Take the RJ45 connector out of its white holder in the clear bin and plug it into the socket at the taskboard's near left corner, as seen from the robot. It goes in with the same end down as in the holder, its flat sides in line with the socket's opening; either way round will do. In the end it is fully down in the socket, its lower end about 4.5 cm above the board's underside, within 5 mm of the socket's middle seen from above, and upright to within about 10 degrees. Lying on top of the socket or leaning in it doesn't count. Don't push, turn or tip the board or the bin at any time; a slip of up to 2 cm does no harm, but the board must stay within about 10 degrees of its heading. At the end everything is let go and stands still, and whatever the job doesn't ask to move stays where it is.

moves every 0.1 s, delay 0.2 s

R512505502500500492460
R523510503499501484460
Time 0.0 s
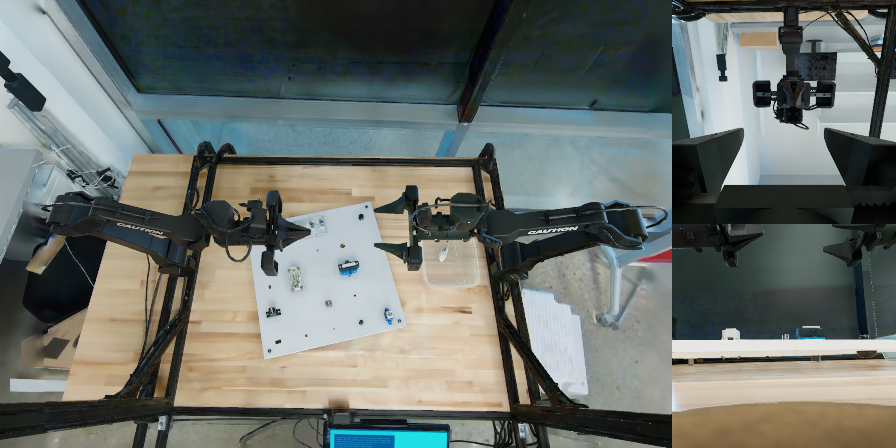C565 R519688334401511504496498400080

R529513504499501480466
R529514503499500479485
R529513504499500479495
R530513503498501479500
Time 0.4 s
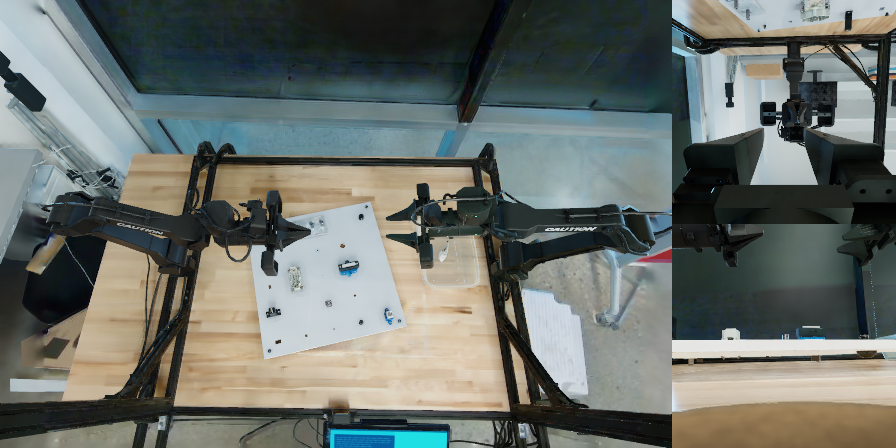C565 R530692336406535505494498400035

R529514503498501480500
R529514503499501480500
R529516503499500480500
R528515503499500480500
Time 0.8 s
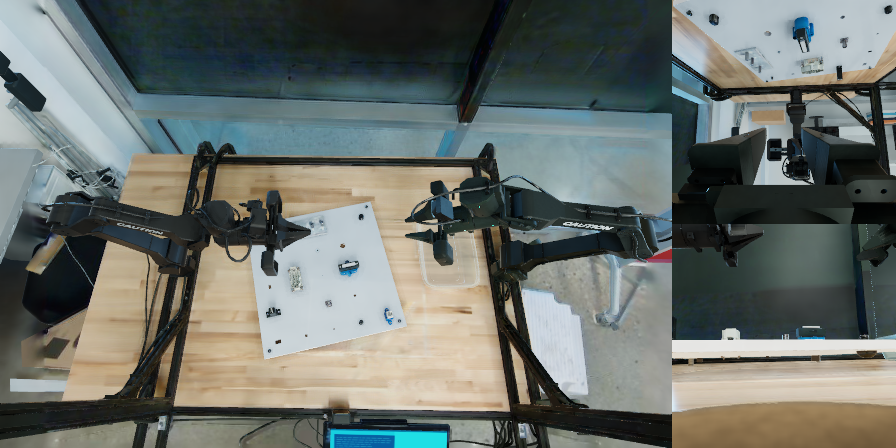C565 R542698337420560505492497400035

R528517504499501479500
R528517503499501479500
R528517503499501479500
R527518504499501479500
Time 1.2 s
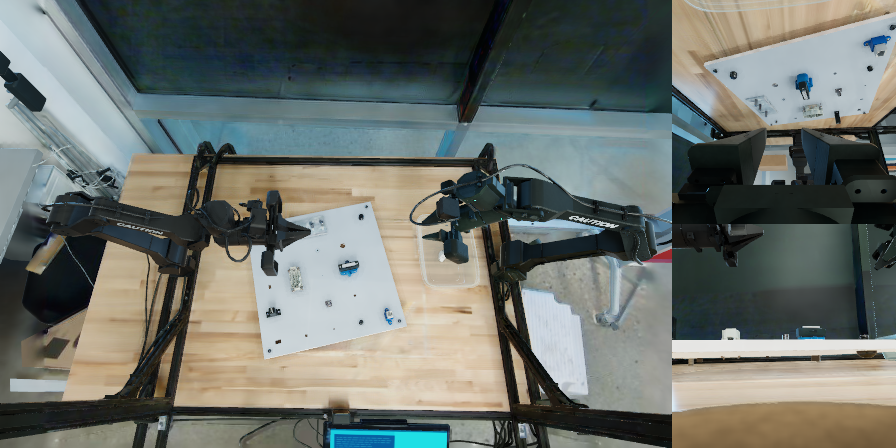C565 R555704338443582503491498400035

R526519503499500480500
R526520503498500480500
R525521503499501479500
R524522503499501479500
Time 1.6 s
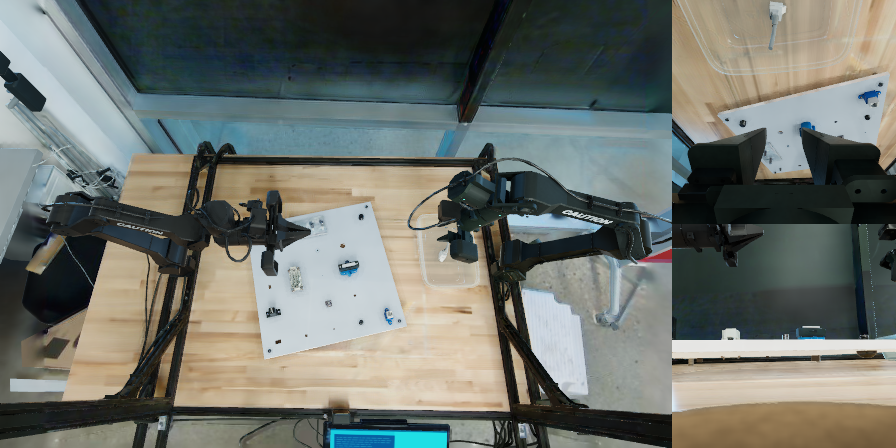C565 R565711339465593502490498401035

R514514502499500488500
R510513502499500490500
R510515501499500489500
R511516501500501488500
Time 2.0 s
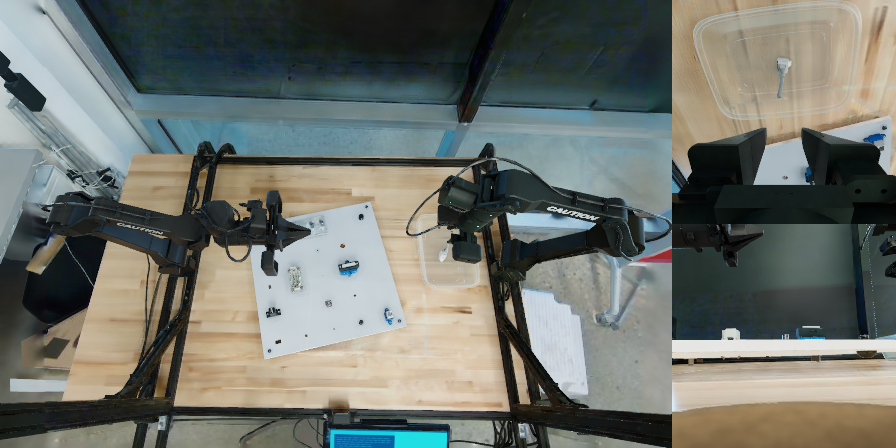C565 R572717340484599501489499401035

R508511500500500491500
R504509500500500494500
R502509500500500496500
R502509500500500496500
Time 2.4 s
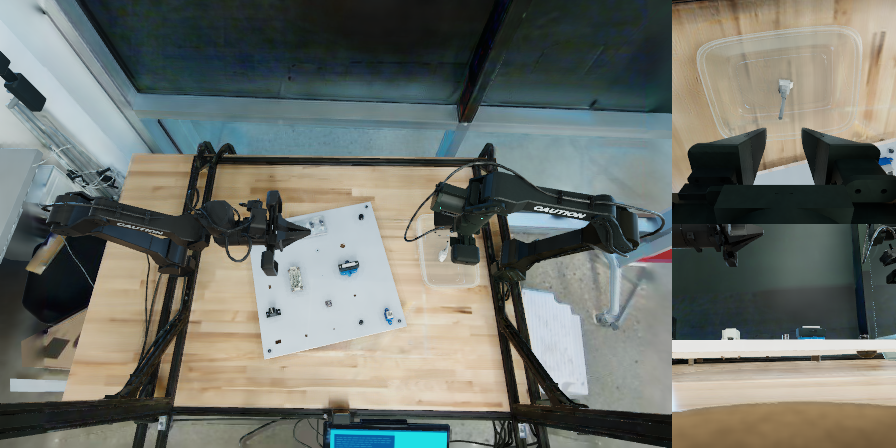C565 R575722340497600500488500401035

R502507500499500497500
R502506500500500497500
R502506500
R502507501500500497500
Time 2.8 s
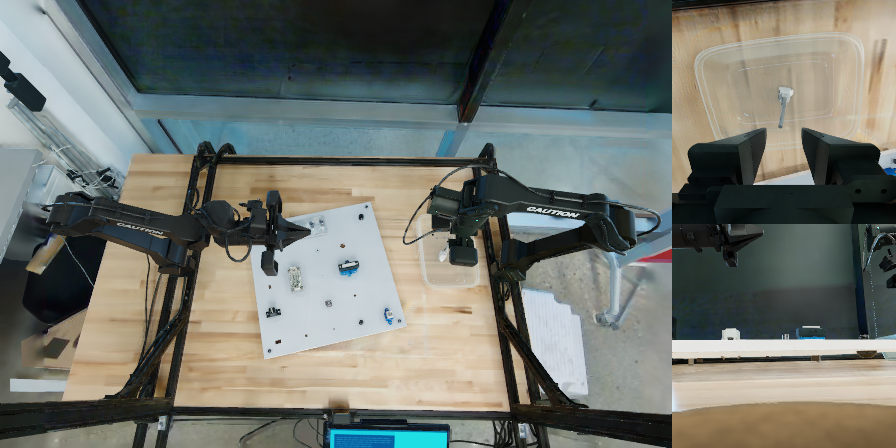C565 R576725340501600500489500401035

R501506500
R501503500
hold
hold
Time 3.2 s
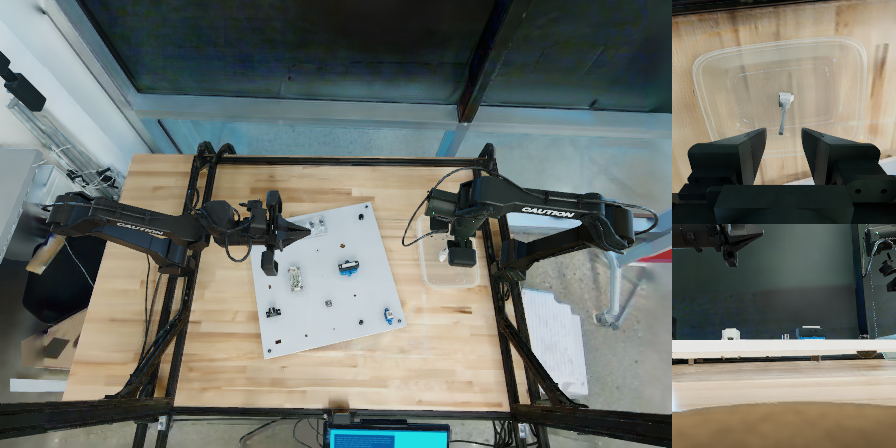C565 R576726340504600500489500401035

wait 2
R500508499500501500500
R499516500500502499500
R500525500500502499495
R500526500500501500495
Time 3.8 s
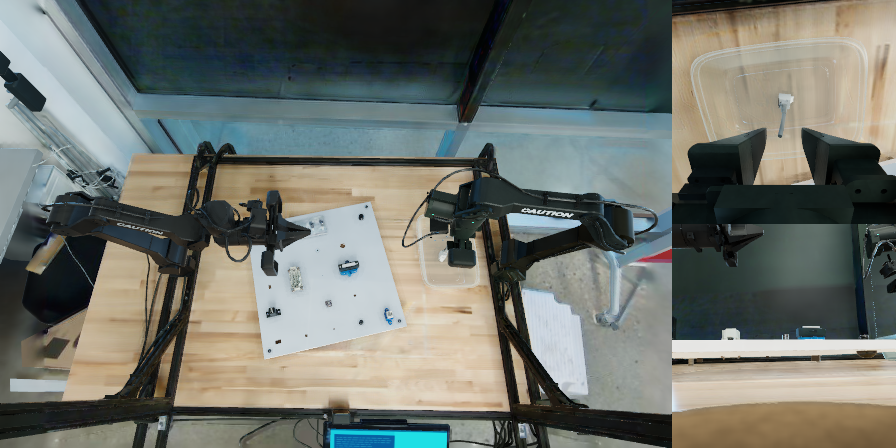C565 R577729340504600500488500401035

R500521500
R500516500500500500494
R500514500500500500494
R500513500
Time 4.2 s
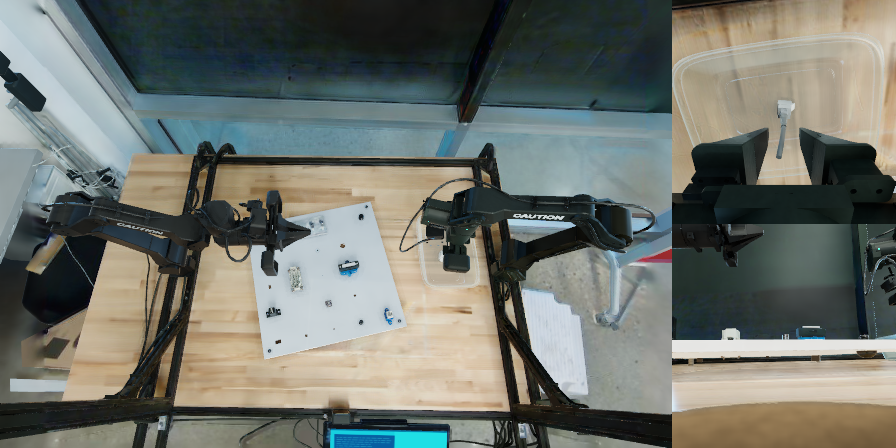C565 R577739340504600500487500401027

R500510500
R500506500
R500505500
R500506500
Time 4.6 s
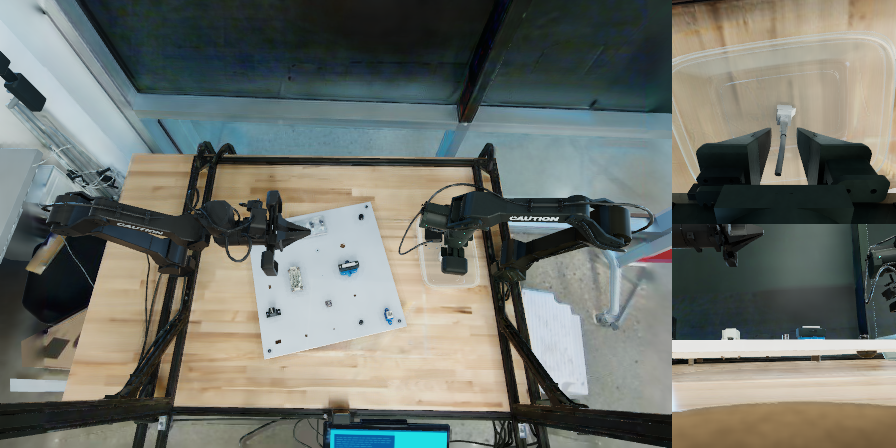C565 R577742340504600500487500401025

R500507500
R500506500
R500504500
R500503500
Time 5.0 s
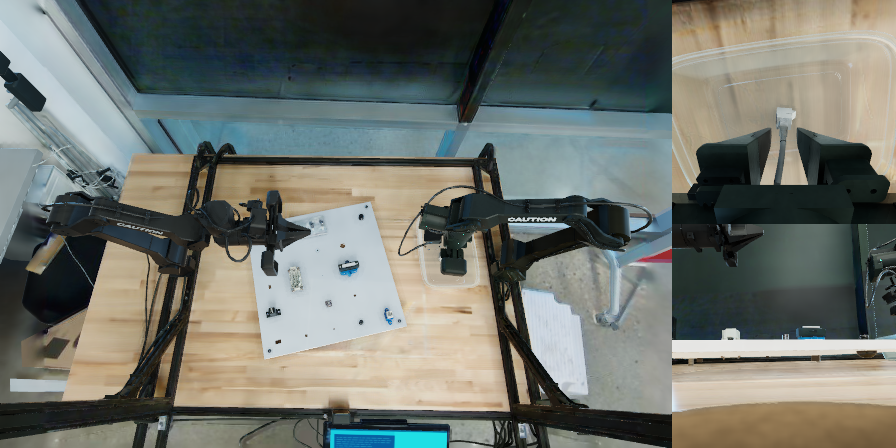C565 R577744340504600500487500401025

R500503500
R500502500500500500476
R500501500500500500476
R500500500500500500487
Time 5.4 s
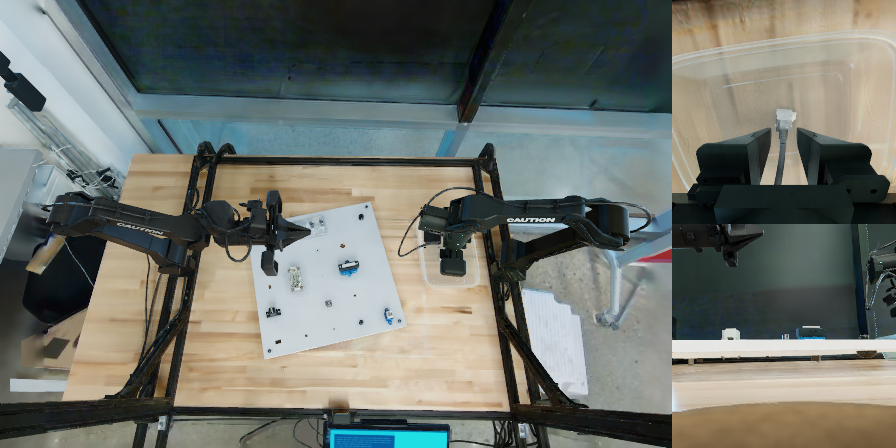C565 R577745340504600500487500401013

R500500500500500500493
R500500500500500500493
R500500500500500500493
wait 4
R500498500
R499496500
R499492500
R500490500
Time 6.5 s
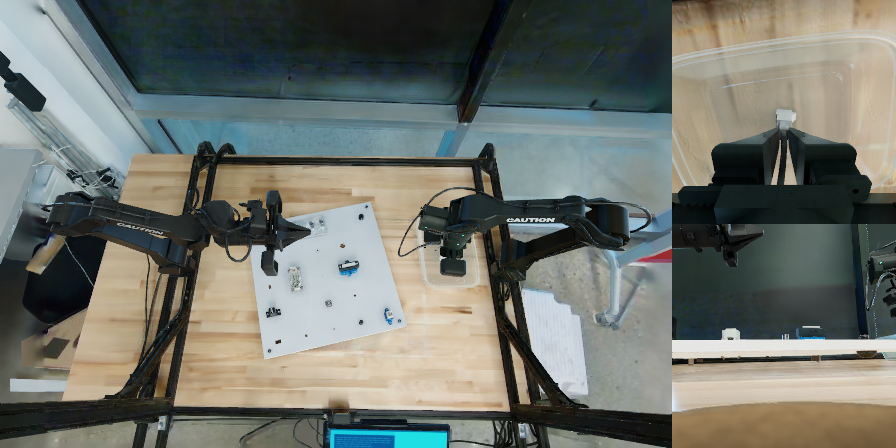C565 R577745340504600500487500401008

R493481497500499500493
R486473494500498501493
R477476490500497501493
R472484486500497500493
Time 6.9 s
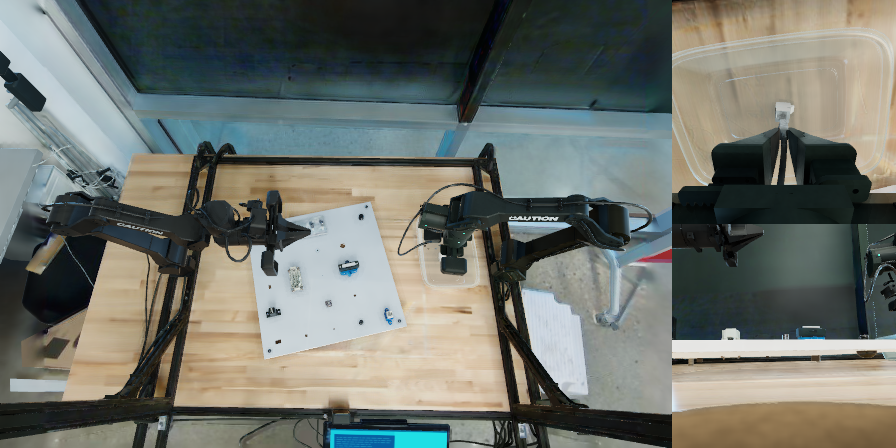C565 R573737338504600500489500401007

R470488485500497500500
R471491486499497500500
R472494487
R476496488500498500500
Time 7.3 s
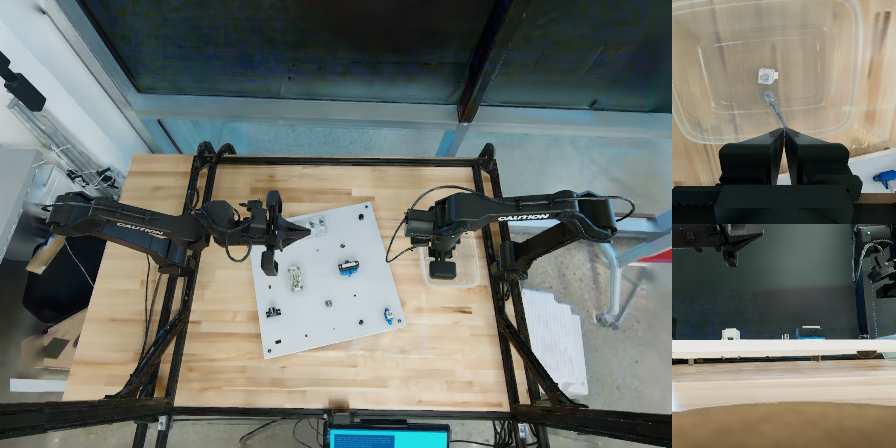C565 R562732333504600500493500400000

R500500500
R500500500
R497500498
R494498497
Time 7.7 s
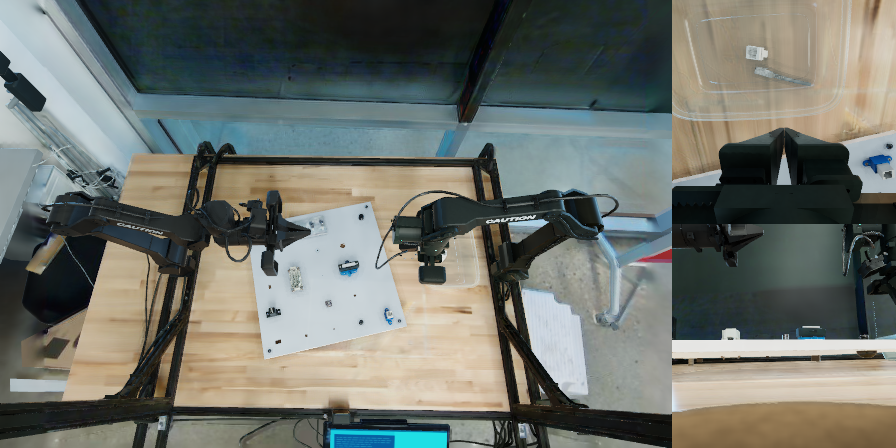C565 R559732332505600500495500400000

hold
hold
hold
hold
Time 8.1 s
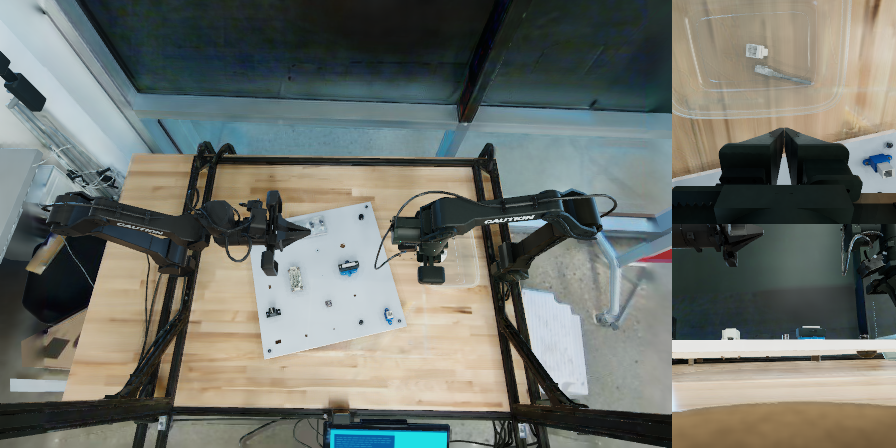C565 R558732332504600500494500400004

R499497508500500500532
R498495517500500500532
R497492526500500500524
R497492527500500500506
R497493520
R498495516
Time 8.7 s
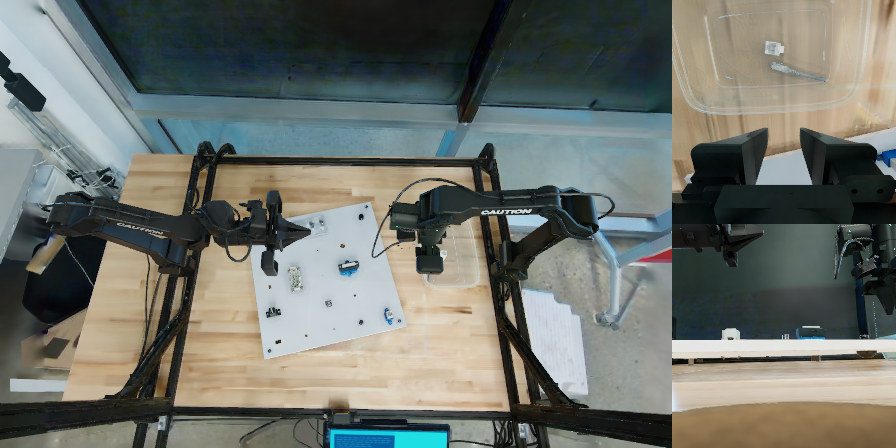C565 R557729341504600500494500400032

R499496515
R499496514
R499497511
R499498507
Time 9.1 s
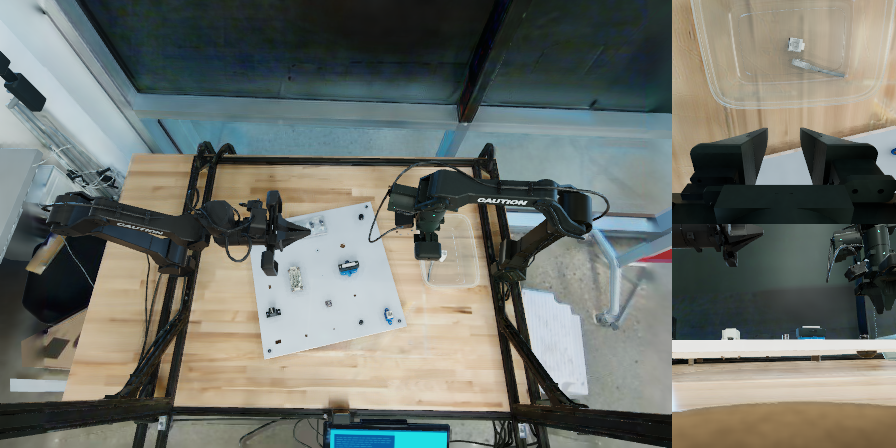C565 R556727346505600500494500400032

R499498506
R499498506
R499498506
R499499506
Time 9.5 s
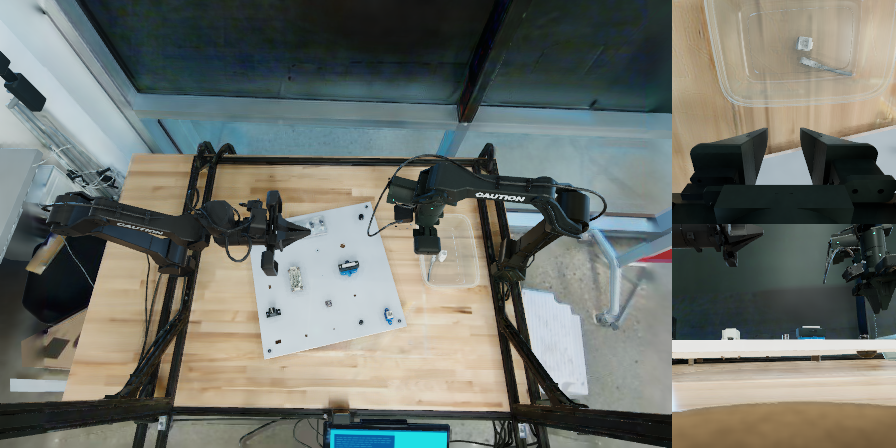C565 R556726349505600499494500400032

R499498505
R500498505
R500499503
hold
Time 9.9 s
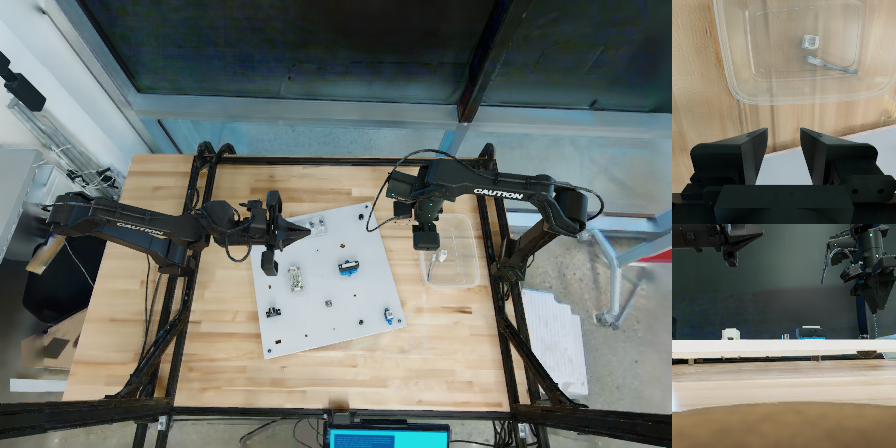C565 R556726351505600499494500400032

hold
hold
hold
R504501495501492500485
R508501489502484500485
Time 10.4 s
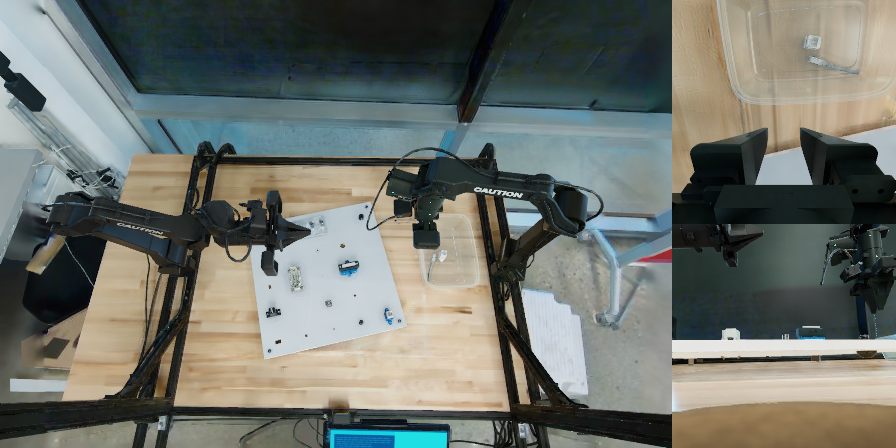C565 R556726351505600499495500400029

R510502487503479499491
R510502488504480499500
R510503487504480499500
R510504487503480499500
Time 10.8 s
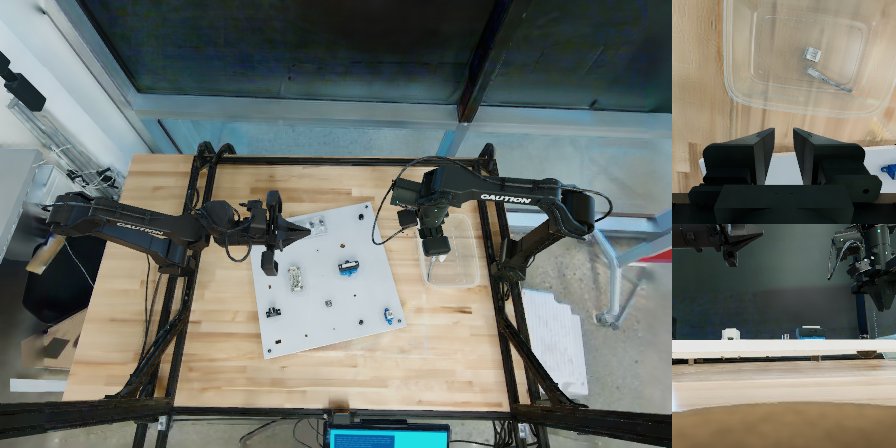C565 R559726346505600503519502402018

R510505488503479499500
R510506489503479500500
R509507489503480500500
R509508489503480499500
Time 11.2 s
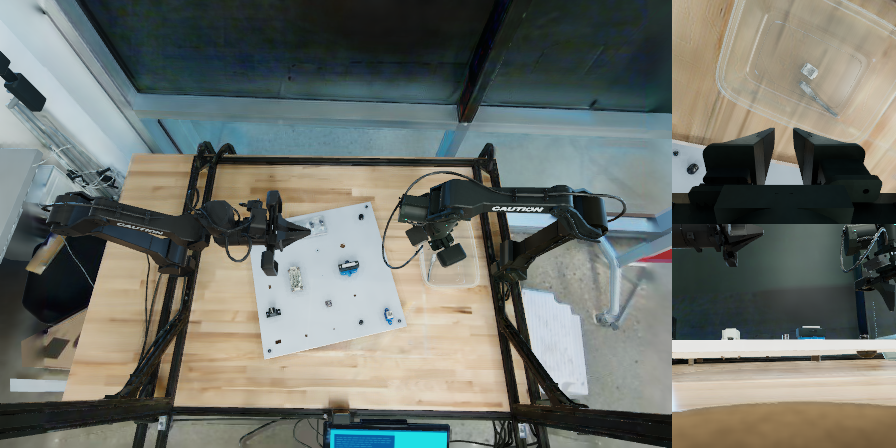C565 R563728341504600509549506413018

R508510491504480499500
R508511492504480499500
R507512493503480499500
R507513494503479499500
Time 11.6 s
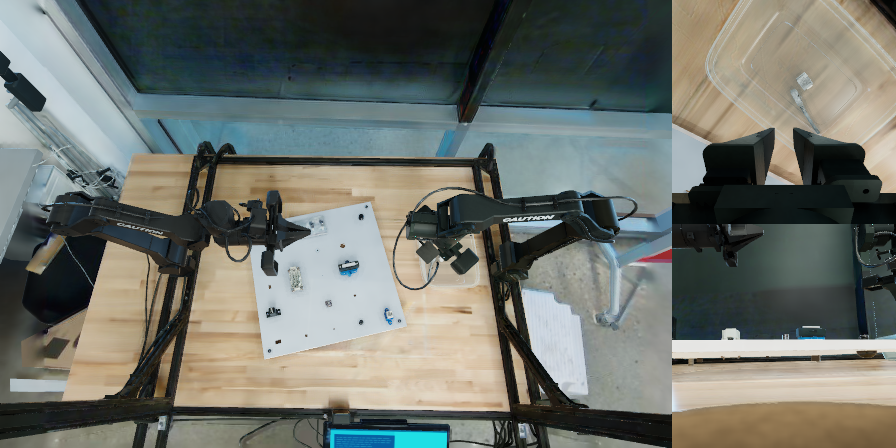C565 R567732337502599514571508430018

R506515495503479500500
R505516496503480500500
R503516498503480499500
R502516499504480499500
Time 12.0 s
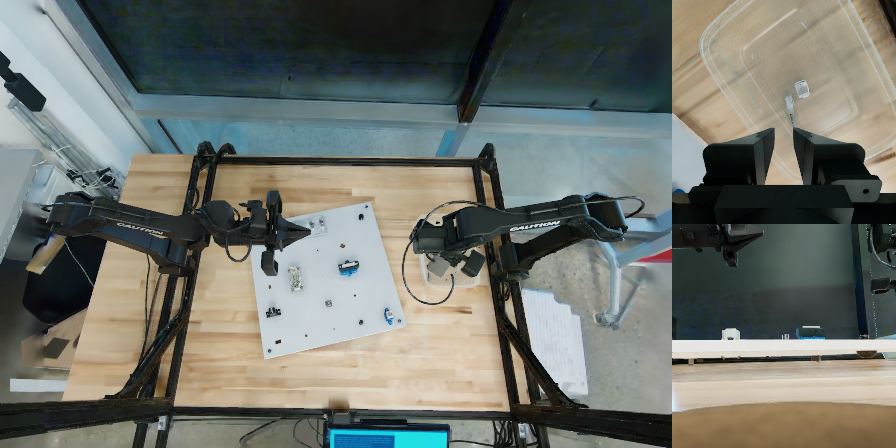C565 R569738335498598518588510454018

R502519501503488500500
R501519501501495500500
R501517502
R500513501
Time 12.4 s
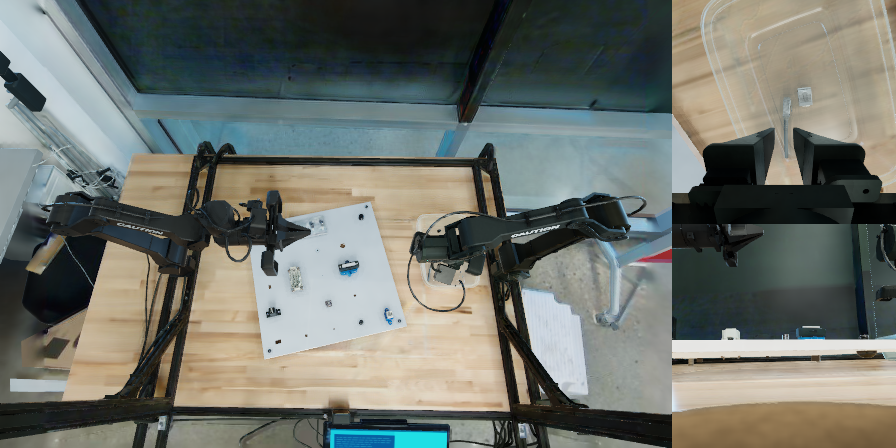C565 R569745336496598520594510468018

R500509501
R501508501
R500507501
R500507501
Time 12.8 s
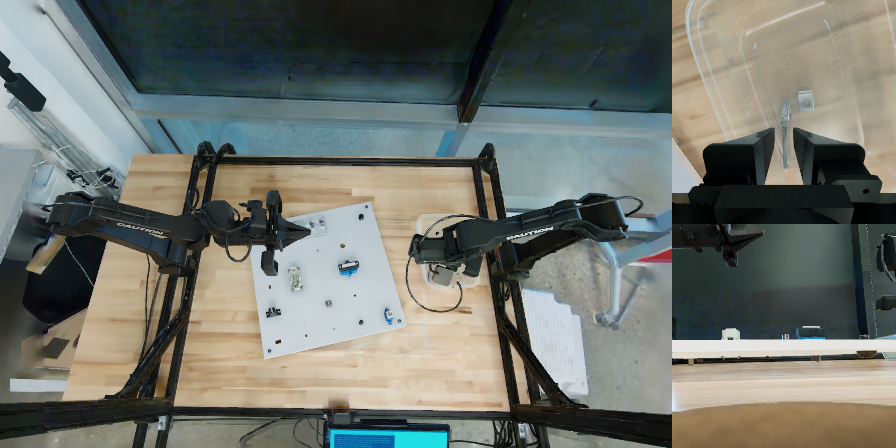C565 R570748336496598520594510468018

R500507501
R500507501
R500506501
R501504501
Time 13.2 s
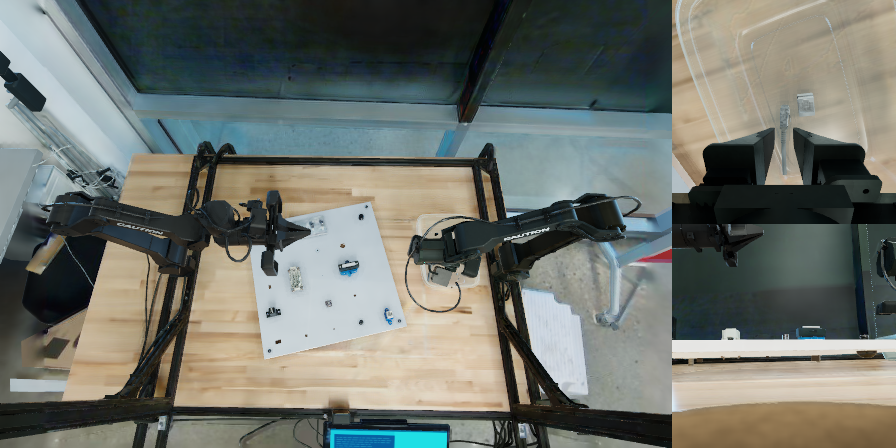C565 R569751336496598520594510468018

hold
hold
hold
hold
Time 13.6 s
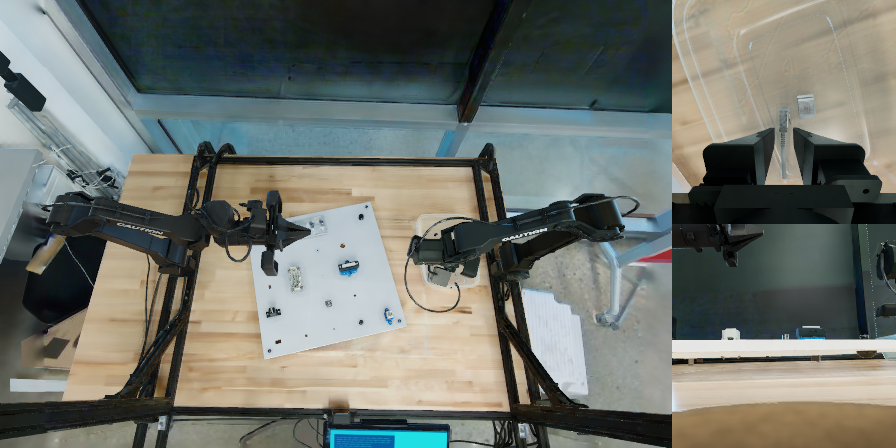C565 R570752337496598520594510468018

R500503500
R499505501
R499505501
R500505501
R500505501
R500505501
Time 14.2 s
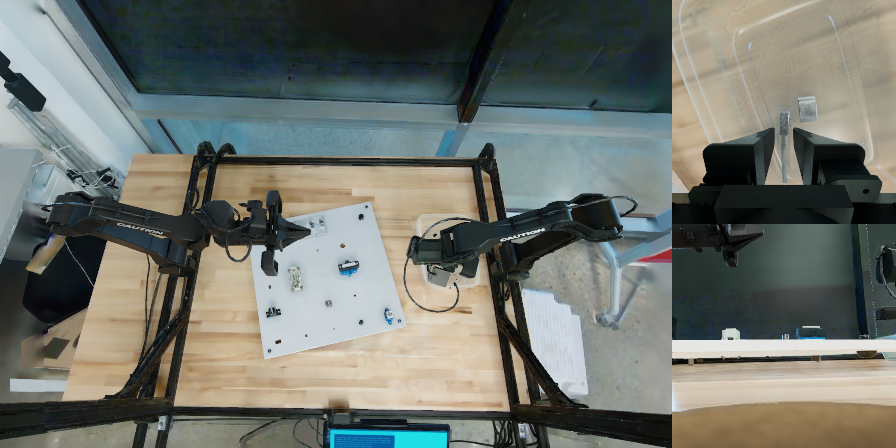C565 R569754337496598520594510468018

R500504501
R500502500500500500483
R500500500500500500483
R501500500500500500493
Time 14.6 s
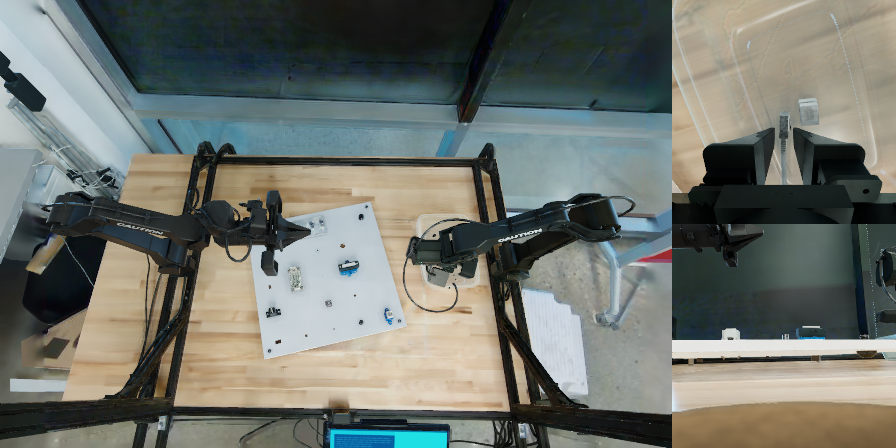C565 R569755337496598520594510468008

R500500500500500500493
R500500500500500500493
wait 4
R500498500
R501497500
R500494500
R500492500
R500480499
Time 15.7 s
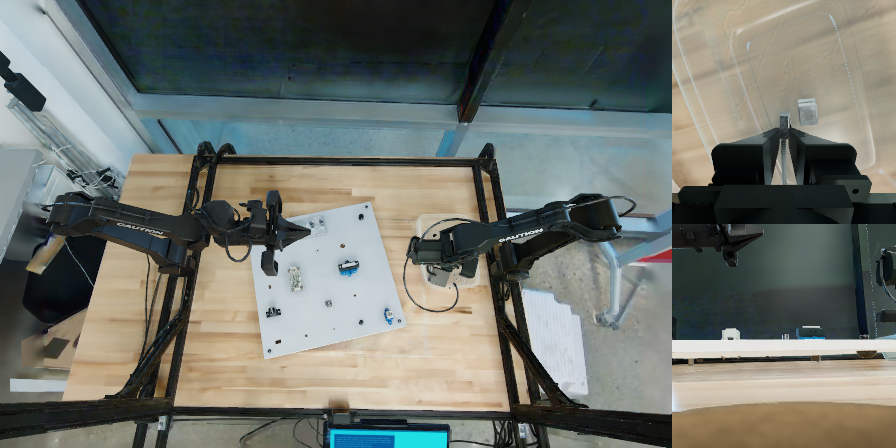C565 R569754337496598520594510468008

R501470499
R496461499500496500493
R492458499500492499493
R483463498500486499493
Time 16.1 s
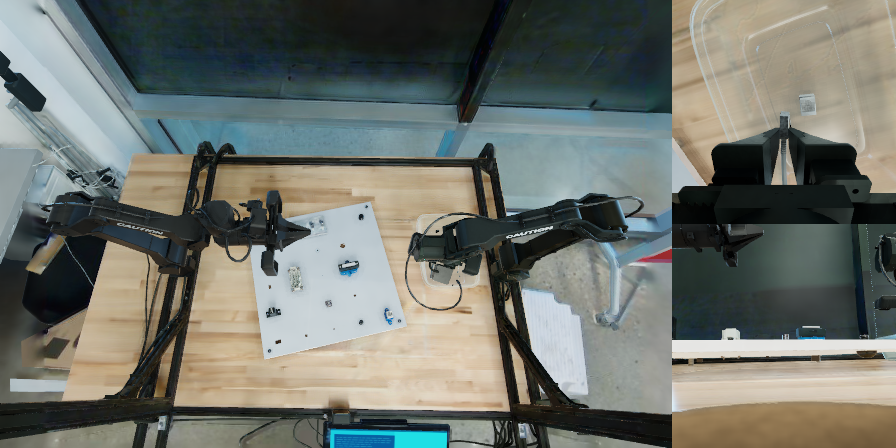C565 R569743337496598520595510469008

R479470498501482498493
R472481498501480498493
R468487497501480498493
R465494497501480498493
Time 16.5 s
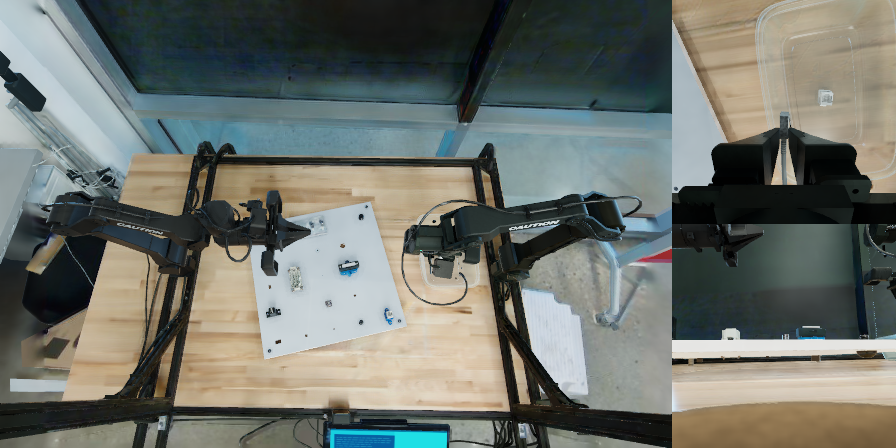C565 R560731336494598520599508492008

R465499497501480498493
R465504498501480497493
R465506497501480497493
R465509497501480498493
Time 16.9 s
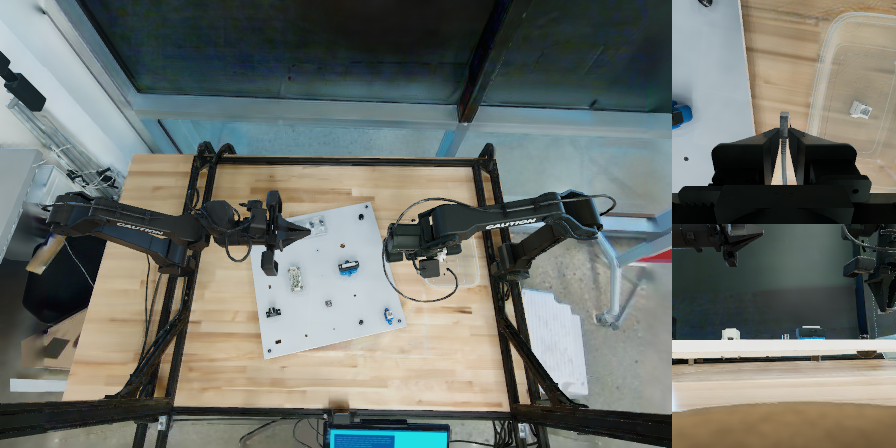C565 R544731335492598518597503523008

R468511497500481498493
R480508499500488499493
R484508499500490499493
R485509500501490499493
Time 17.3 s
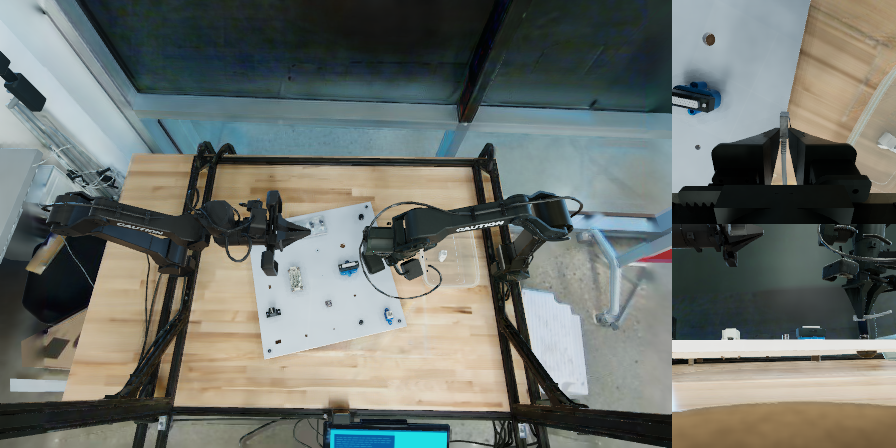C565 R533735334491598516590501544008

R485510499501490499493
R488508499500492499493
R493505500500496499493
R496505500500498500493
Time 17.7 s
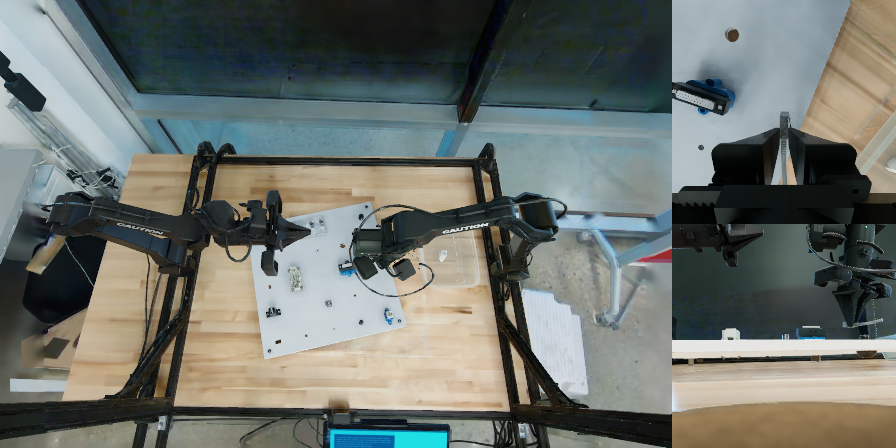C565 R528739334491598515584499555008

R496506501500498500493
R497507500
R497506500
R497505500500499500493
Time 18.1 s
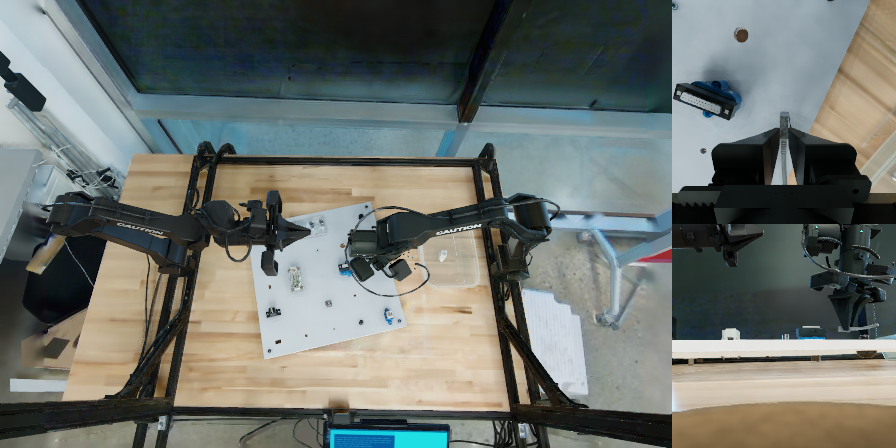C565 R527741334491598515582499557008

R497506500
R498505500
R499503500
hold
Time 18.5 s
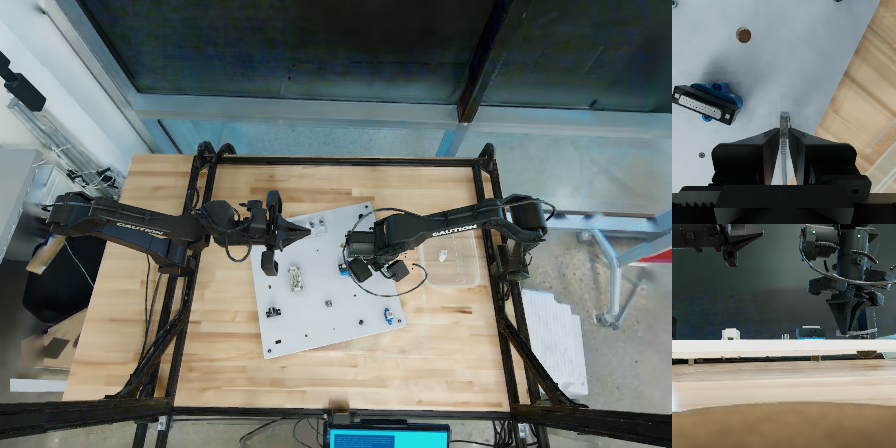C565 R526743334491598515582499557008

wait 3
R500506500
R499511500
R498508500
R499506500
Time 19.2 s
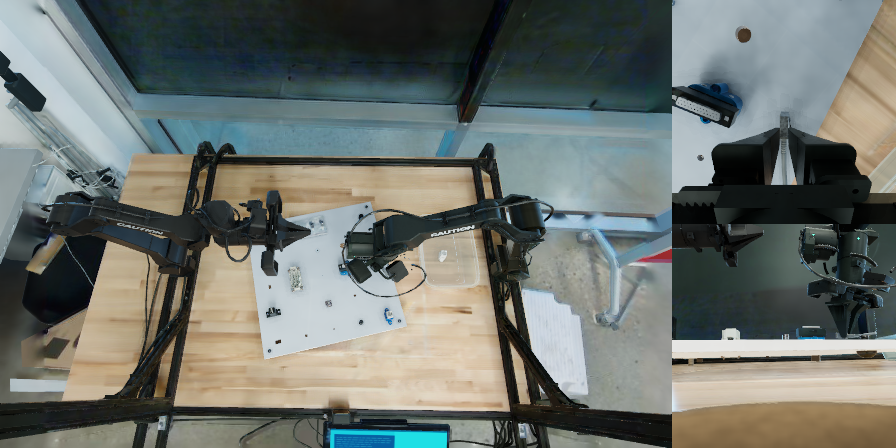C565 R525745334491598515582499557008

R500506500
R500505500
R500504500
R500503500
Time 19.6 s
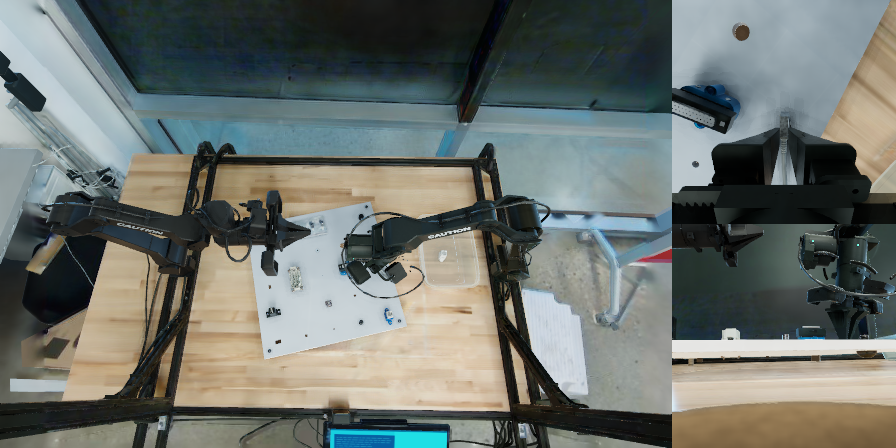C565 R525747334491598515582499557008

R500502500
R500501500
hold
hold
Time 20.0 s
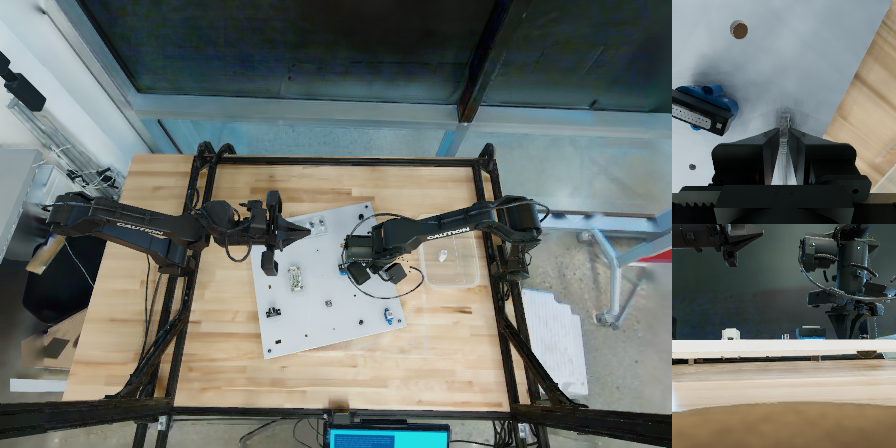C565 R525748334491598515582499557008

R500500500500500501514
R500500500500500501510
R500500500500500500507
hold
hold
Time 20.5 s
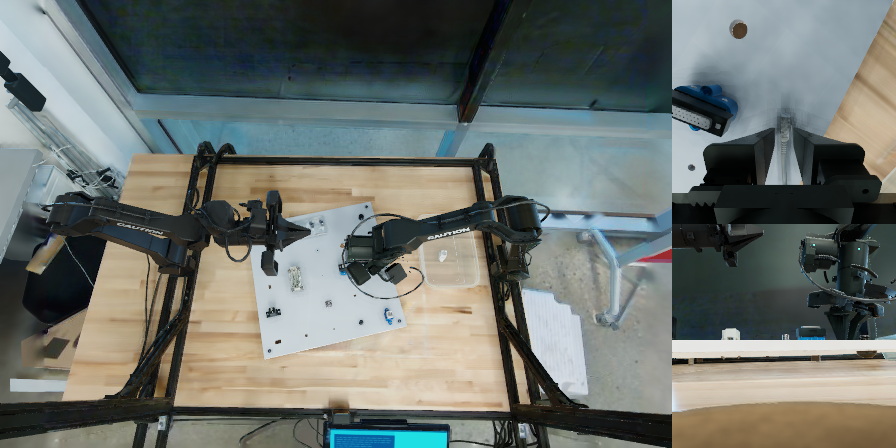C565 R525749334490598515582500557018

hold
R500499500503500503500
R499498500506500505500
R500498499510500507500
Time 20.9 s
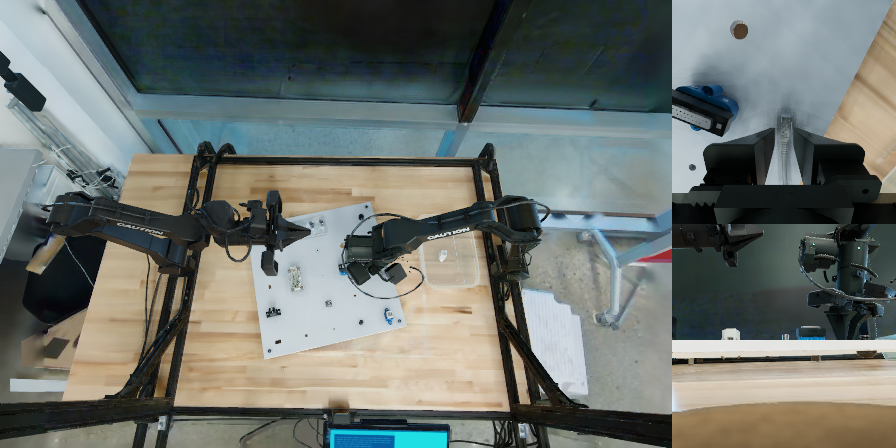C565 R525748334490598515582500558018

R500498500513500509500
R501499500514500511500
R500499500514501511500
R500499500514501510500
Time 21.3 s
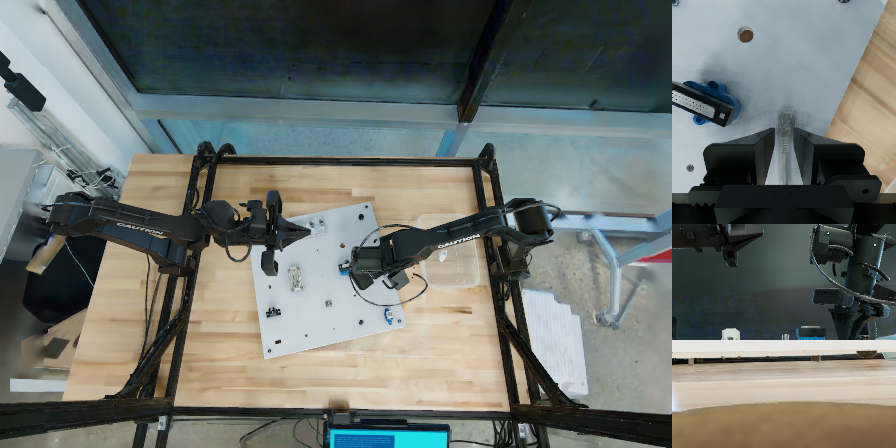C565 R525748334478592531581500558018

R500499500513500509500
R500500500509500507500
R500501500506500505500
R500500500503500503500
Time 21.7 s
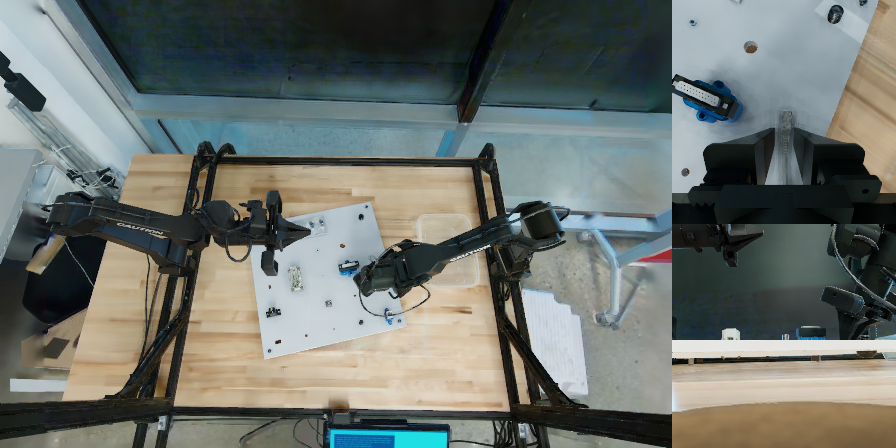C565 R525747334467582547581500558018

R500500500
R501500500500500500483
R500500500500500500483
R500500501500500500493
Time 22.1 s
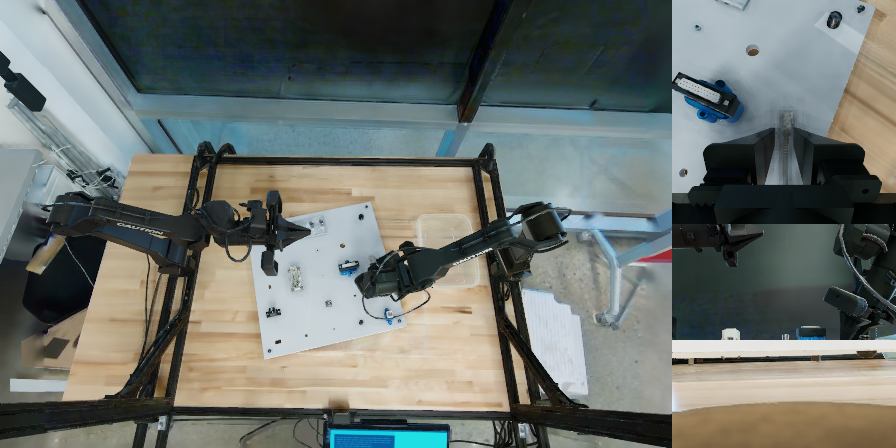C565 R525747334465580548581500559008

R501500500500500500493
R500500500500500500493
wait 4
R500498500
R500497500
R500495500
R500492500
R500487498498502501493
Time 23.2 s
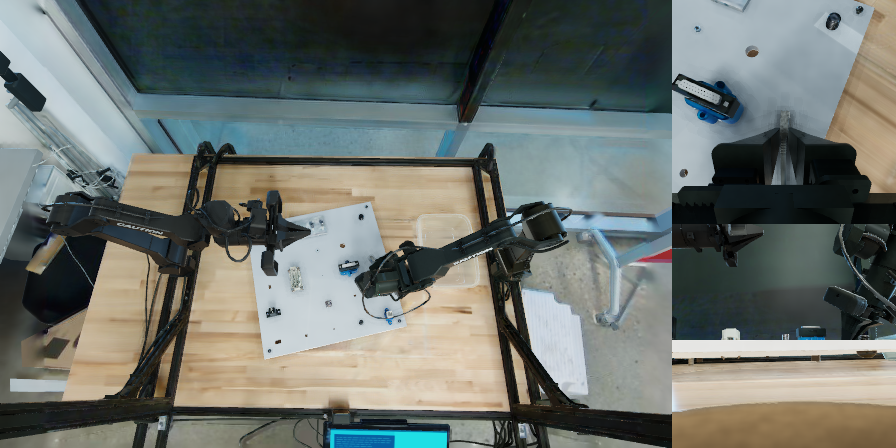C565 R525746334465580548581500558008

R501483495495504502493
R502484493490508505493
R502487492487511506493
R502490491486512506493
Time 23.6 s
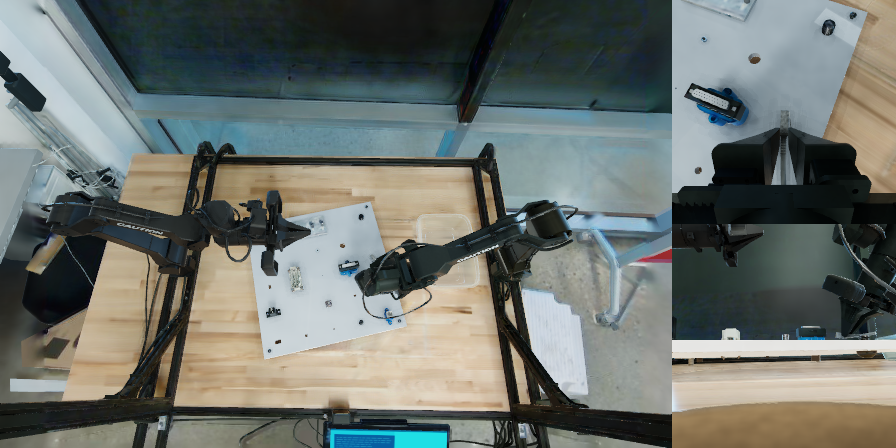C565 R525740332465583544585508552008

R501489491486513507493
R502490490486512507493
R502491490486512507493
R502492489486512506493
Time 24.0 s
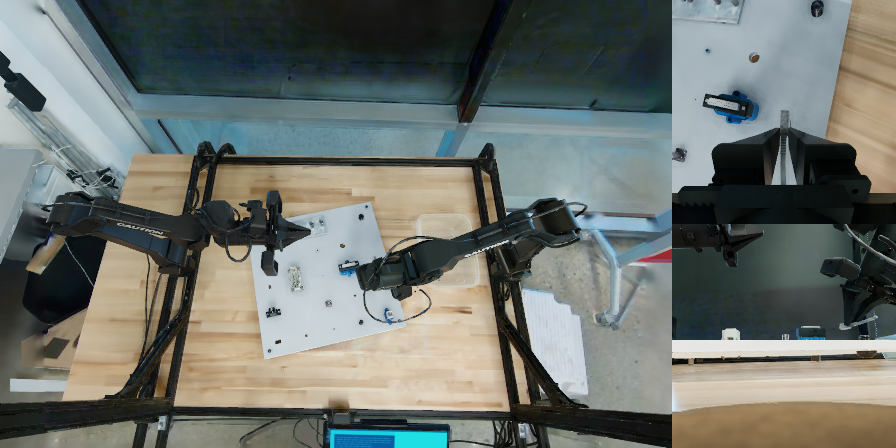C565 R526737329464586535591523535008

R502492488486512506493
R502492488486512507493
R502493488486512507493
R503495488486512506493
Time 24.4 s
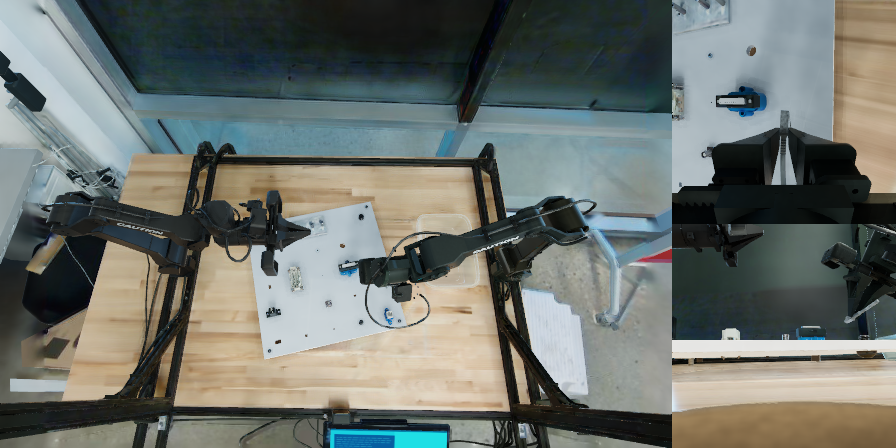C565 R527734324461589525592536514008

R503495487486512506493
R503495487486512507493
R503495487486512507493
R504496487486512506493
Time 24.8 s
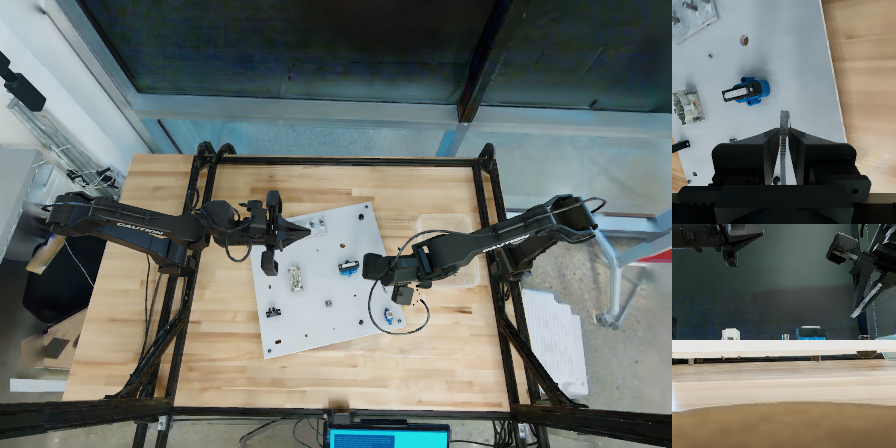C565 R528732319456589516589545490008

R503495487486512507493
R503497486485512507493
R503497487485513507493
R503497487486513506493
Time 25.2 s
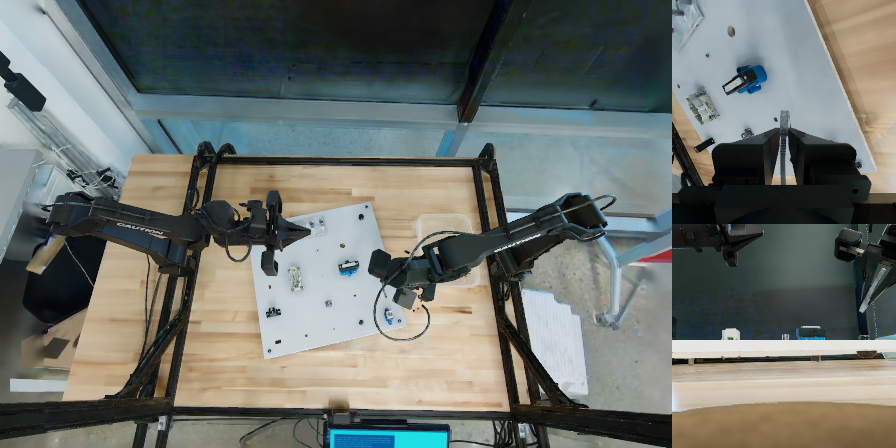C565 R529730314449586507580550466008

R503497487486512506493
R503498487486512507493
R503499487486512507493
R503499487486512507493
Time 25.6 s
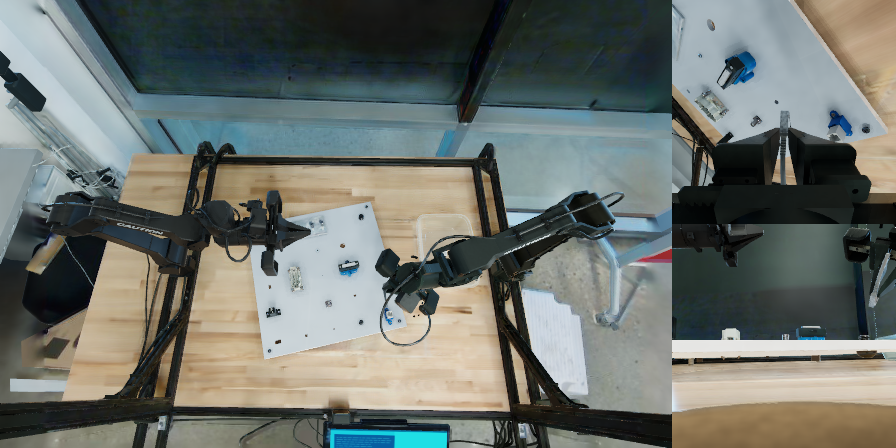C565 R530729308441581500565548441008

R503499487486512506493
R503500487486512506493
R503500487486512507493
R503502487486512507493
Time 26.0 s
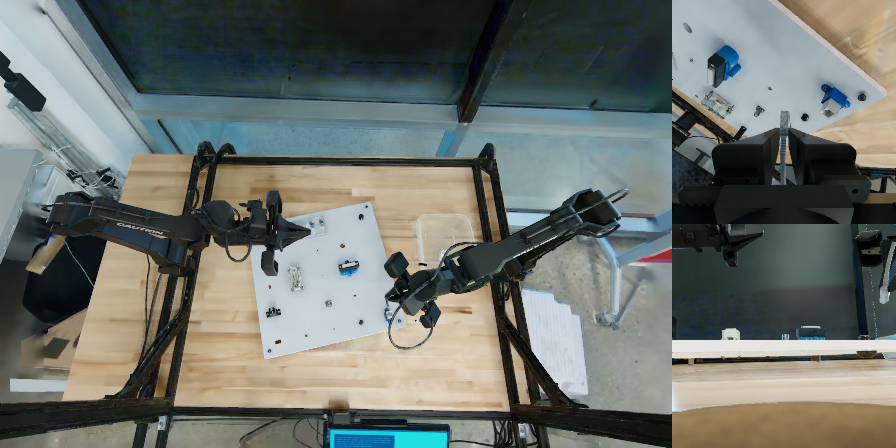C565 R531729302433575496549540423008

R503502488486512507493
R503504489487512506493
R503504491488511505493
R502504494491508504493
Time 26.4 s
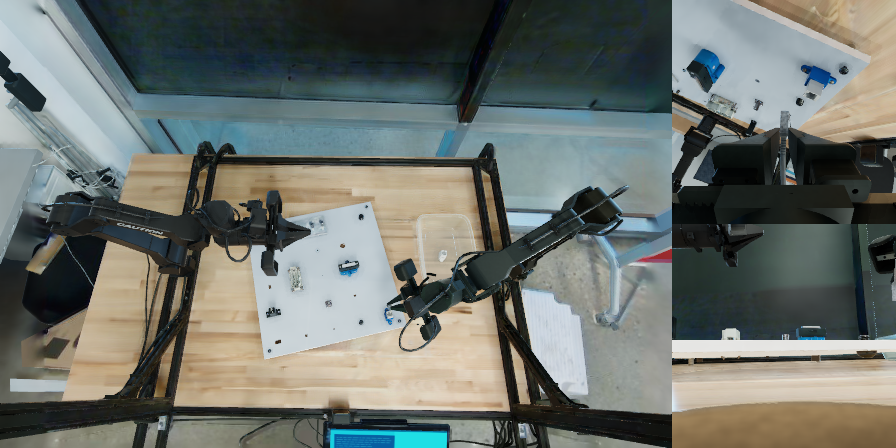C565 R532730297426567495532529410008

R502505496495504503493
R501506497497502501493
R501506498498502501493
R501506498
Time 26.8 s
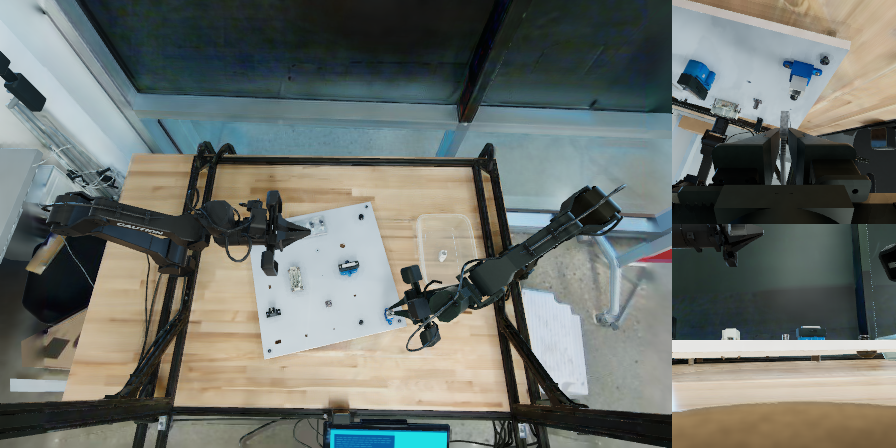C565 R532732296423564495525523406008

R501506498499502501493
R500504499
R501502500
hold
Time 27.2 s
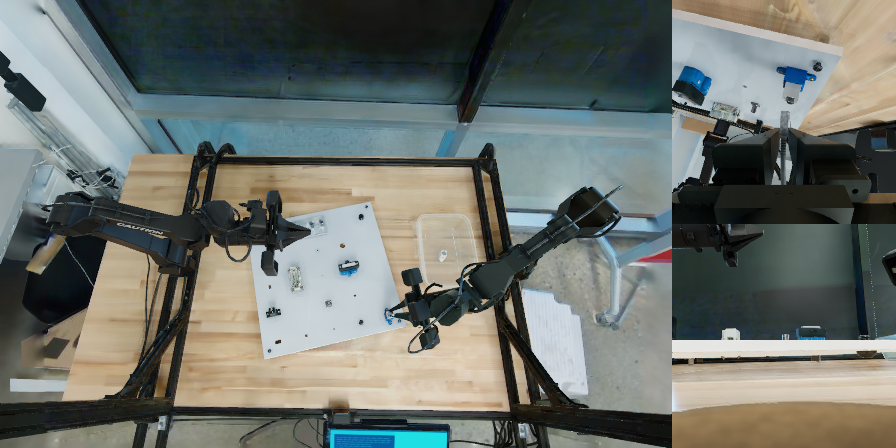C565 R533734295422562496523522405008

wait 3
R500505500499499502493
R500508500499499504493
R500508500499499504493
R500505500
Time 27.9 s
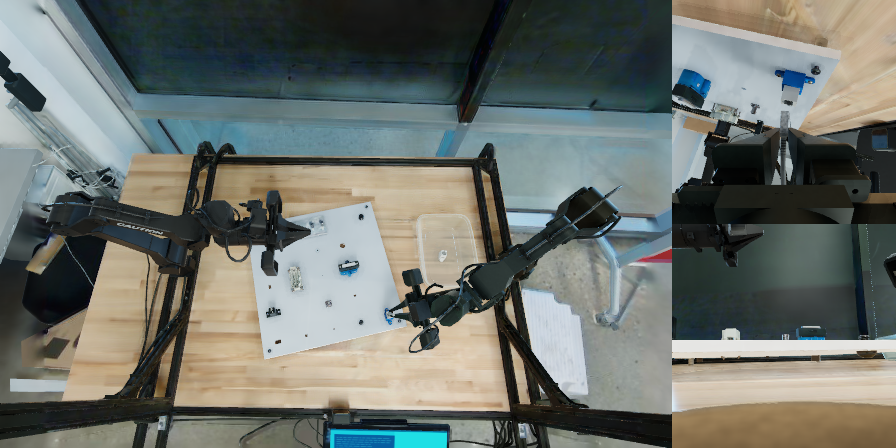C565 R533736295420560495523522405008

R499502500
R499502498
R499501497
R498500496
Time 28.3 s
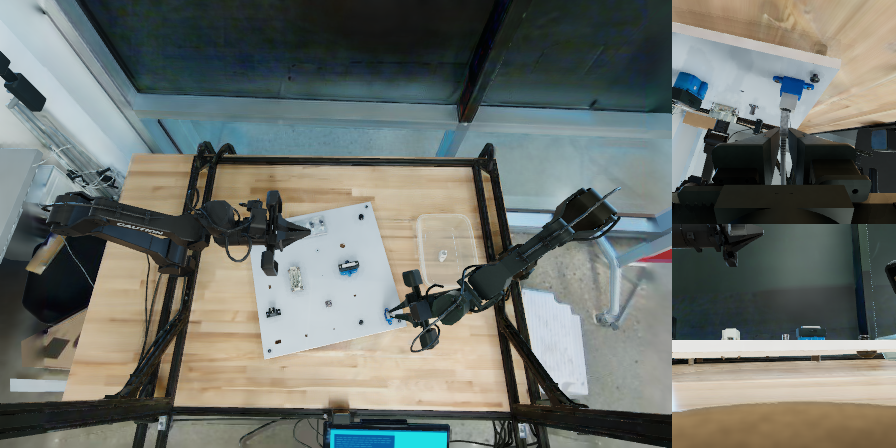C565 R533737295419559494523522405008

R497500496
R497500497
R498500497
R499501499496500501493
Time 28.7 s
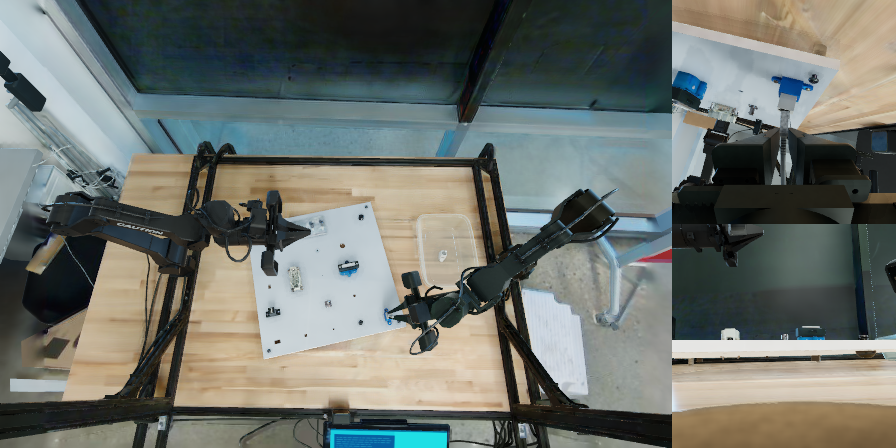C565 R532737294419559495522523405008

R500501500493500503493
R501502502489500506493
R502503503486500508493
R503504504484499509493
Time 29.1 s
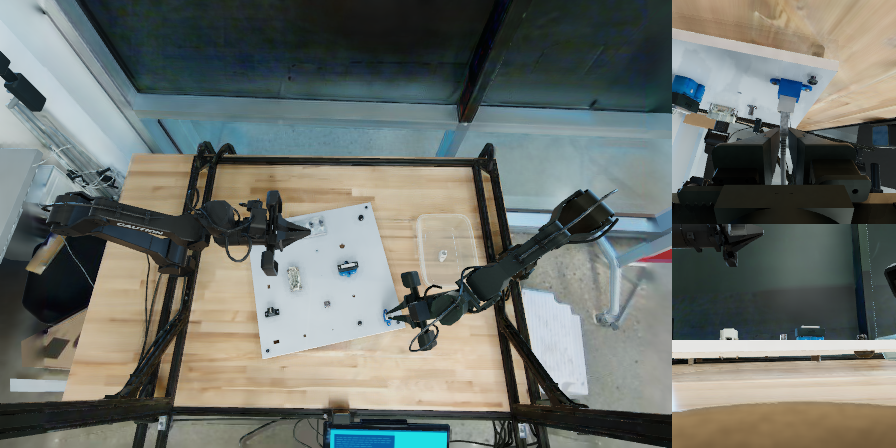C565 R532738294417555491521516404008

R502503504486499508493
R502503502492500505493
R501504501497500502493
R501506501
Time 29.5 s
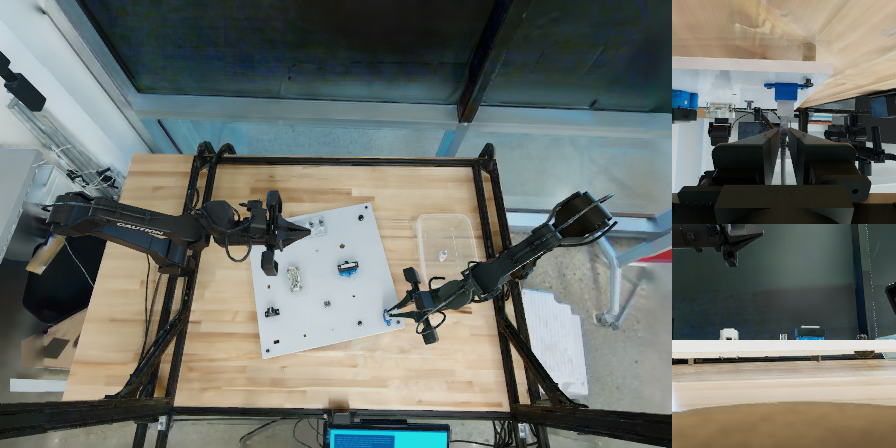C565 R532738295411542481521500402008

R501508501
R501507500
R500504500
R501502501
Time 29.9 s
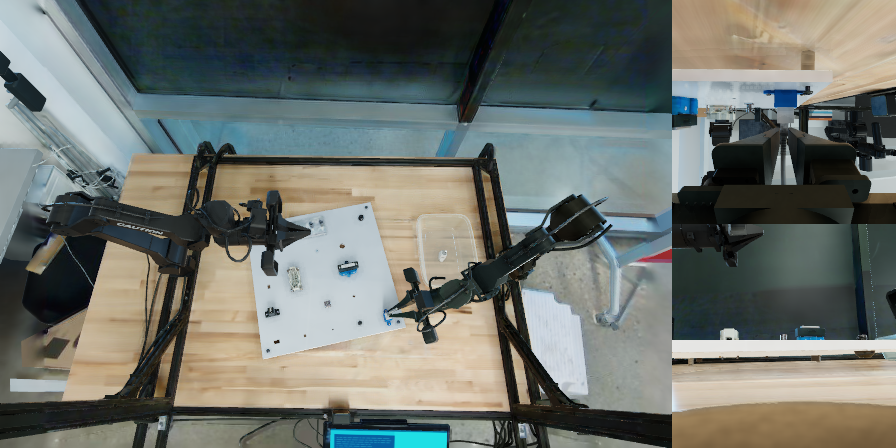C565 R532740295411542481521500402008

R500501501
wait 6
R500500500500500500517
R500500499500500500517
R501499500500500500517
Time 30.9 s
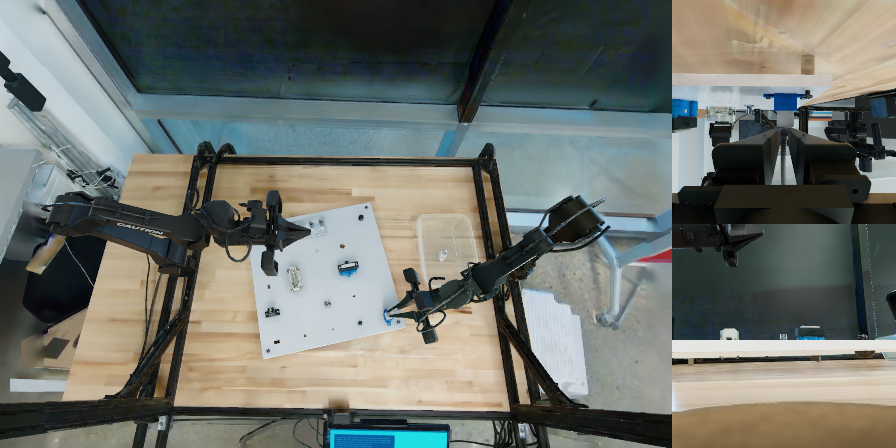C565 R533741295411542481521500402010

R502497500500500500506
R506493501500500500506
R509489502
R514481504
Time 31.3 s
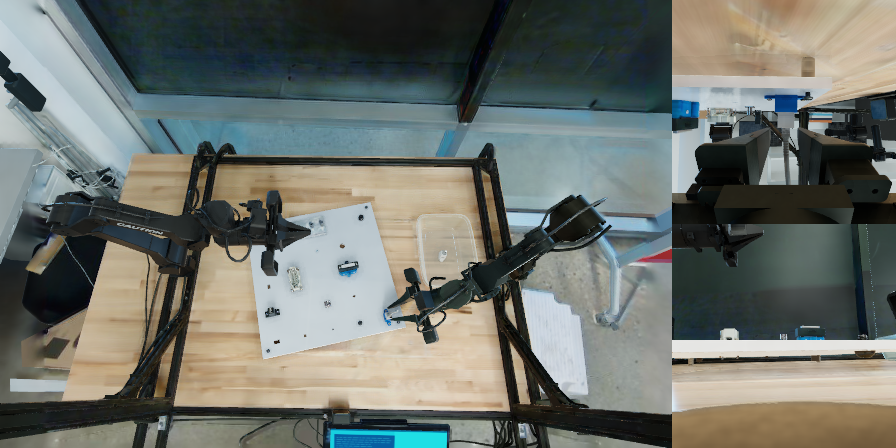C565 R534739296412543481521500402029

R517474504
R515471503
R512470502
R508475501
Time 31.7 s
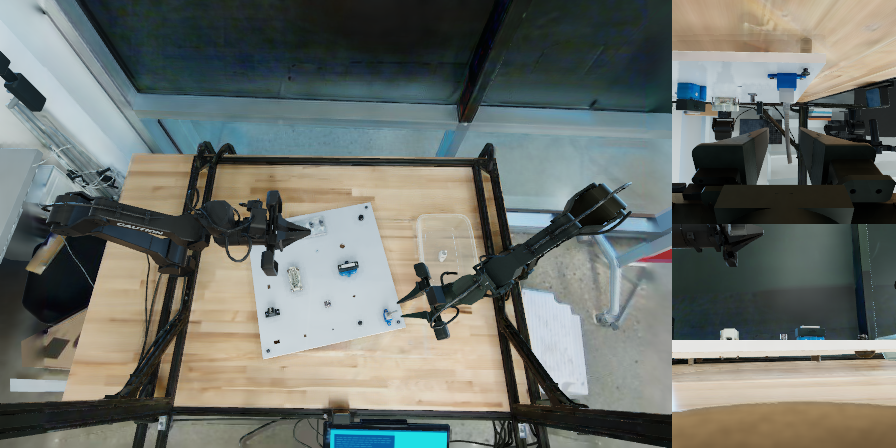C565 R540730297412543481521500402030

R506480501
R502489501
R501496500
R500498499
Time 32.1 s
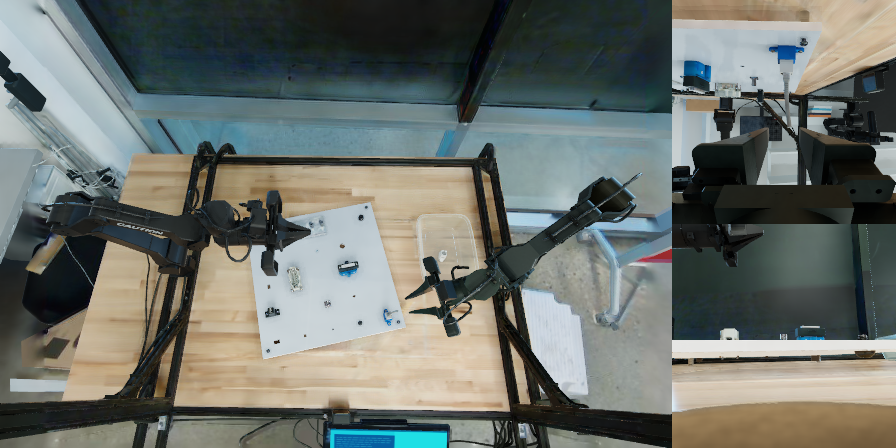C565 R542724297412543481521501402030

hold
hold
hold
hold
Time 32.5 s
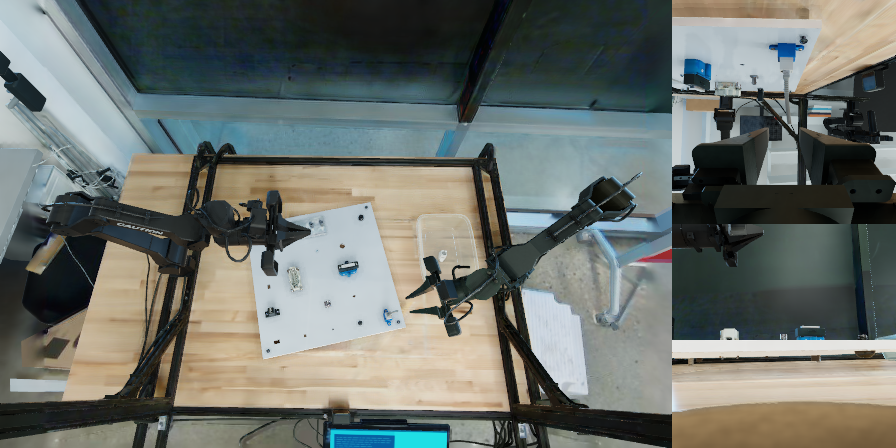C565 R542724297412543481521500402030

hold
hold
hold
hold
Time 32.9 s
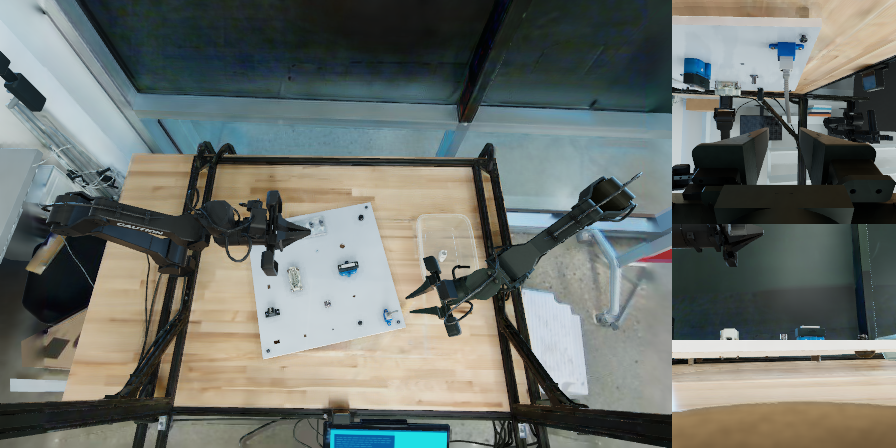C565 R542723297411542481521500402030

hold
hold
hold
hold
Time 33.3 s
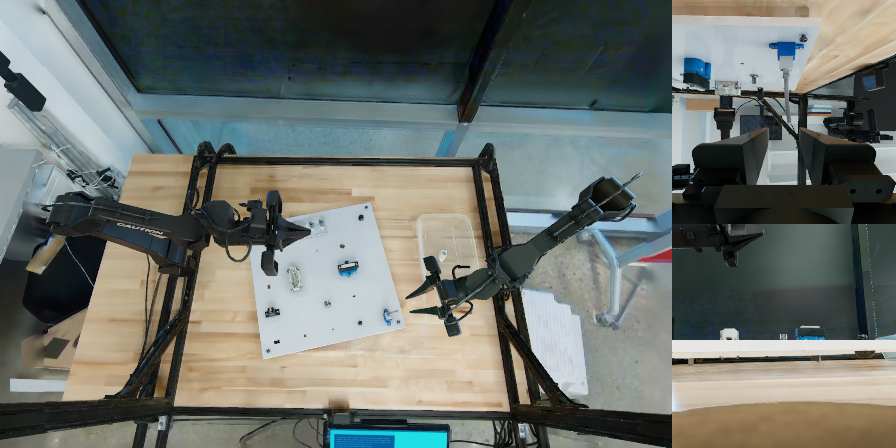C565 R542723297411542481521500402030

done
